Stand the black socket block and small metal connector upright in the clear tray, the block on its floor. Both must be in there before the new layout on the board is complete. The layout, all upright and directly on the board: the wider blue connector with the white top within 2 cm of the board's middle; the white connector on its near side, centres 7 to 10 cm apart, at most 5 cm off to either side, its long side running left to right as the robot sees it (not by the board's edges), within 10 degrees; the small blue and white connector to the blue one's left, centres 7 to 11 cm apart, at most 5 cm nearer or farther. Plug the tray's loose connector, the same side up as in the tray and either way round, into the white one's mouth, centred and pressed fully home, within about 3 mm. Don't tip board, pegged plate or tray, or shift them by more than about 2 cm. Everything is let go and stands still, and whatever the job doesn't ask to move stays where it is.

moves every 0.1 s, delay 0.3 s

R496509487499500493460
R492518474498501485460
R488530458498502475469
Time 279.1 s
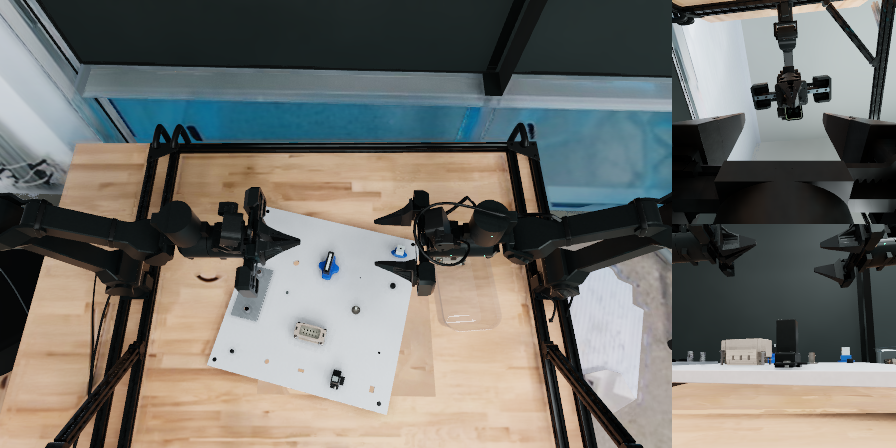C565 R517694332400508503496491401080

R486537450497502468489
R485540444497502465500
R485539444497503464500
R486539443497503465500
R487538444498503465500
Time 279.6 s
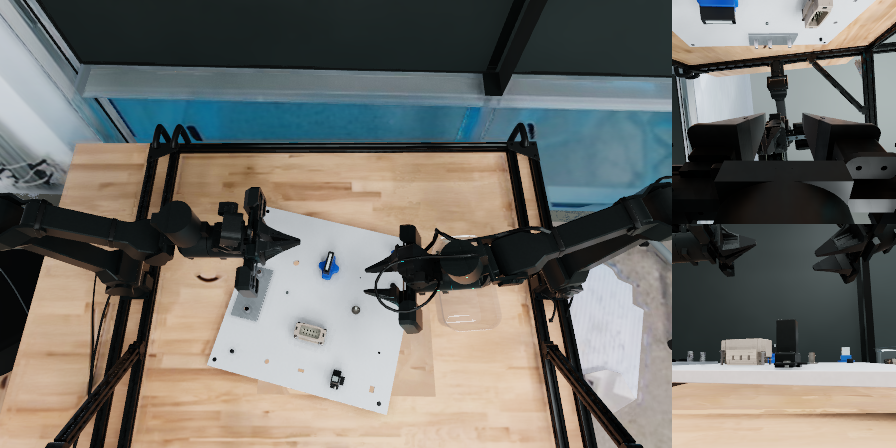C565 R512706314410544504491491401037

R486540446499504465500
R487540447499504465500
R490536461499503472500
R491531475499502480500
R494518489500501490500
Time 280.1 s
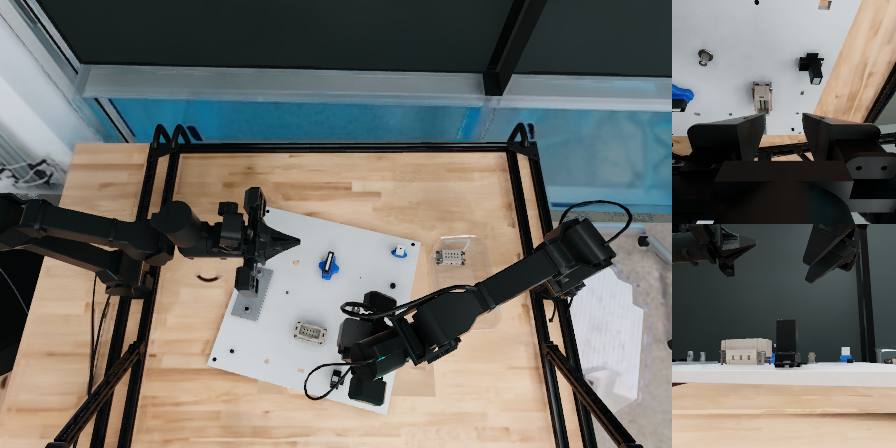C565 R504725286452588507480496402037

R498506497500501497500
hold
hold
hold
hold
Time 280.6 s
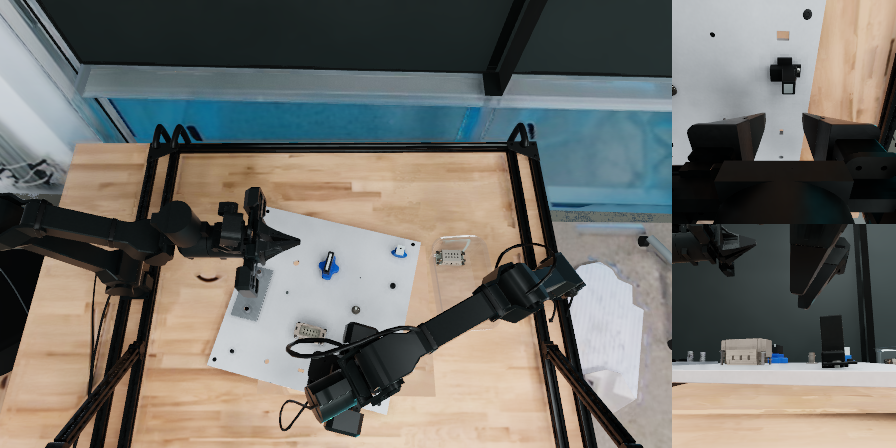C565 R501735277475597507477501403037

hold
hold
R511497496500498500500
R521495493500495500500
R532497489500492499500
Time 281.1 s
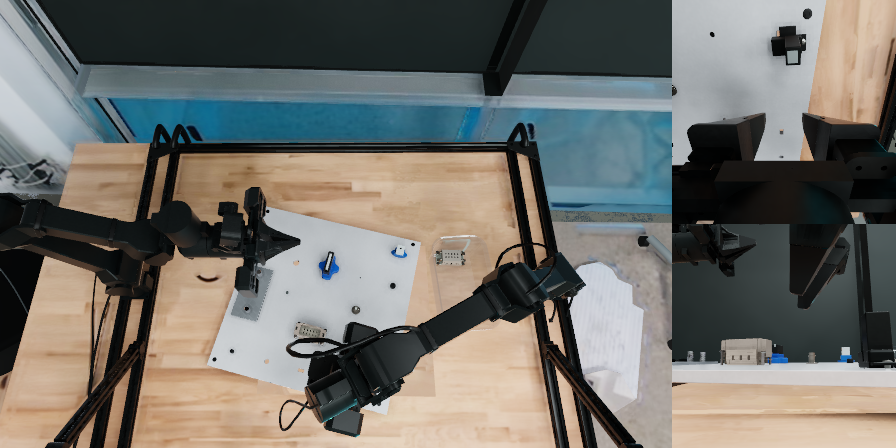C565 R501735277475596507477501403037

R537499487500491500500
R529507490500492500500
R518512493500494500500
R507508497
R502503499
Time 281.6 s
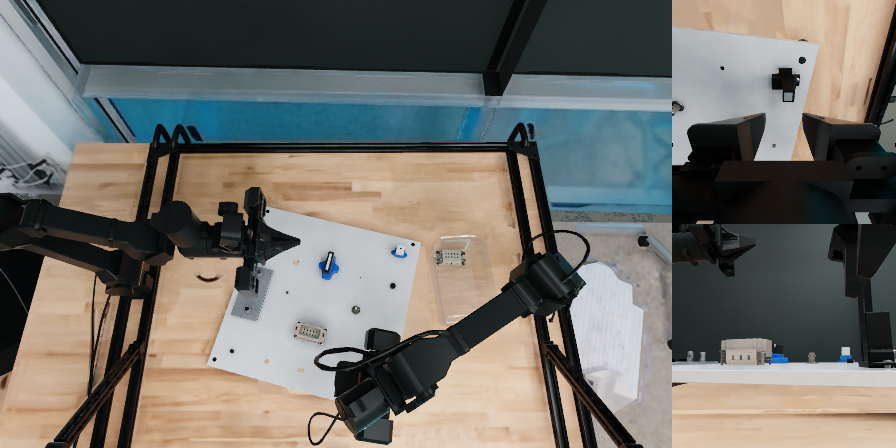C565 R514734273474597504486501401037

hold
hold
hold
R496512500
R493525501
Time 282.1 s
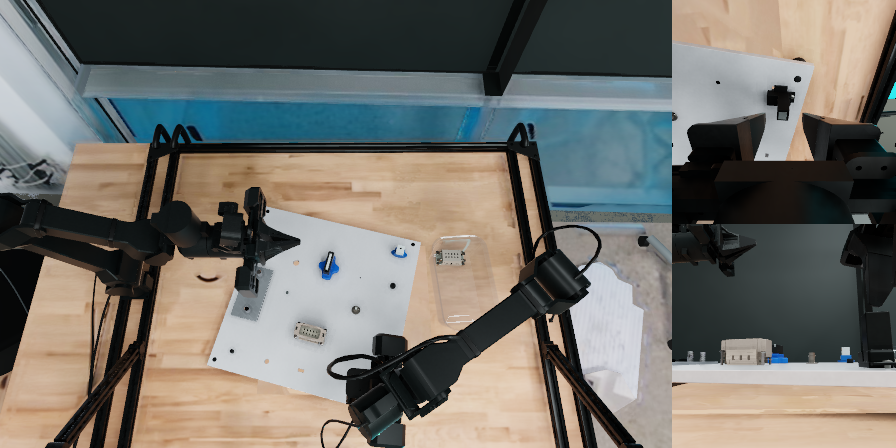C565 R517736272474596503490500400037

R493526501
R495519501
R498509501
R499504500
hold
hold
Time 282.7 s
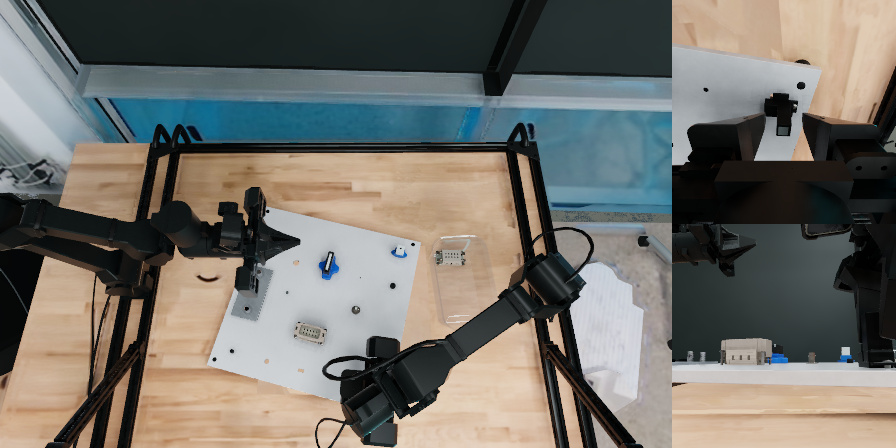C565 R514745272474596503490500400037

hold
hold
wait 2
R500500500500501500463
R500500500500500500463
R500500501500500500477
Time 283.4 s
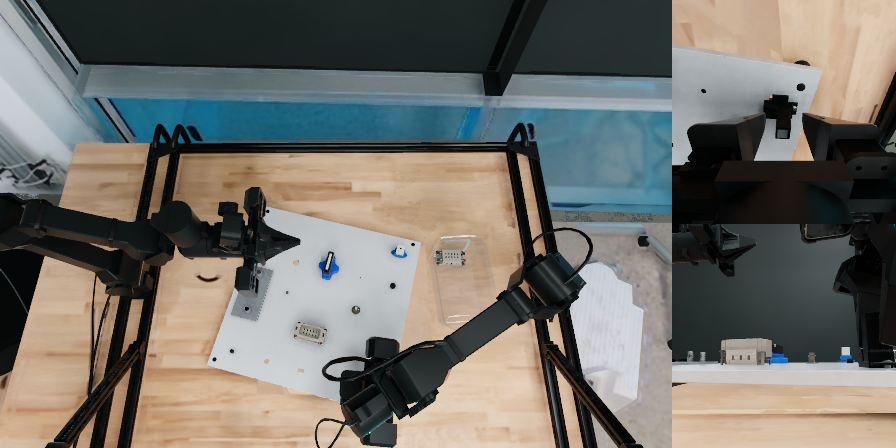C565 R514745272474596503490500400037

R500500501500500500488
R501500500500500500488
R500500500500500500488
R501489501
R501478502
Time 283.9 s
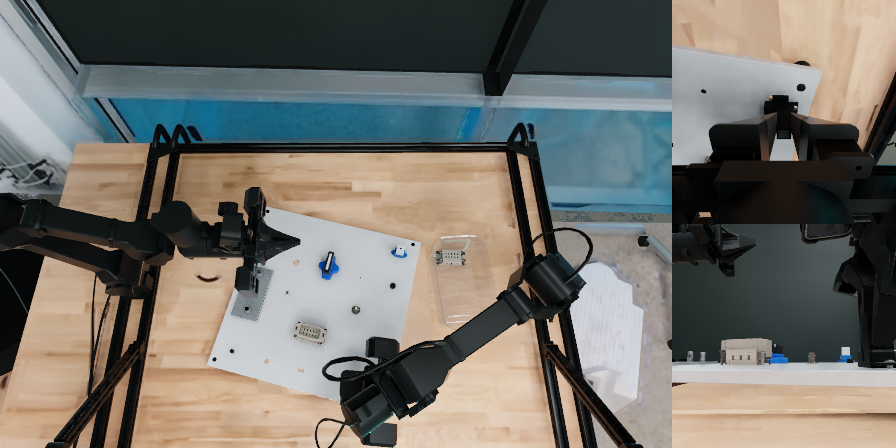C565 R514745272474596503490500400013

R506474505
R510476509
R508487506
R503496502
hold
hold
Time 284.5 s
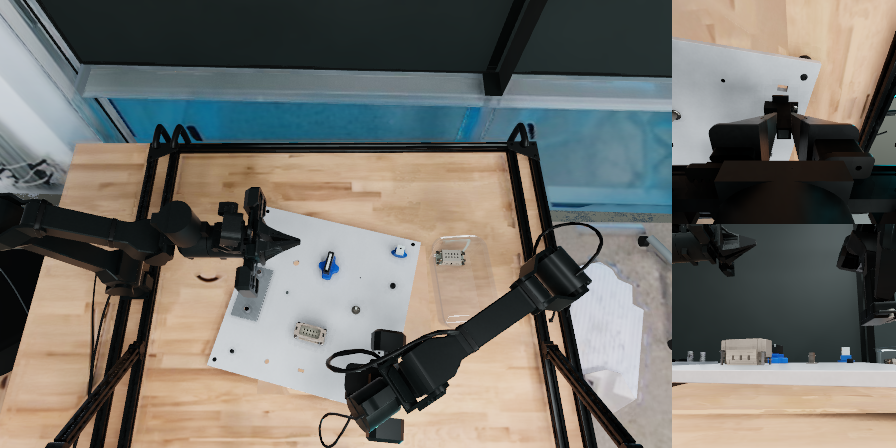C565 R516736274474596503490500400013

R511501509
R521500518501499499490
R535501529501497500490
R544501536500496500490
R548501539500496500490
R548501539500496500490
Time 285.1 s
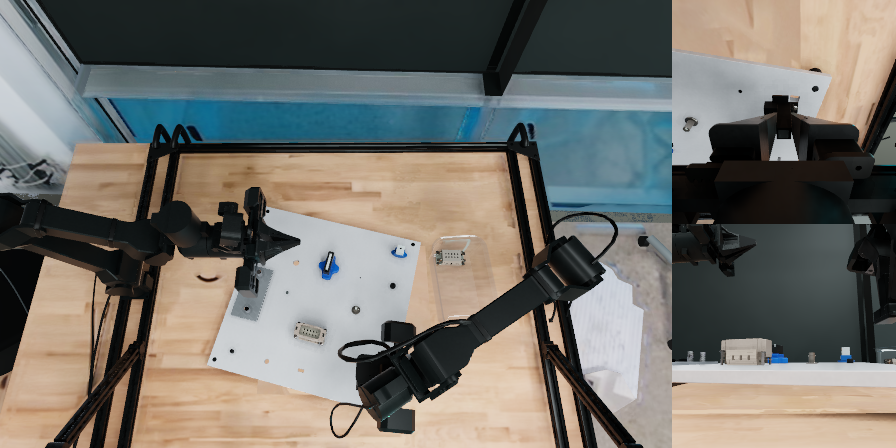C565 R523735279474597503491501400013

R549501540501496500490
R550501540501496500490
R549504540500495500490
R548509540500495500490
R539519532500496500490
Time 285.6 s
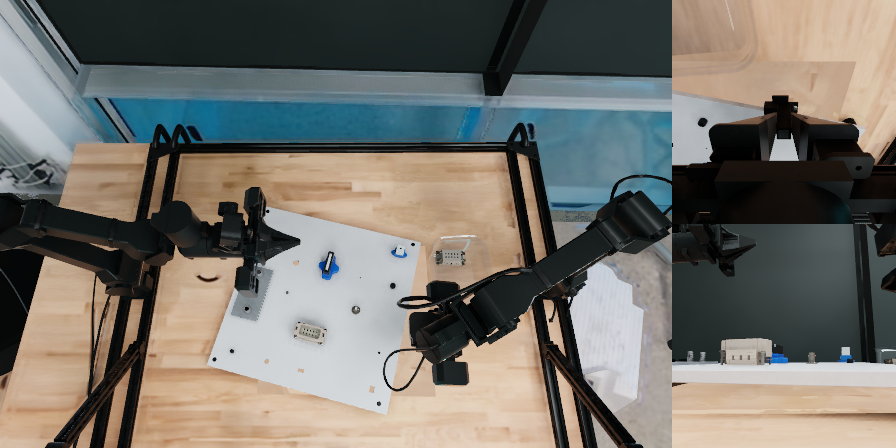C565 R547735298474597501498501400013

R529527524
R515532513501499500490
R504533504
R500524499
R500516500
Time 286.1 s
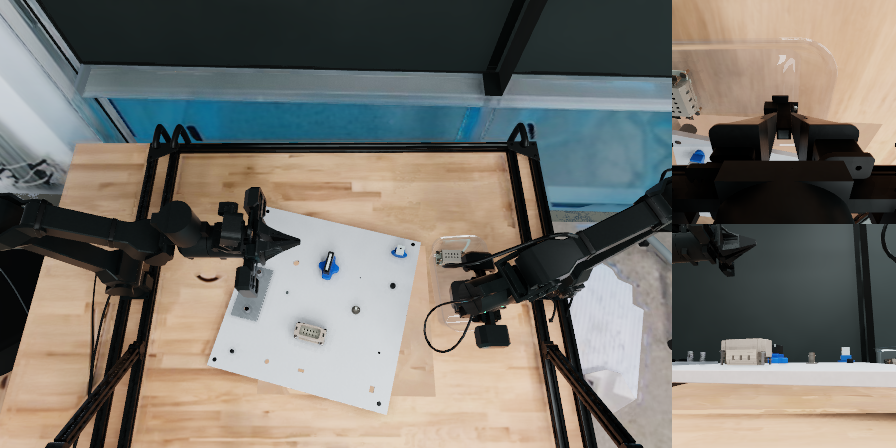C565 R567743314474597499504501400013

R499507500
R500503500
hold
hold
R500500501500500500524
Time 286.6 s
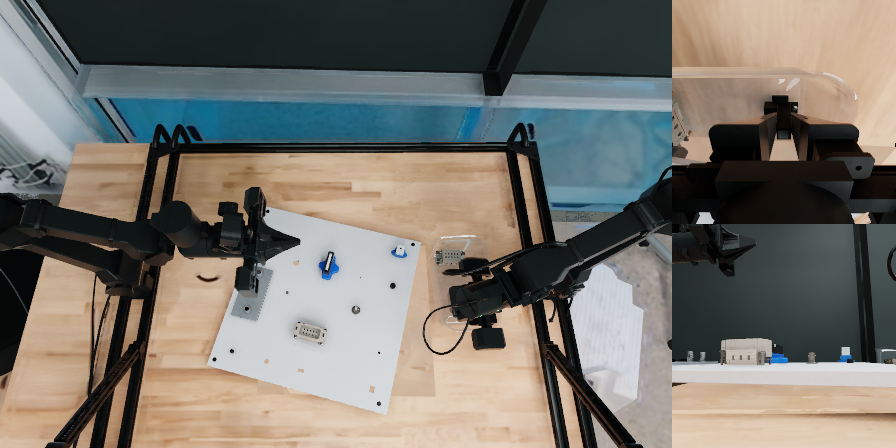C565 R567752314474596499505501400013

R500500501500500500524
R500500500500500500519
hold
hold
hold
hold
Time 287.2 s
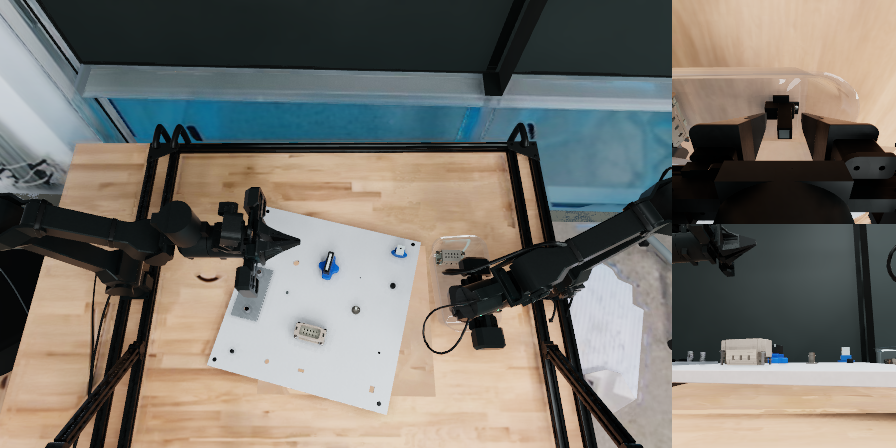C565 R567752314474596499505501400035

R500487501
R500474501
R492468500
R484470500
R464476500
R450483501
R441490501
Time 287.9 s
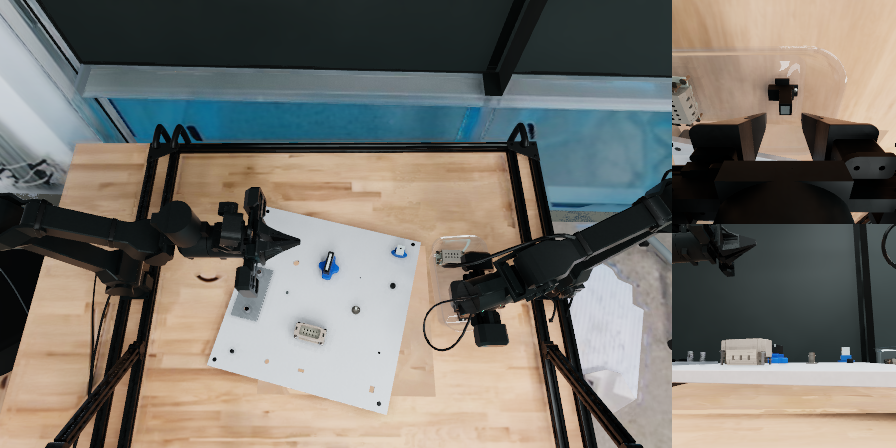C565 R565743314474597500505501400035

R440495501
R440498500
R439498500
R440501501500500501500
R442504501
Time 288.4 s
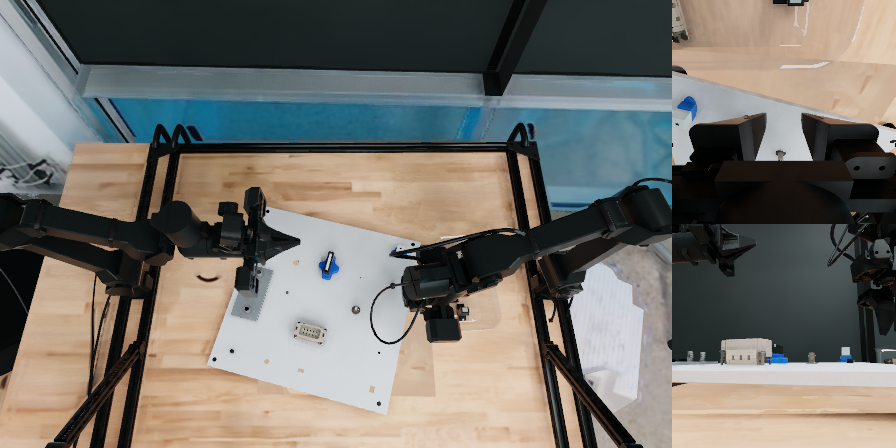C565 R540737315474597500505501400035

R457509500
R469512500
R486509499
R495502500
hold
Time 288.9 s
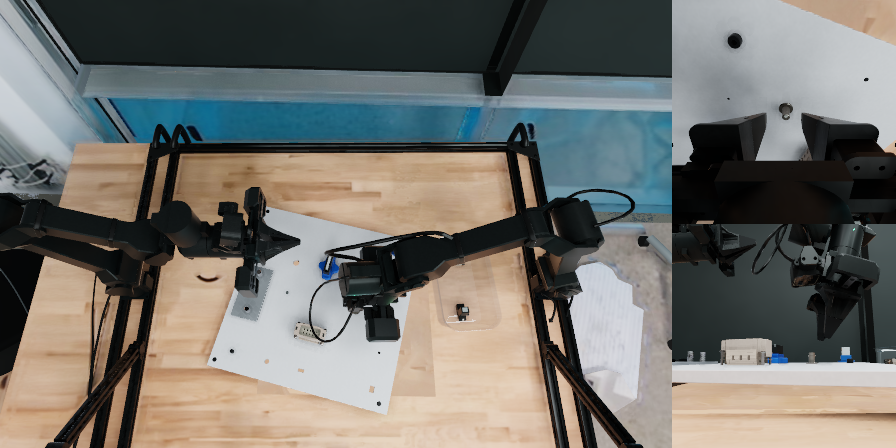C565 R514740315474597500504501400035

hold
R497508500
R494517500
R494519499
R496514499
R498506499
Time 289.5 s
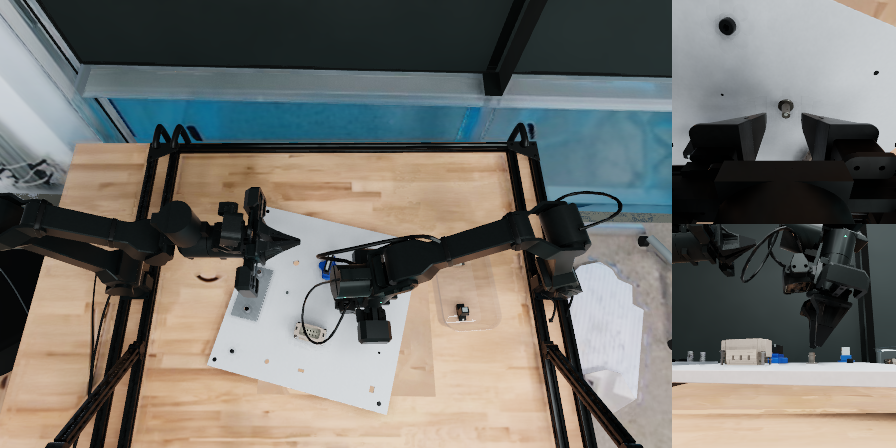C565 R511743315474597499505501400035

R500502500
hold
hold
R500500500500500500465
R500500500500500500465
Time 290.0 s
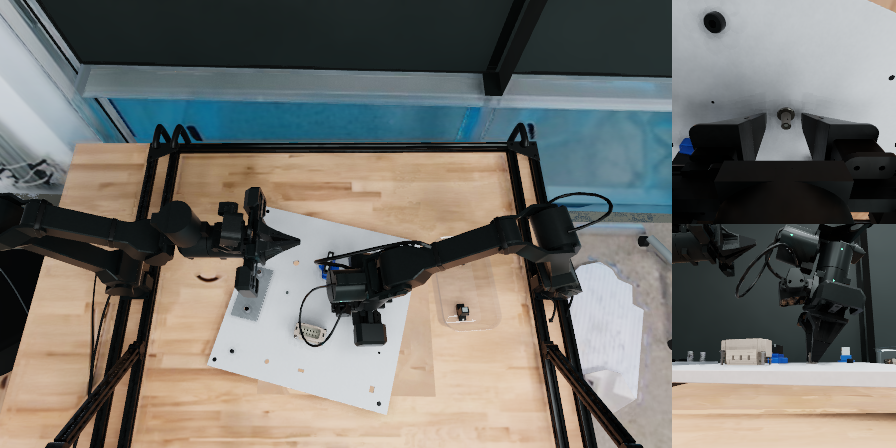C565 R509748315474597499505501400035

R500500500500500500478
R500500500500500500484
R500500500500500500484
R500500500500500500484
R501490500
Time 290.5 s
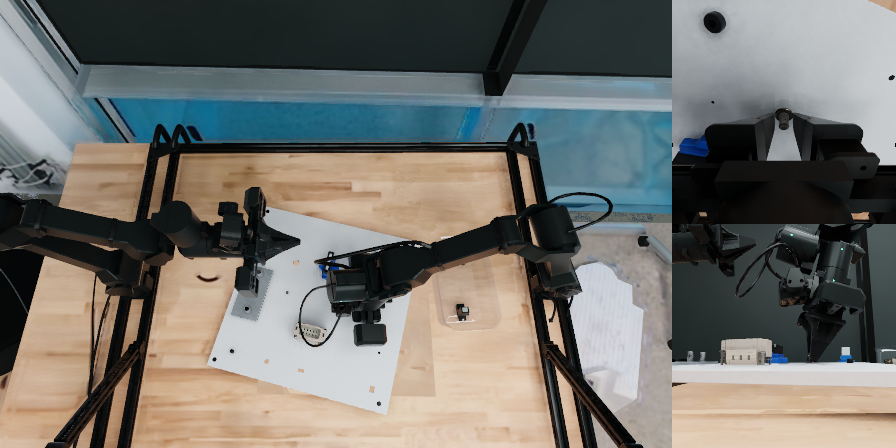C565 R509748315474597499505501400017

R501479501
R507474502
R513476503
R510486502
R503495501
hold
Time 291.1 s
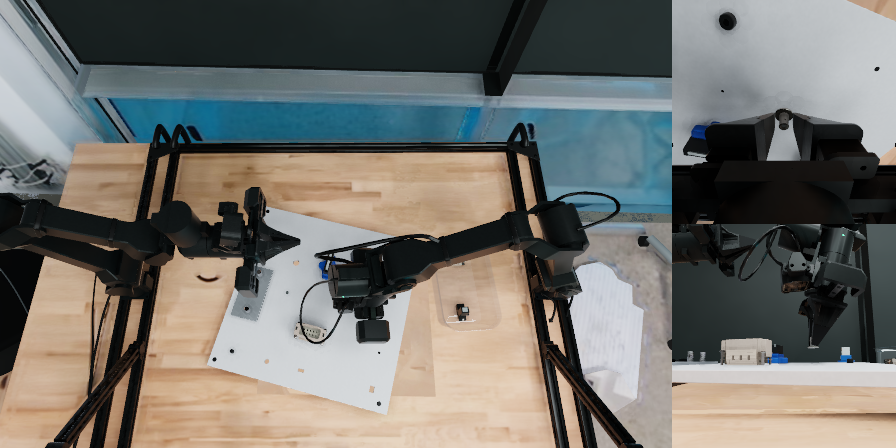C565 R511741316474597499505501400017

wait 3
R514497504
R527494507
R546495512
R557497516
R564501518
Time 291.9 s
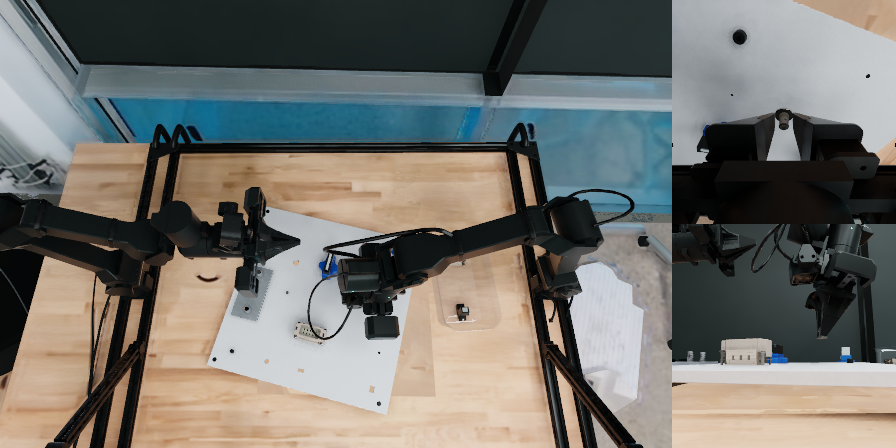C565 R516737317474597499505501400017

R565502518
R564506517
R563509518
R553521515501499499490
R542531512
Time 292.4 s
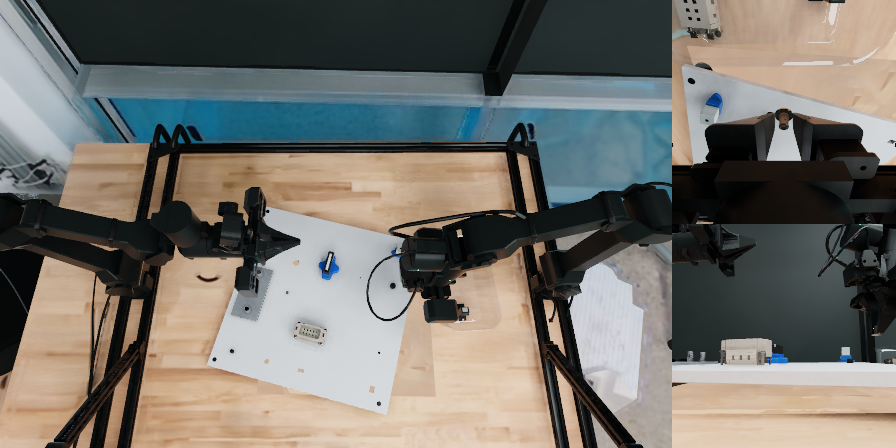C565 R545736324473596499505500400017

R523537506
R507538502
R500528500
R500518500
R500507500
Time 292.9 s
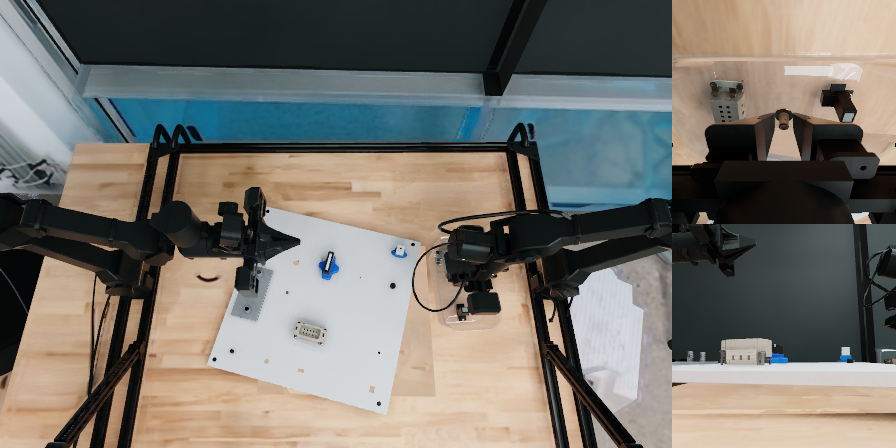C565 R566748330474597499506501400017

R501503500
hold
hold
hold
R500501500500500500538
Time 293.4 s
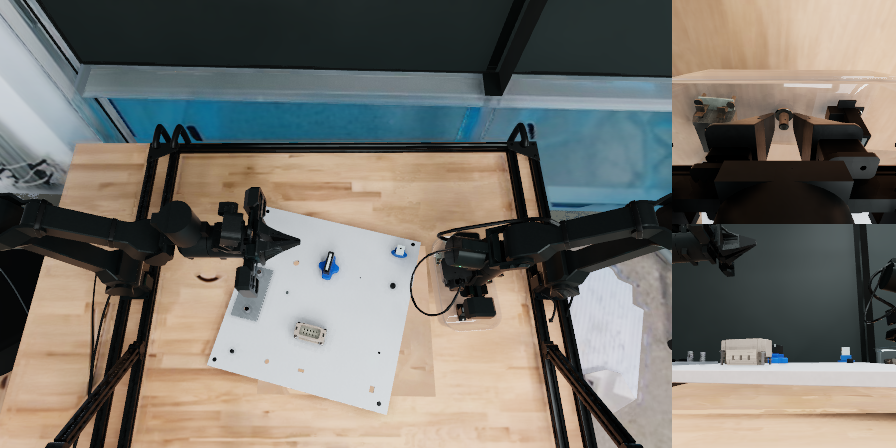C565 R566755330474597499506501400017

R500500500500500500538
R500500500500500500531
R501500500500500500510
hold
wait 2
R500487500
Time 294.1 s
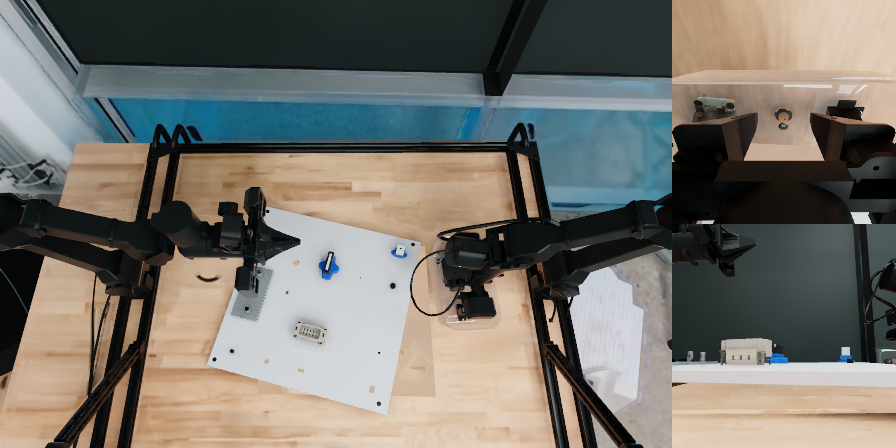C565 R566755330474596499506501400053

R500473500500501500500
R491459496500503500500
R484453493500505499500
R465459486499506500500
R454472481499506500500
R444485477500506501500
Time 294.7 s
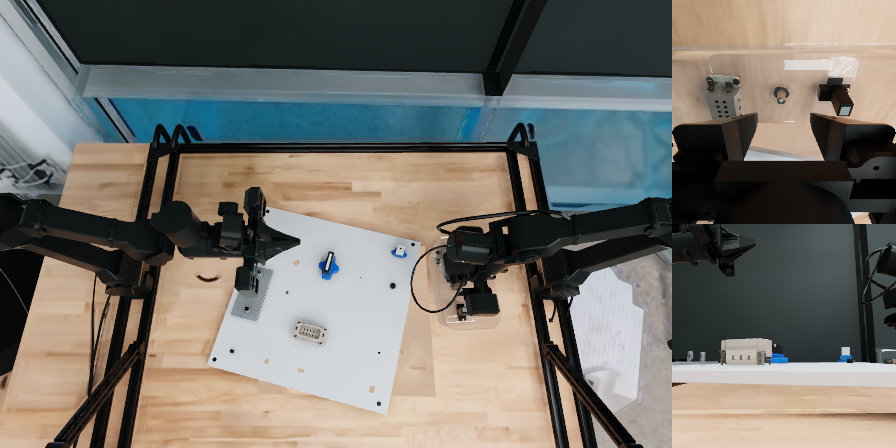C565 R564743329474597499504500400053

R442493477500506500500
R442498478500506500500
R442498477499506500500
R442498477500507500500
R441498477500507501500
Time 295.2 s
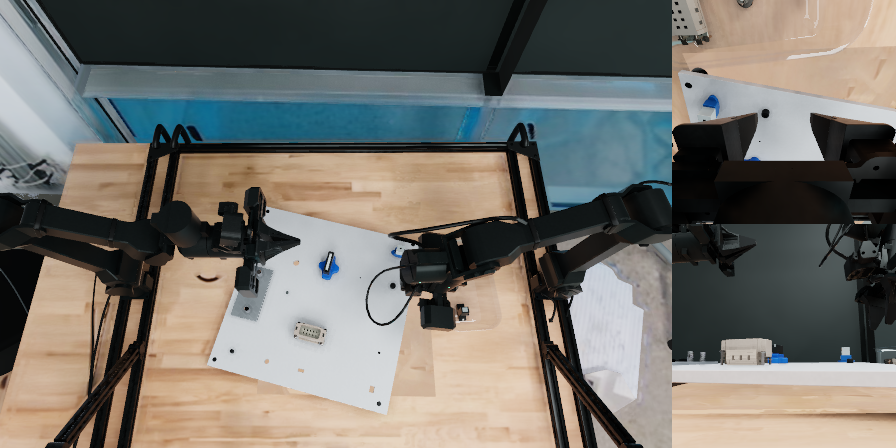C565 R539733319475597502493501400053

R442498478500506501500
R442498477499506500500
R443501478499506500500
R444504479500506500500
R457509485500504501500
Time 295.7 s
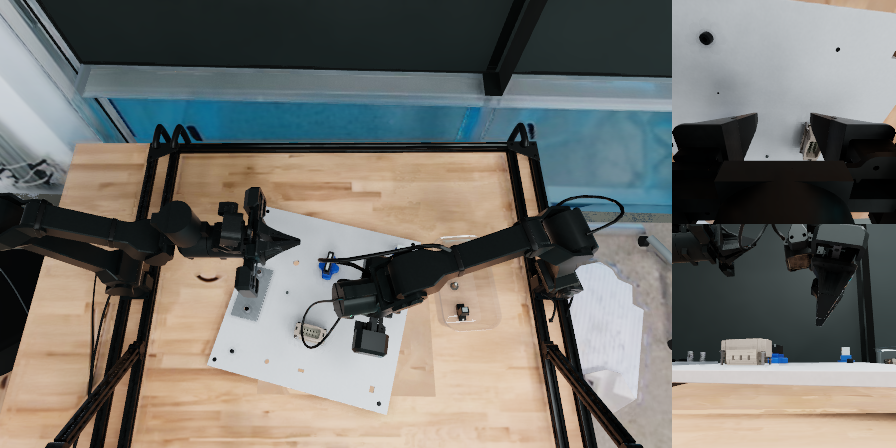C565 R509733308474597505483501401053

R470512490500503501500
R485509495
R495503499
hold
hold
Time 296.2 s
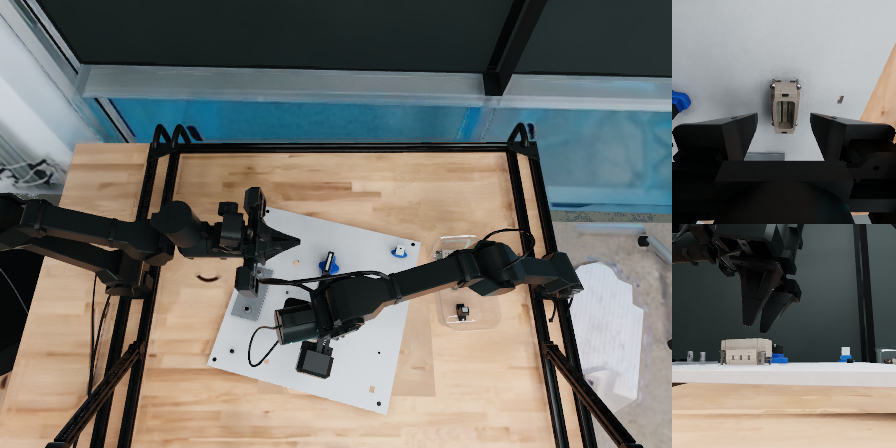C565 R488737301475597507476500403053

hold
R496512500
R492524501
R492525502
R495519502
R497508500
R499503500
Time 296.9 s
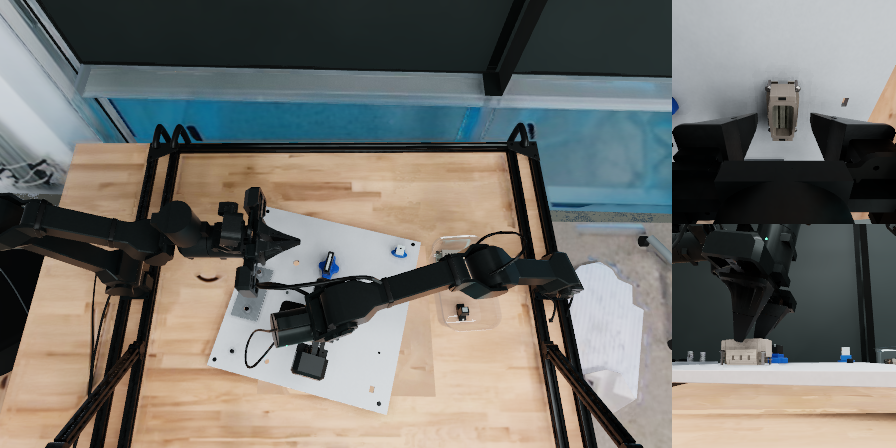C565 R485743301475596507475500403053

hold
hold
hold
R500500500500500500460
R500499500500500500460
R500500500500500500460
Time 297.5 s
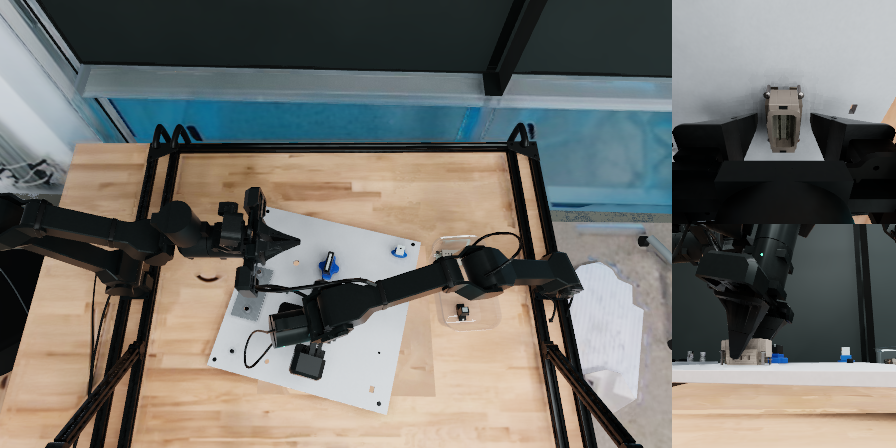C565 R485747301475596507475500403053

R500500500500500500468
R500500500500500500468
R500500500500500500468
R502488501
R503476501
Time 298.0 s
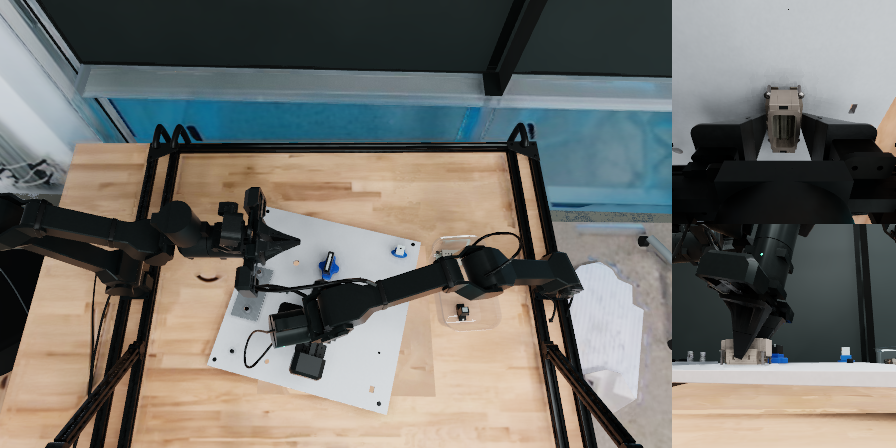C565 R485747301475596507475500403033

R511473504
R519478507
R513490505
R504497501
hold
hold
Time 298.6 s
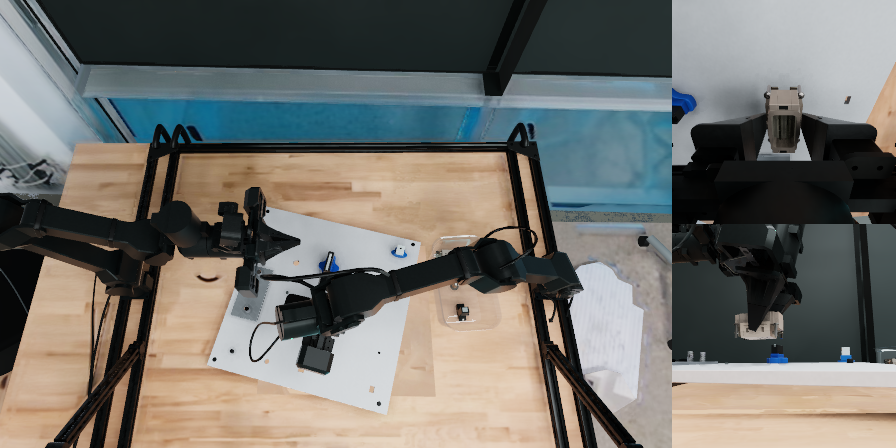C565 R489737303475597507475501403033

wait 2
R504501504499507499490
R509501507498514498490
R514502509497524497490
R517503512497530496490
R518504513498533497490
R519504514498534498490
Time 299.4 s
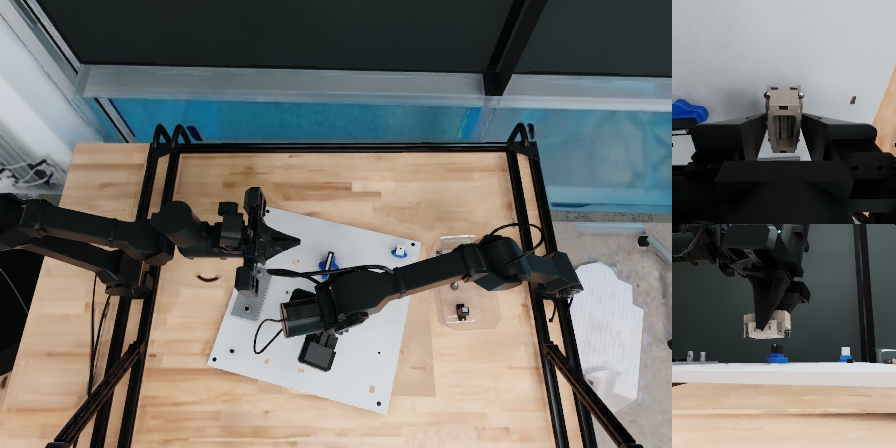C565 R492737305477597509463500407033

R519504514499535498490
R518505514499534498490
R518505514500534499490
R518506513501534500490
R517507512502533501490
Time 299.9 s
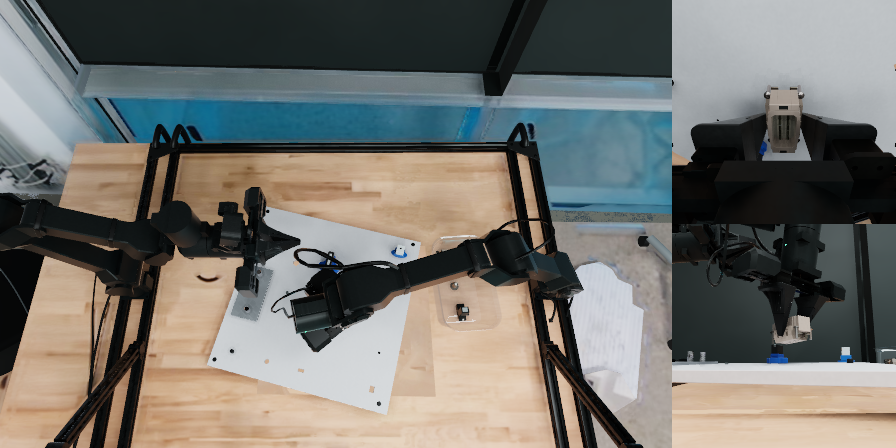C565 R501738311489598517418501443033

R516508512502531501490
R512512509502520501490
R509516507502511501490
R505516504501504500490
R501513501
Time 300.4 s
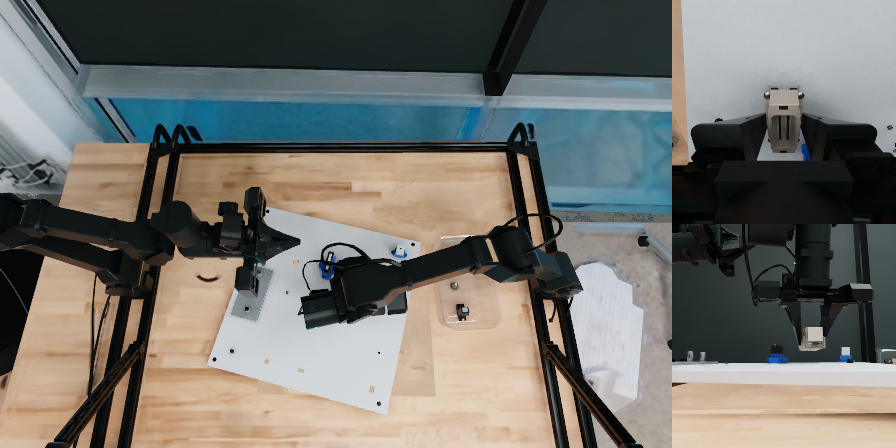C565 R509742317499597525400501495033

R500507500
R500503500
hold
hold
R499500500500500500532
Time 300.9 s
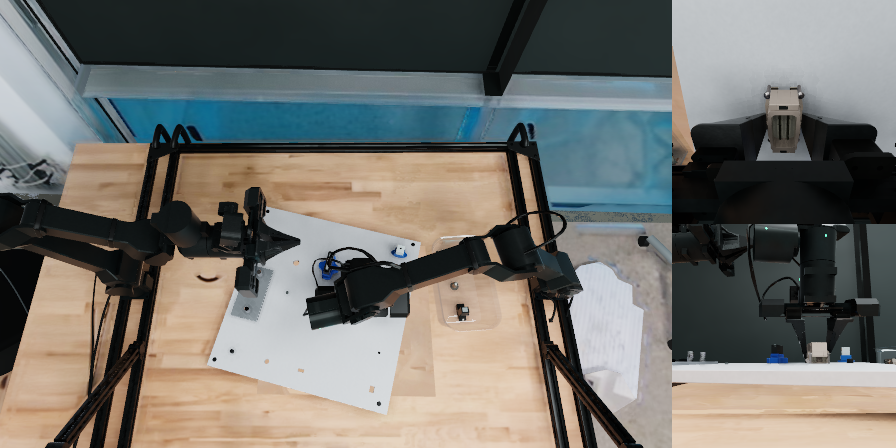C565 R511747319500596526400500501033

R499500500500500500532
R500501500500500500527
R501501500500500500508
hold
hold
hold
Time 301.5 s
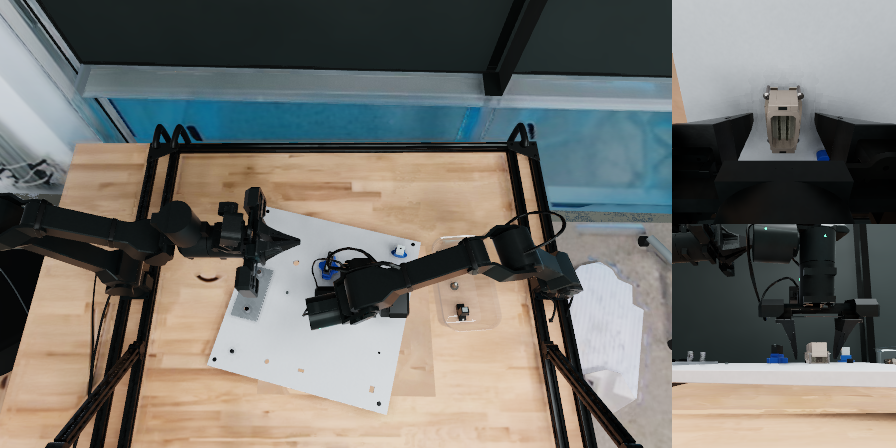C565 R511747319500596526400500501063

R500485500
R500470501500499500500
R498466504499486502500
R496472508499473503500
R492481514501465505500
R489486518503465506500
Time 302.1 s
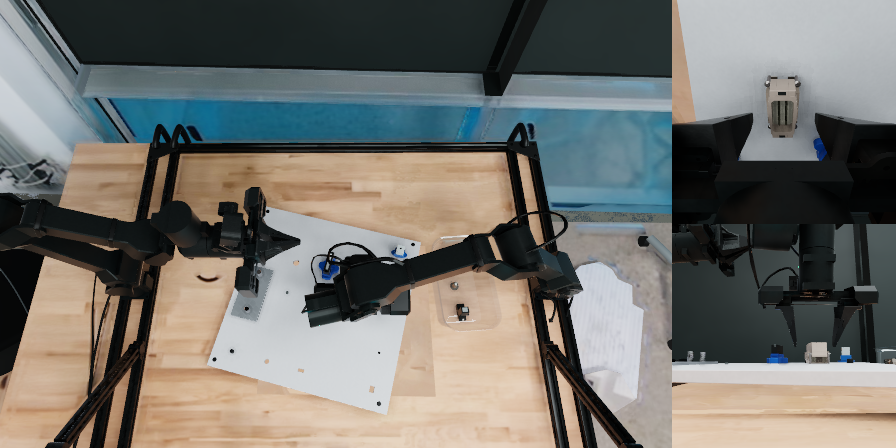C565 R511740319499597526400499499063

R488492521505466506500
R487495522506465506500
R487499522508465507500
R486500522509466508500
R486503522510467508500
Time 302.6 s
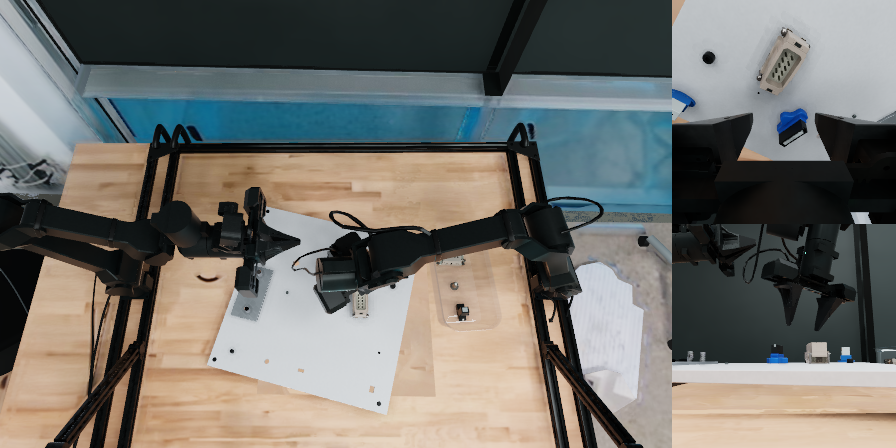C565 R506732327478595521418493444063

R485505520511468507500
R487508513511474506500
R490510508509481505500
R495506503504491503500
R499502501501497501500
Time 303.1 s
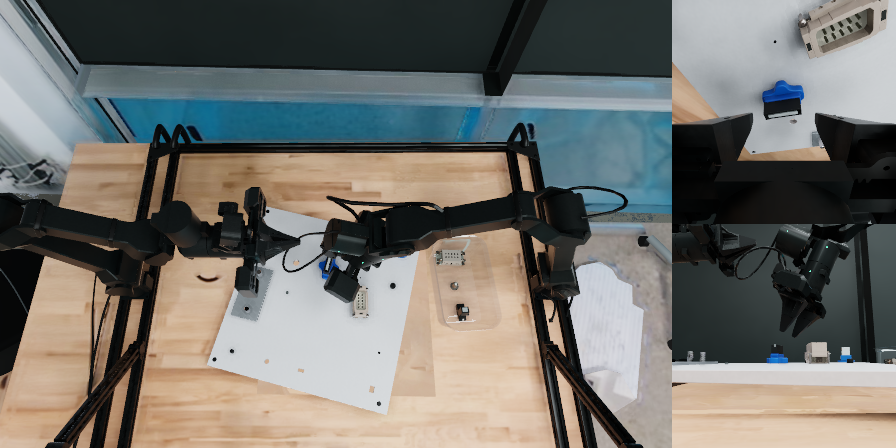C565 R500734337456589514463497407063

hold
hold
hold
hold
R494510501
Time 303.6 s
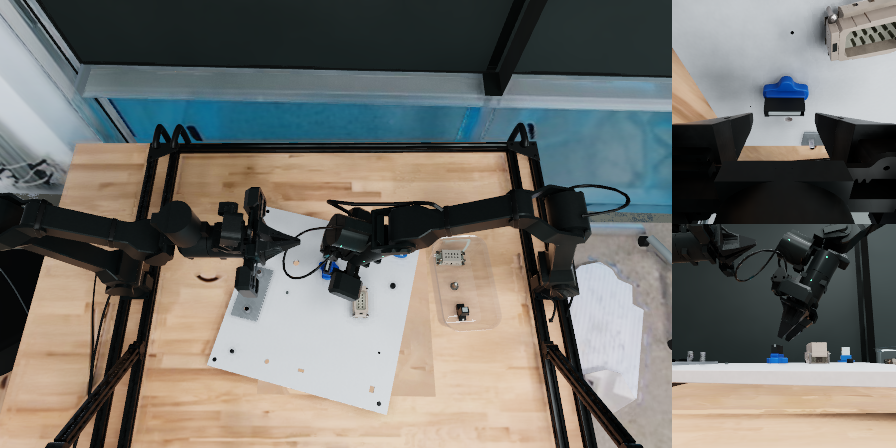C565 R498736338451587513475500403063

R488520503
R489520504
R492513503
R495506501
R498501501
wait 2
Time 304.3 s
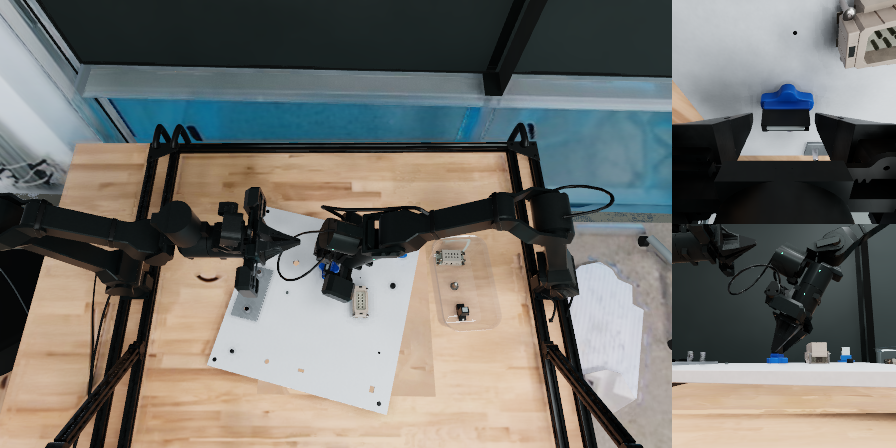C565 R495743340452587513474500403063

hold
R500500500501500500460
R500500500501500500460
R500500500500500500460
R500500500500500500460
R500500500500500500460
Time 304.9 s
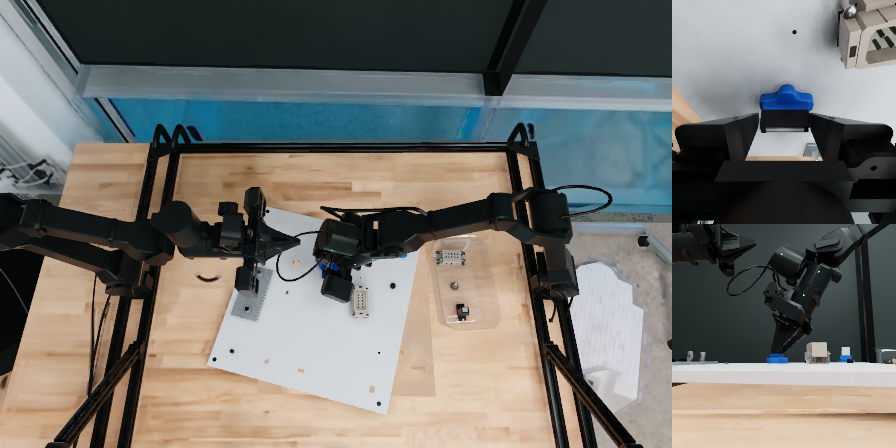C565 R494744339452587513475500403049

R500500500500500500460
R500489500
R501478499
R503473493
R505476487
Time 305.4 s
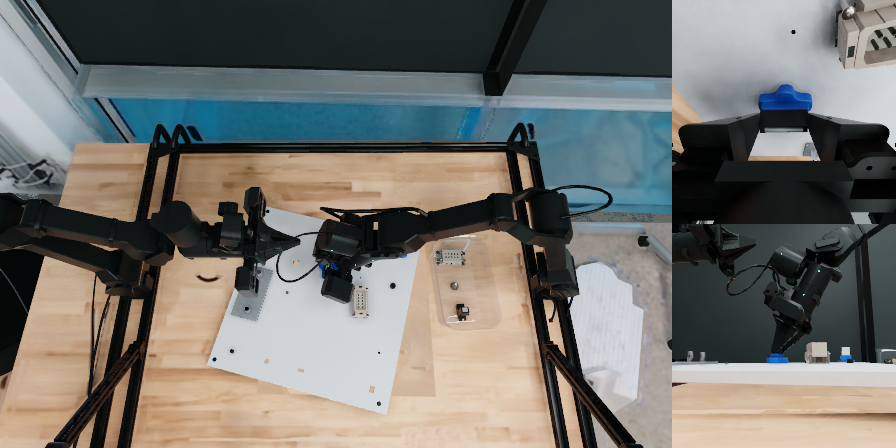C565 R494743339452587513475500403047

R503487490
R501496497
hold
hold
hold
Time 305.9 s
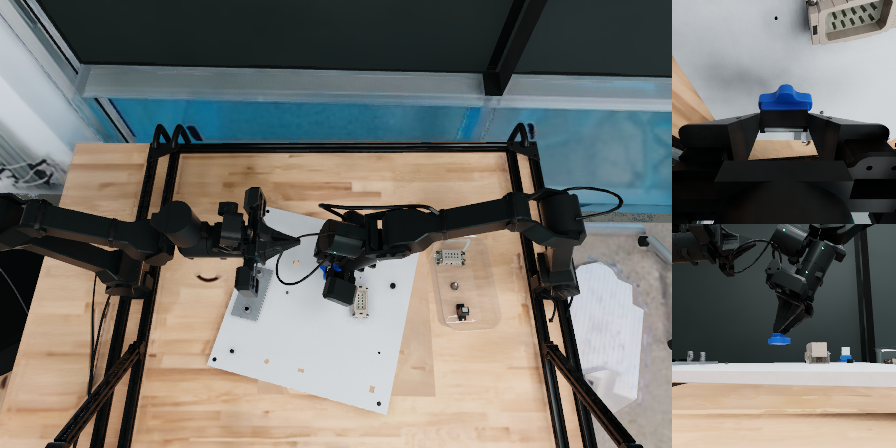C565 R495733335452587513475501403047

hold
R497503489
R493506478
R489510466
R487513461499500500490
R491516473
R495516485
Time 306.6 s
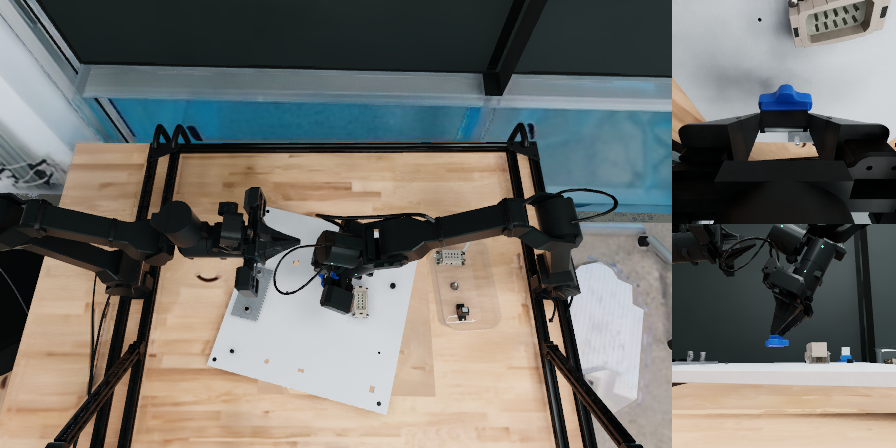C565 R494735330452587513475501403047

R498515496
R499512499
R500506499
hold
hold
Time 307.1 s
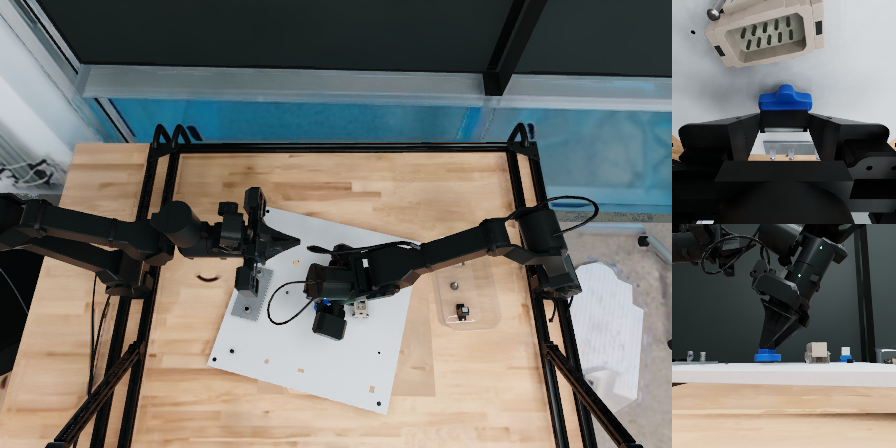C565 R490743321452587513475501403047

hold
R500501500500500500514
R500500500500500500512
R500500500500500500510
hold
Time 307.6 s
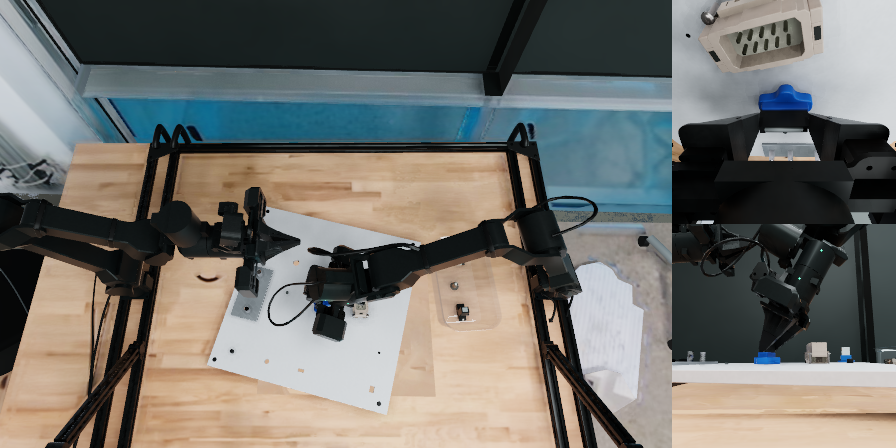C565 R490744320451586513475501403047

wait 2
R500486500
R501471500
R511459506499500497500
R521455511498500495500
R538466520498501494500
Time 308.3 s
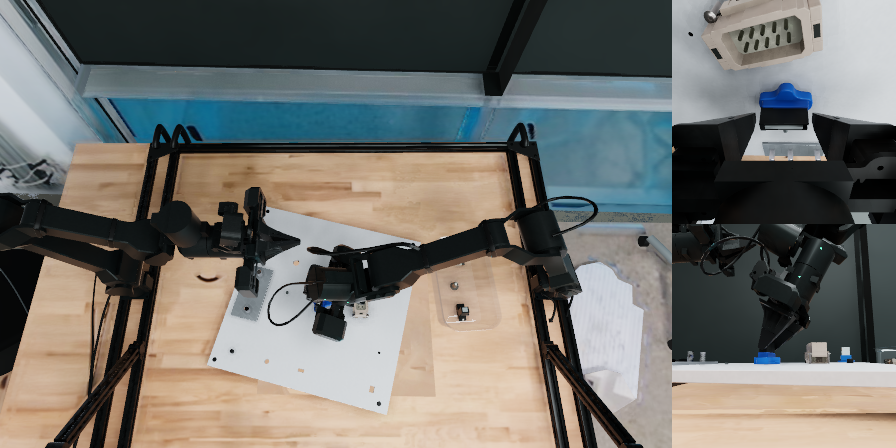C565 R490741320452587513475501403057

R549479526499501493500
R556493529499500493500
R557499531498500493500
R557504531498500493500
R556506531499500493500
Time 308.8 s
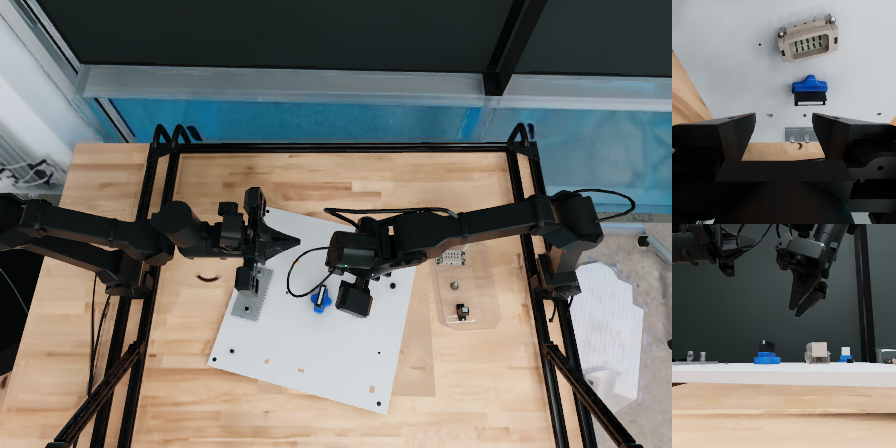C565 R507724329460591511474501404057

R548516528499500493500
R539526525499501494500
R520531517499501495500
R505531509499500497500
R499518503
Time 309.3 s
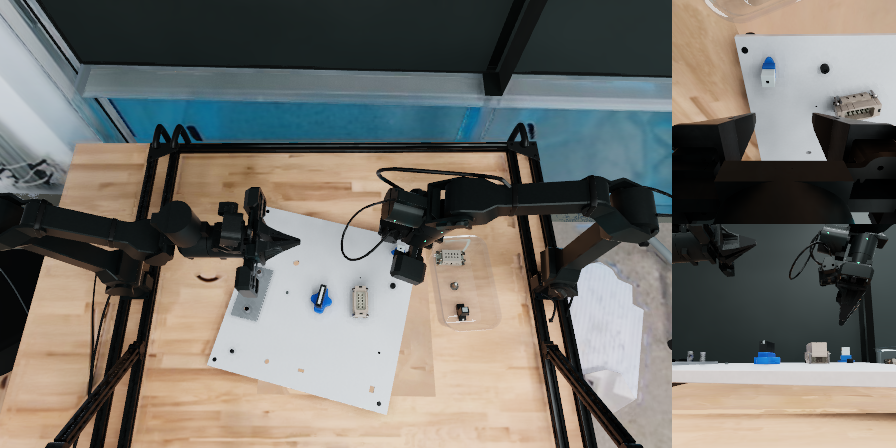C565 R533728343471595509473501404057

R500506501
hold
hold
R497509502500500500482
R494520503500500500482
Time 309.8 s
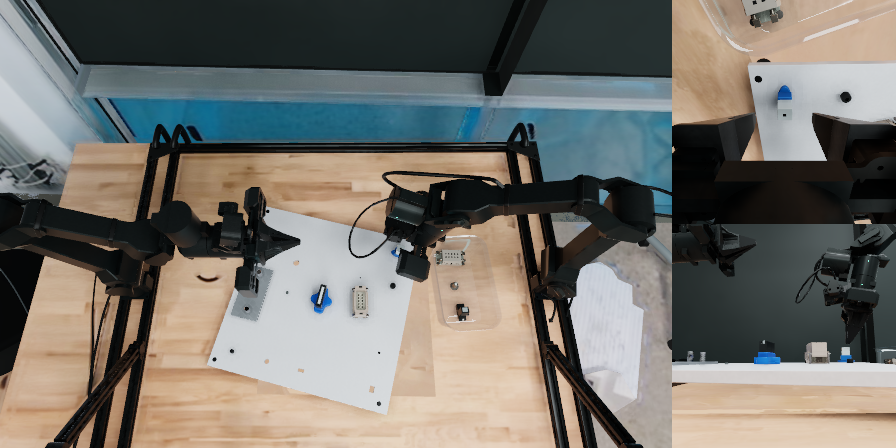C565 R537737347475596508473500404057

R494521501500500500489
R496515501
R499507500
R500503500
hold
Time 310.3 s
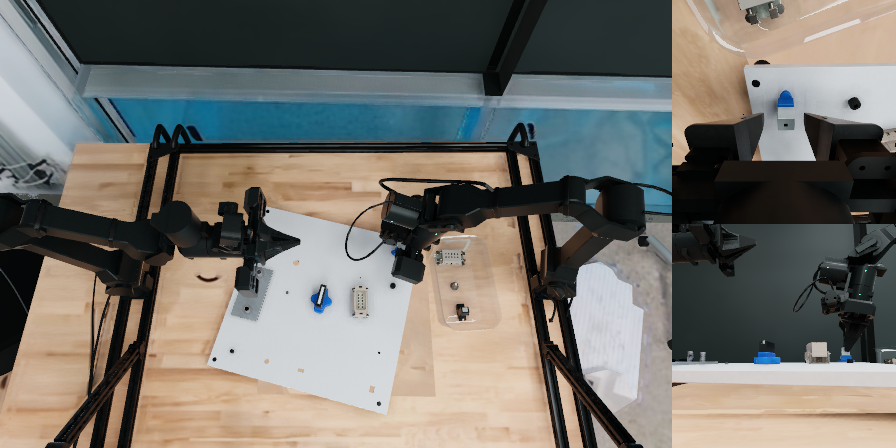C565 R535743347475596508473500404040

hold
R500500500500500500460
R500500500500500500460
R501501500500500499474
R500500500500500500485
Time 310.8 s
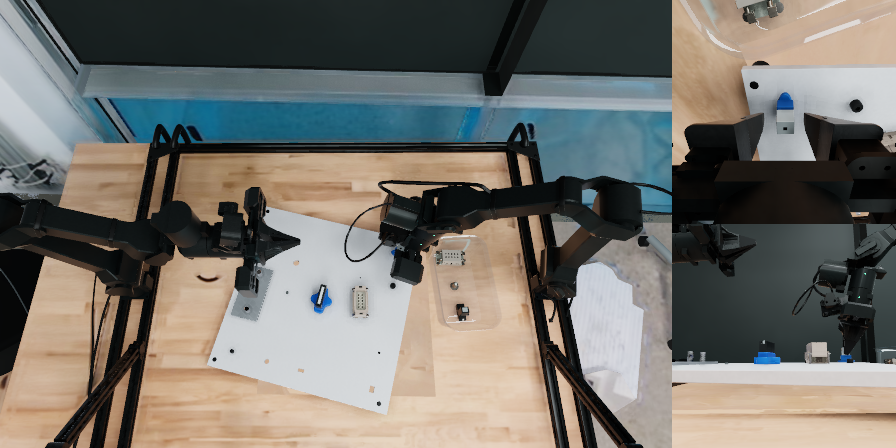C565 R535745347475596508473500404033

R499500500500500500485
R500500500500500500485
R500489500
R500478499
R495473494
R492476489
R494486492
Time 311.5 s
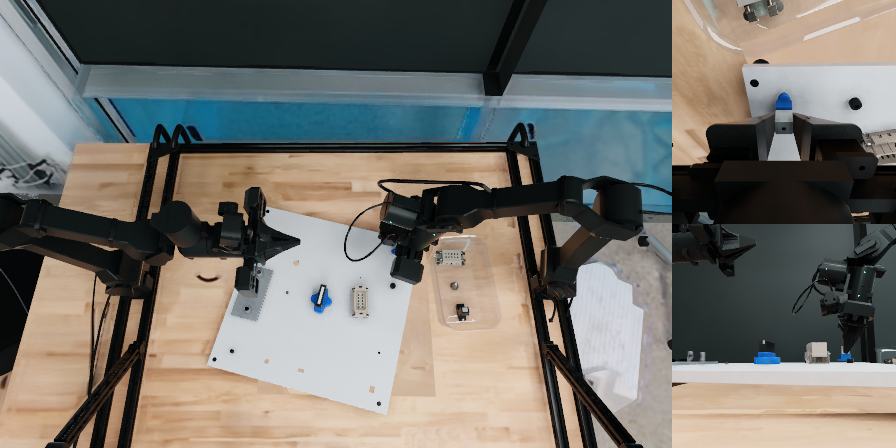C565 R535742347475597508473500404016

R498495498
hold
hold
hold
R490500489
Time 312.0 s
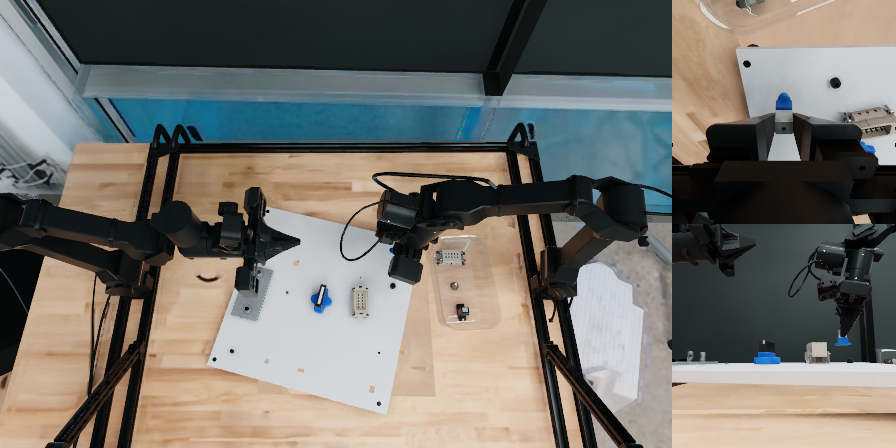C565 R532735344475596507473500404016

R481500478
R469499463
R462499455
R458499450499500500490
R458498450
R458499450
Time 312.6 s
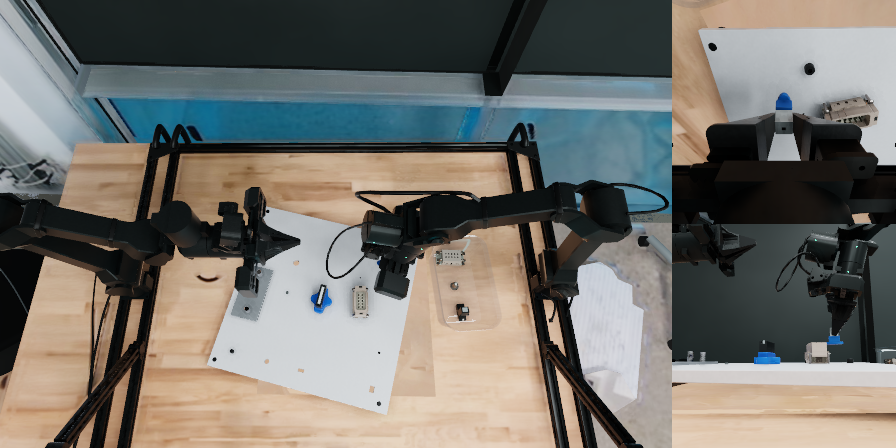C565 R523735334475596508473501404016

R458500450
R460503452499500500490
R461507454
R472515468
R483521481
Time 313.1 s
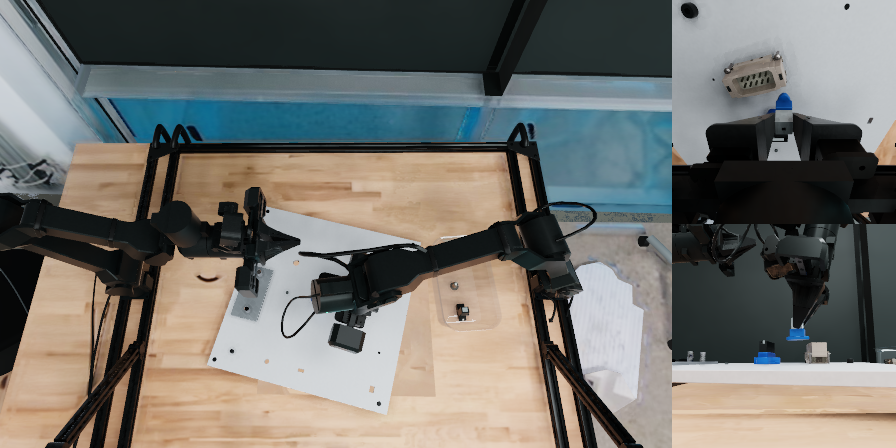C565 R501735310475597508474501404016

R493520493
R497515498
R500508500
R500503500
hold
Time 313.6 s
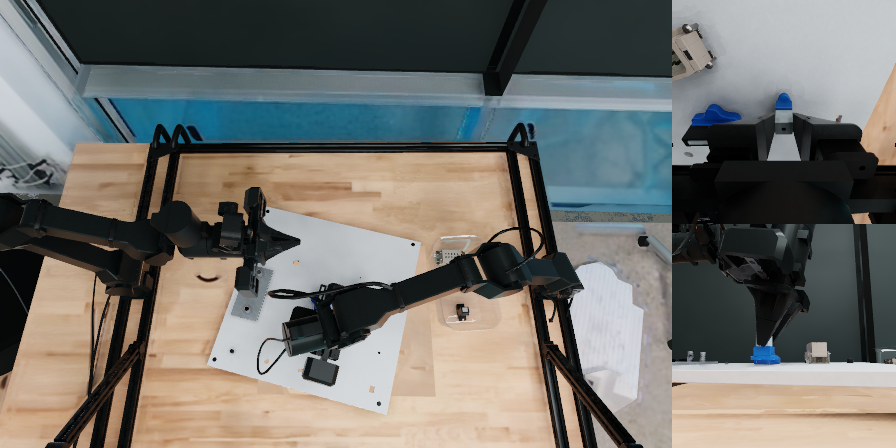C565 R491744298475597507474501404016

hold
R500500500500500500528
R500500500500500500528
R500500500500500500523
hold
hold
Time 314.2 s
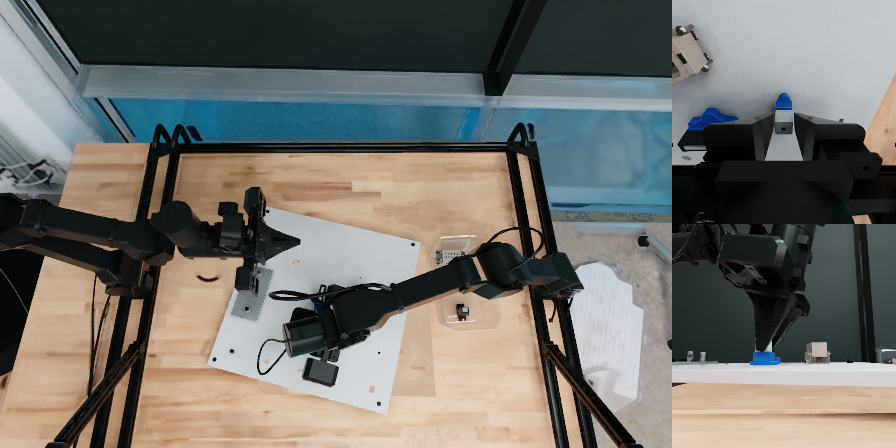C565 R491745298475597507474501404029

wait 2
R501486500
R502472501
R515469509500499501500
R529474517500498500500
R542484526500496500500
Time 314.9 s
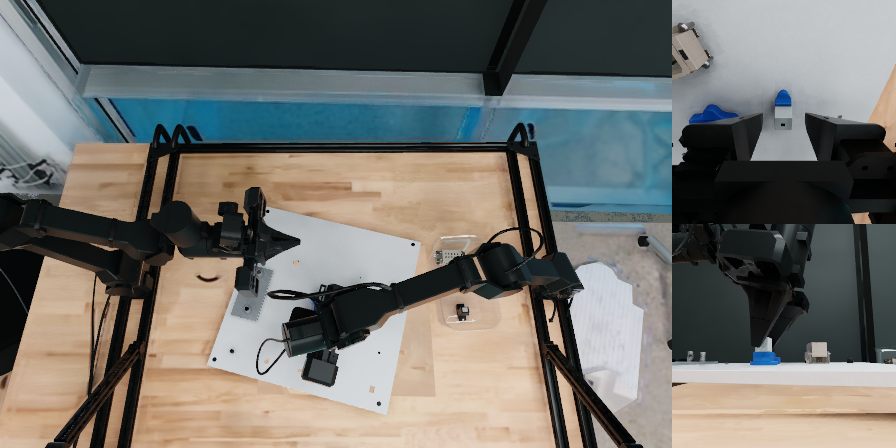C565 R491742298475597507474501404043

R551493532500495500500
R555499535500496500500
R555502534501496500500
R556502534501496500500
R556502535500495500500
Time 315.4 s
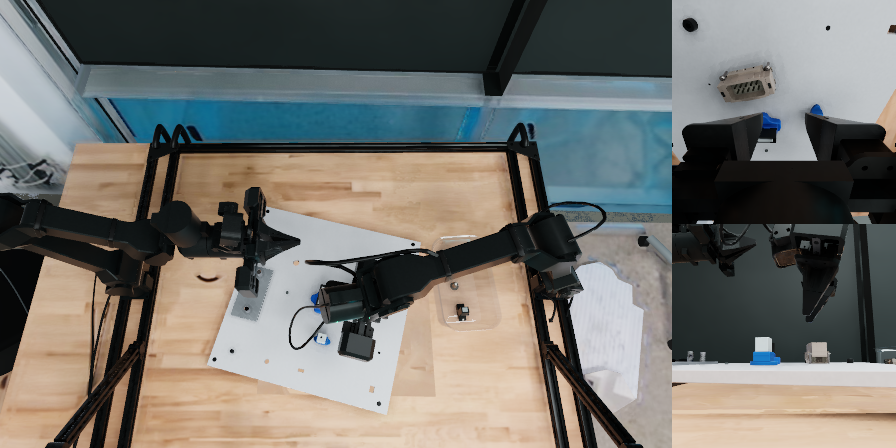C565 R510732309475597506478500402043

R556502534500495500500
R555502534500495500500
R555501534501496500500
R556502535501496500500
R554505534501495500500
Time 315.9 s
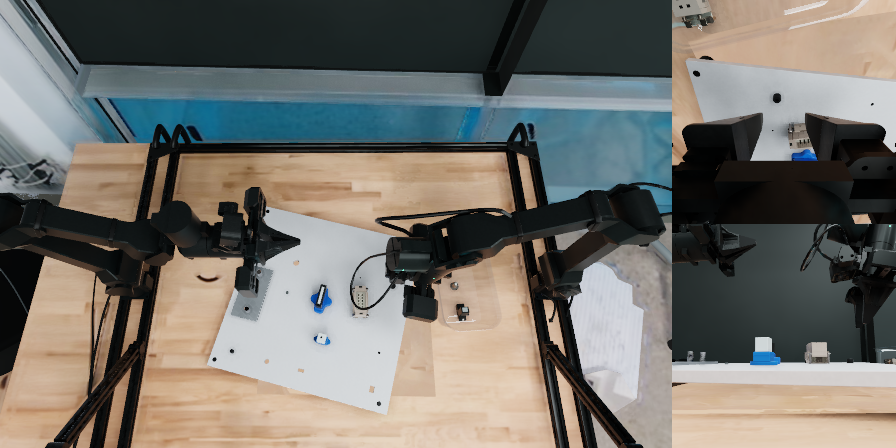C565 R538732326474597504486500401043

R551509533501495500500
R535515524501497500500
R520520516
R508513506
R502504502
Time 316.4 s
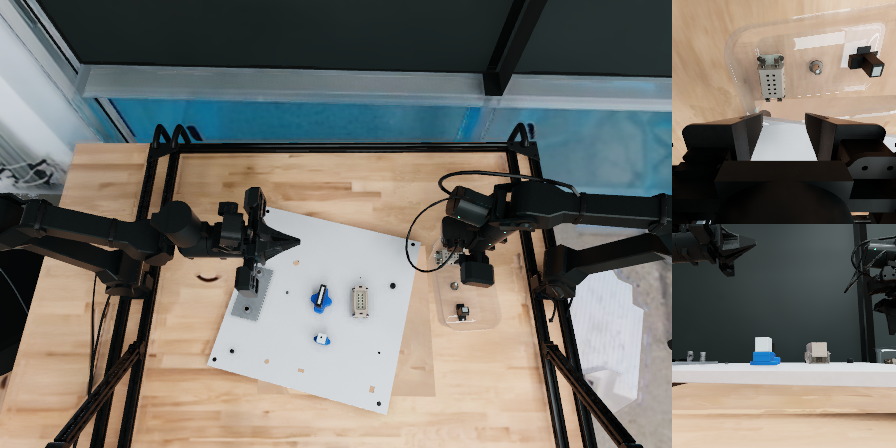C565 R565734342474597503493501400043

hold
hold
hold
hold
R497511500500499500500
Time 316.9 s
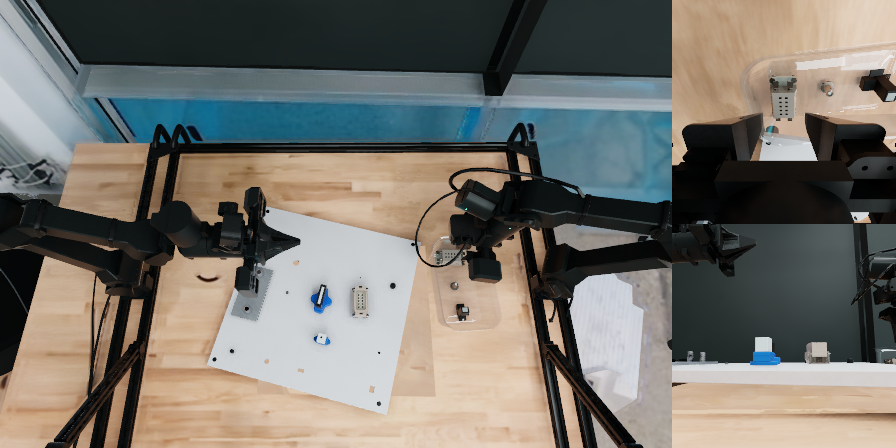C565 R568738345474597503494501400043

R493522501
R492527500
R492526500
R495520500
R496514500
R498506500
R500502500
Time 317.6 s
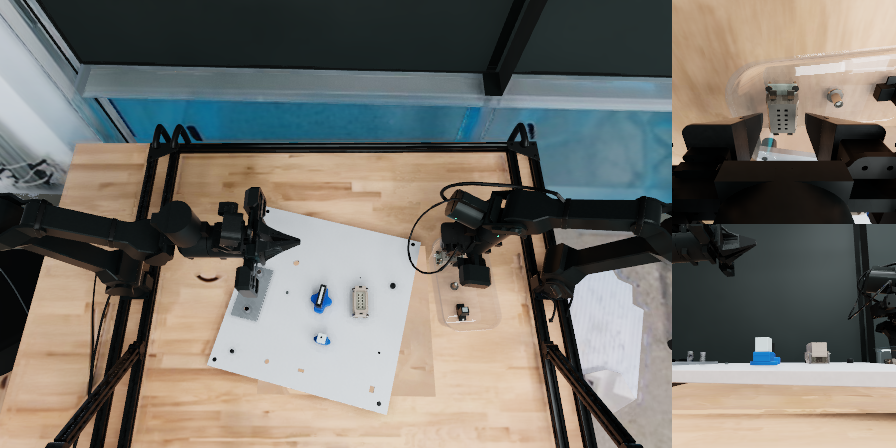C565 R565748345474596502495501400043

hold
hold
hold
R500500500500500500460
R500500500500500500460
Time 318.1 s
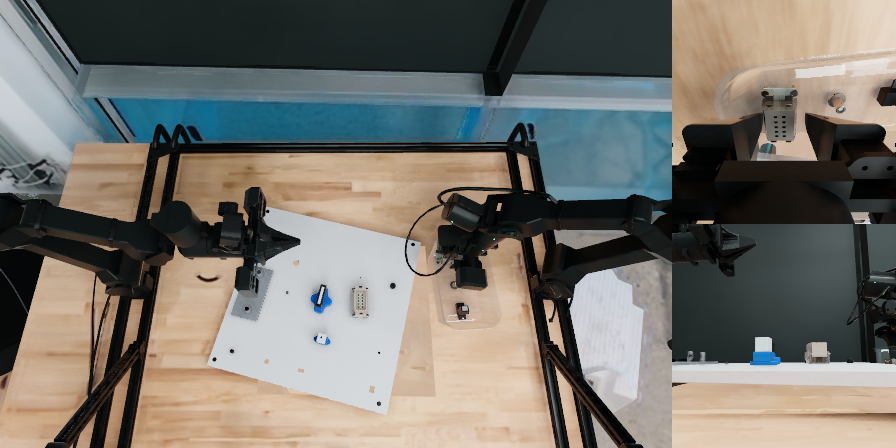C565 R564751345474596502495501400043

R500500500500500500468
R500500500500500500468
R500500500500500500468
R500484500
R501467500
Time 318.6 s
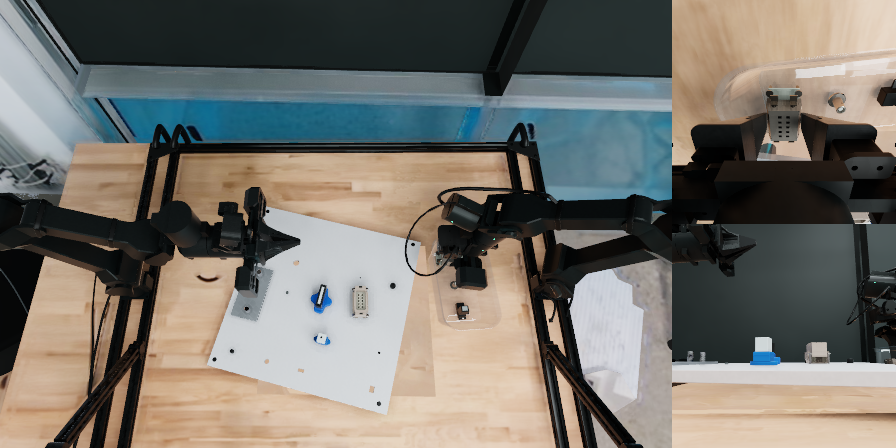C565 R564751345474596502495501400033

R502458497
R503458494
R501474496
R500491499
hold
hold
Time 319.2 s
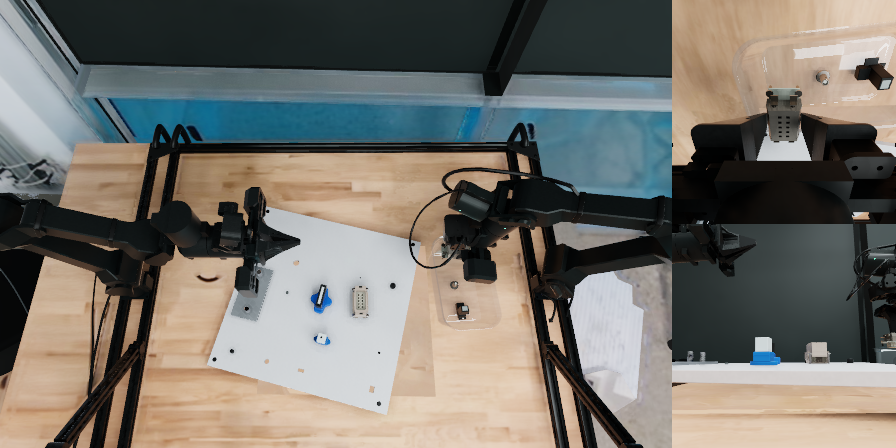C565 R565735344474597502495501400033

hold
R492495495499507499490
R483491491498514498490
R472489484497524498490
R466491482496530497490
R462493479496533497490
R462495480497534497490
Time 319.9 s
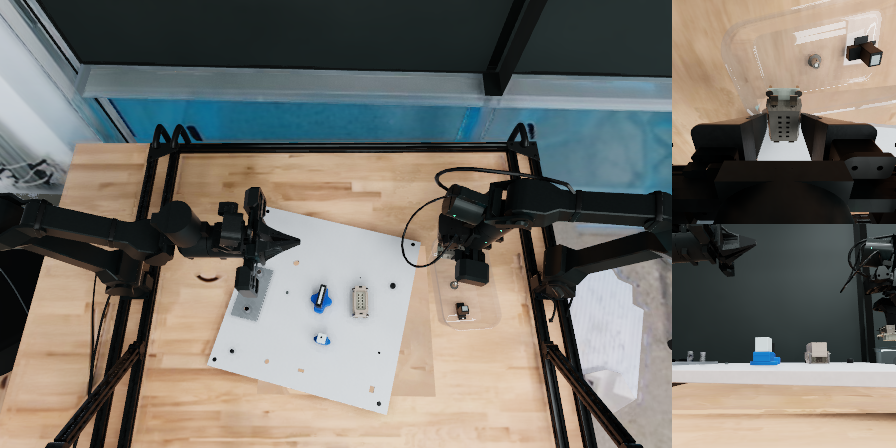C565 R560732341476597504482500402033

R461497479498534498490
R461498480499535498490
R461499479500534499490
R460499479500534499490
R461500480501534500490
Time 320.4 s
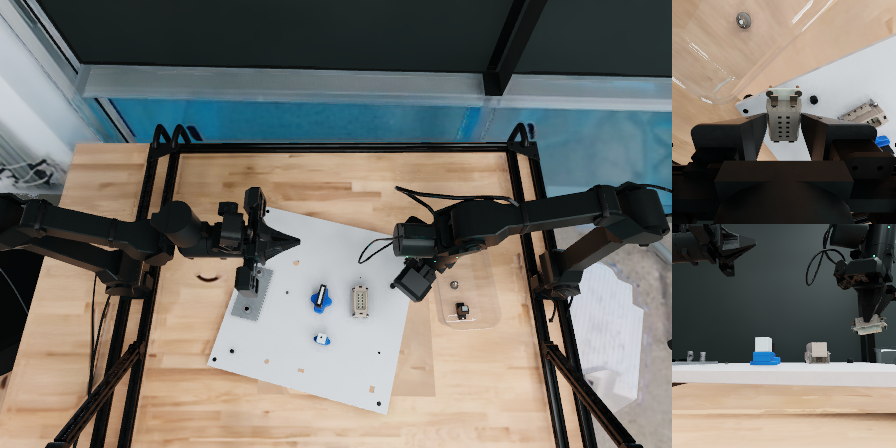C565 R541729332486598513431499428033

R461501480502534501490
R463504481502532502490
R465505482502530502490
R476510488502520501490
R484515492501510501490
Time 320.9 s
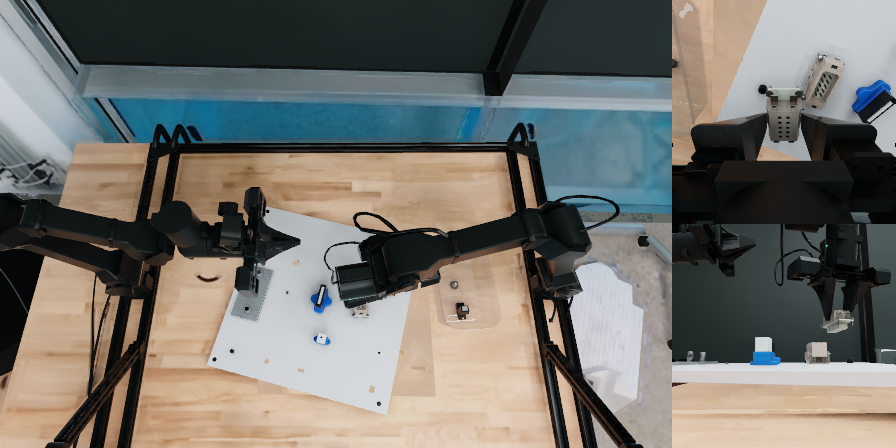C565 R520730322496597522402501479033

R493511496
R497503499
hold
hold
hold
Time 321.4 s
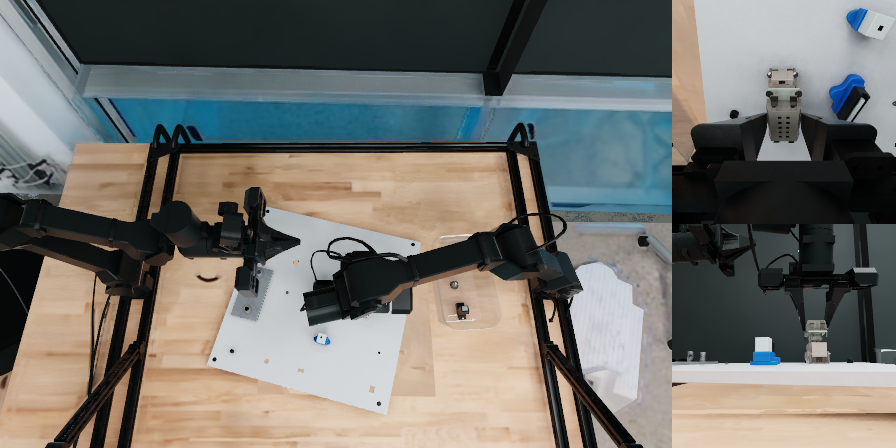C565 R511735317500597526400500502033

hold
R501502499
R501503500
R502506500
R500507500
R500507500
R500507500
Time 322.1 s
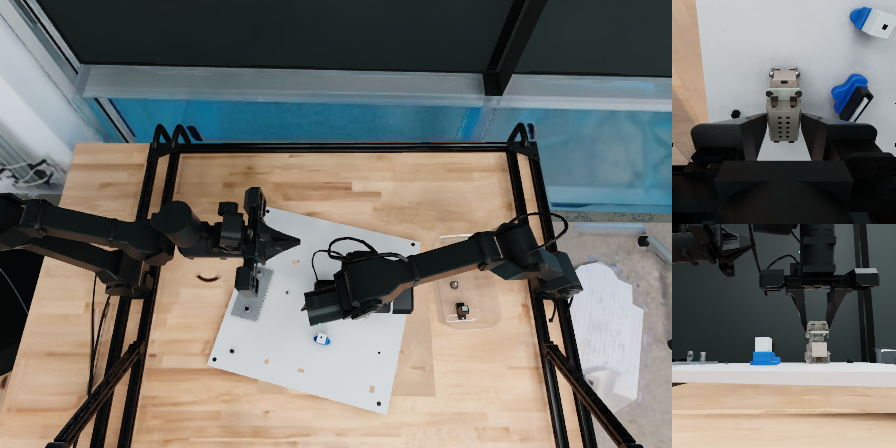C565 R511735318501597526400500503033

R500508500
R500508500
R500505500
hold
hold
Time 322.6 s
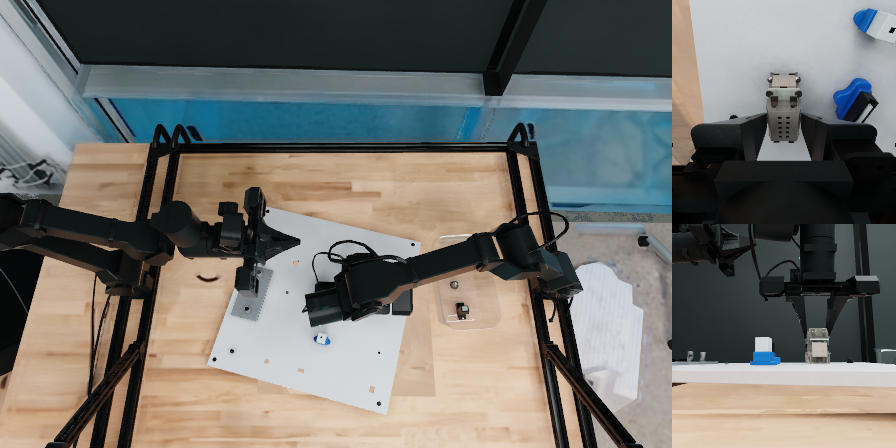C565 R511738318500597526400500503033

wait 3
R501501500500500499522
R501501500500500499522
R500501500500500500519
hold
hold
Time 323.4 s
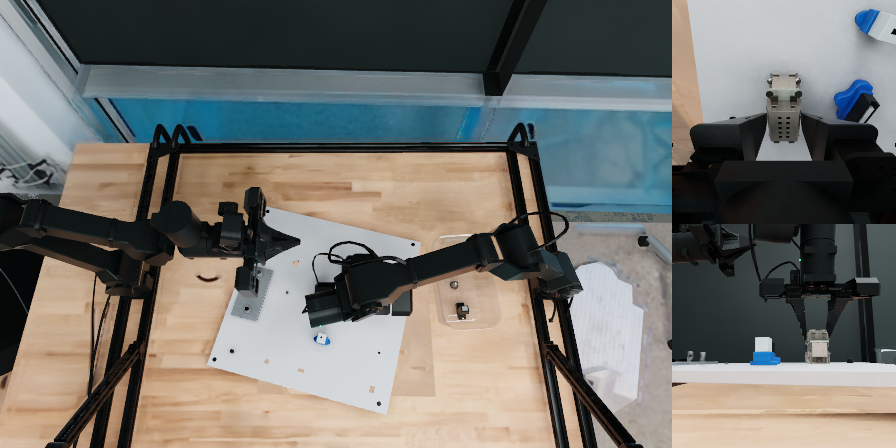C565 R511739318501597526400500503042

hold
hold
R501485500
R501472500
R507462501
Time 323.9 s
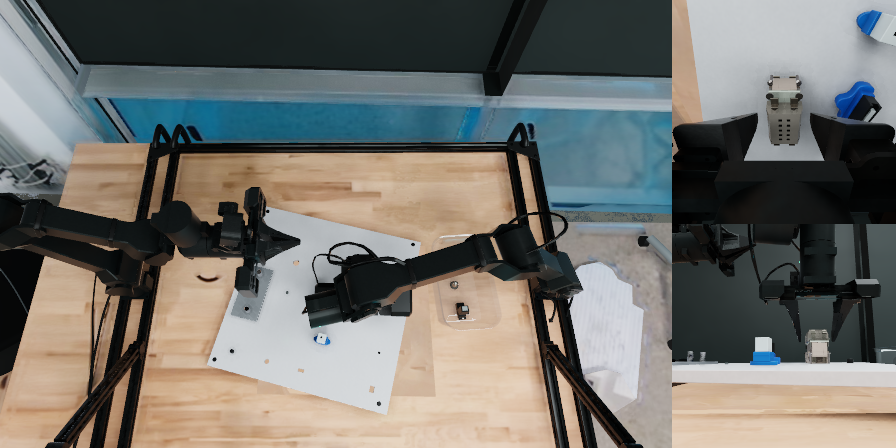C565 R511740318501597526400500503053

R514460503
R529468505
R541476508
R540485508
R534489506501500499500
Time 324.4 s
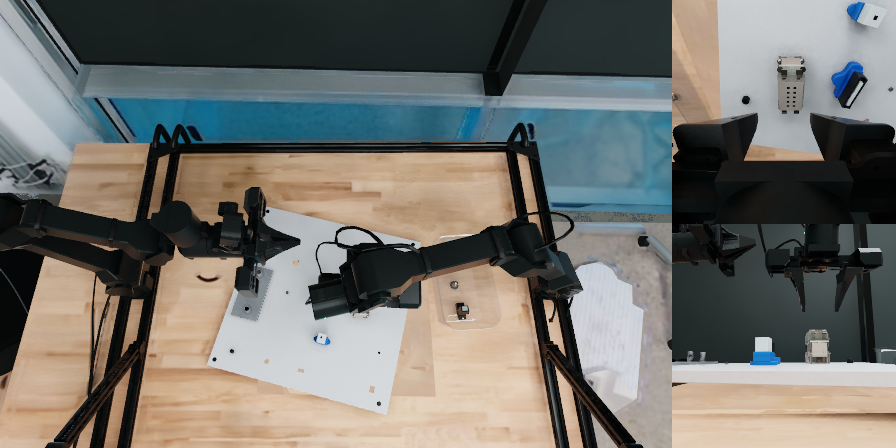C565 R515724318500597526400500503053

R519495503
R506499501
hold
hold
hold
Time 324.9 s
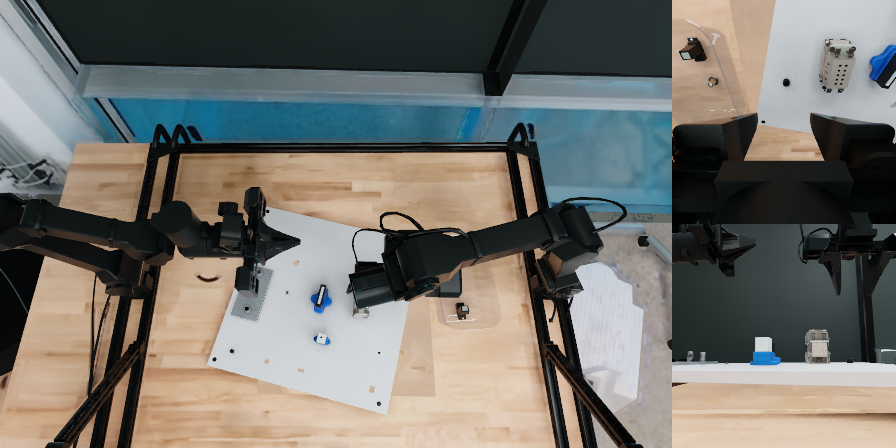C565 R530718321501596526400501502053

hold
hold
hold
hold
hold
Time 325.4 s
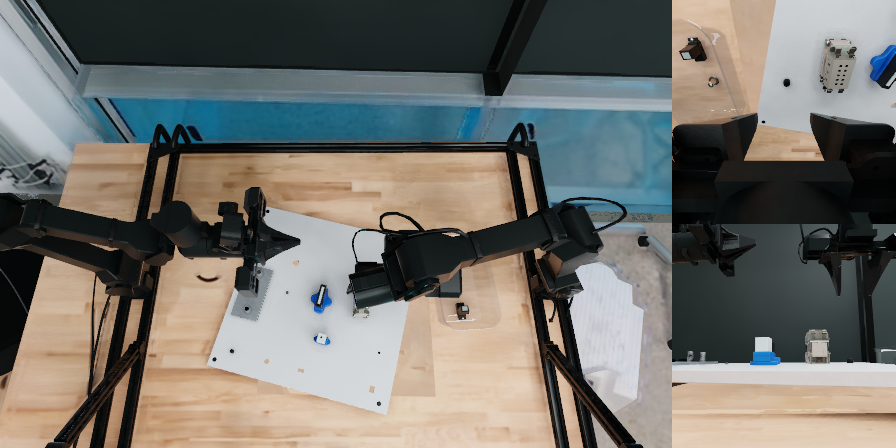C565 R530718321501596526400501502053

hold
hold
hold
hold
hold
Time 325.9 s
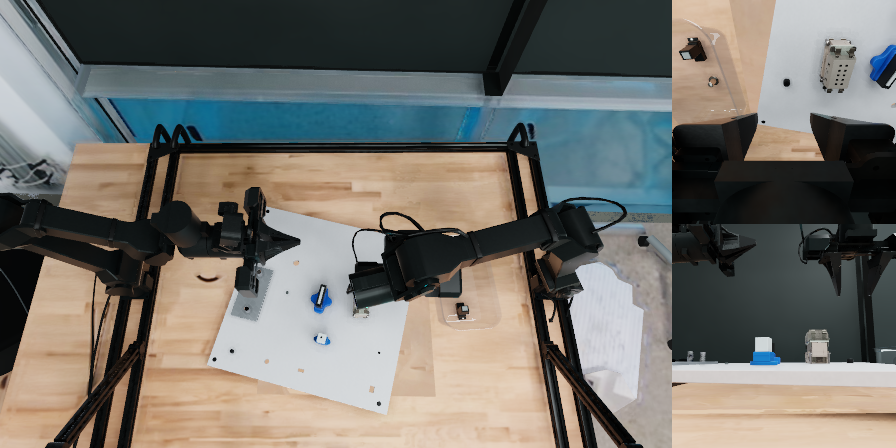C565 R530718321501596526400501502053

hold
hold
hold
hold
hold
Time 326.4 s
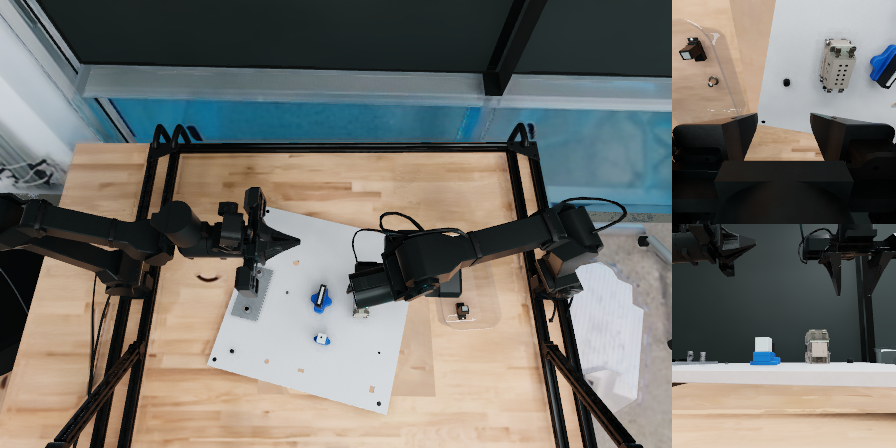C565 R530718321501596526400501503053

done
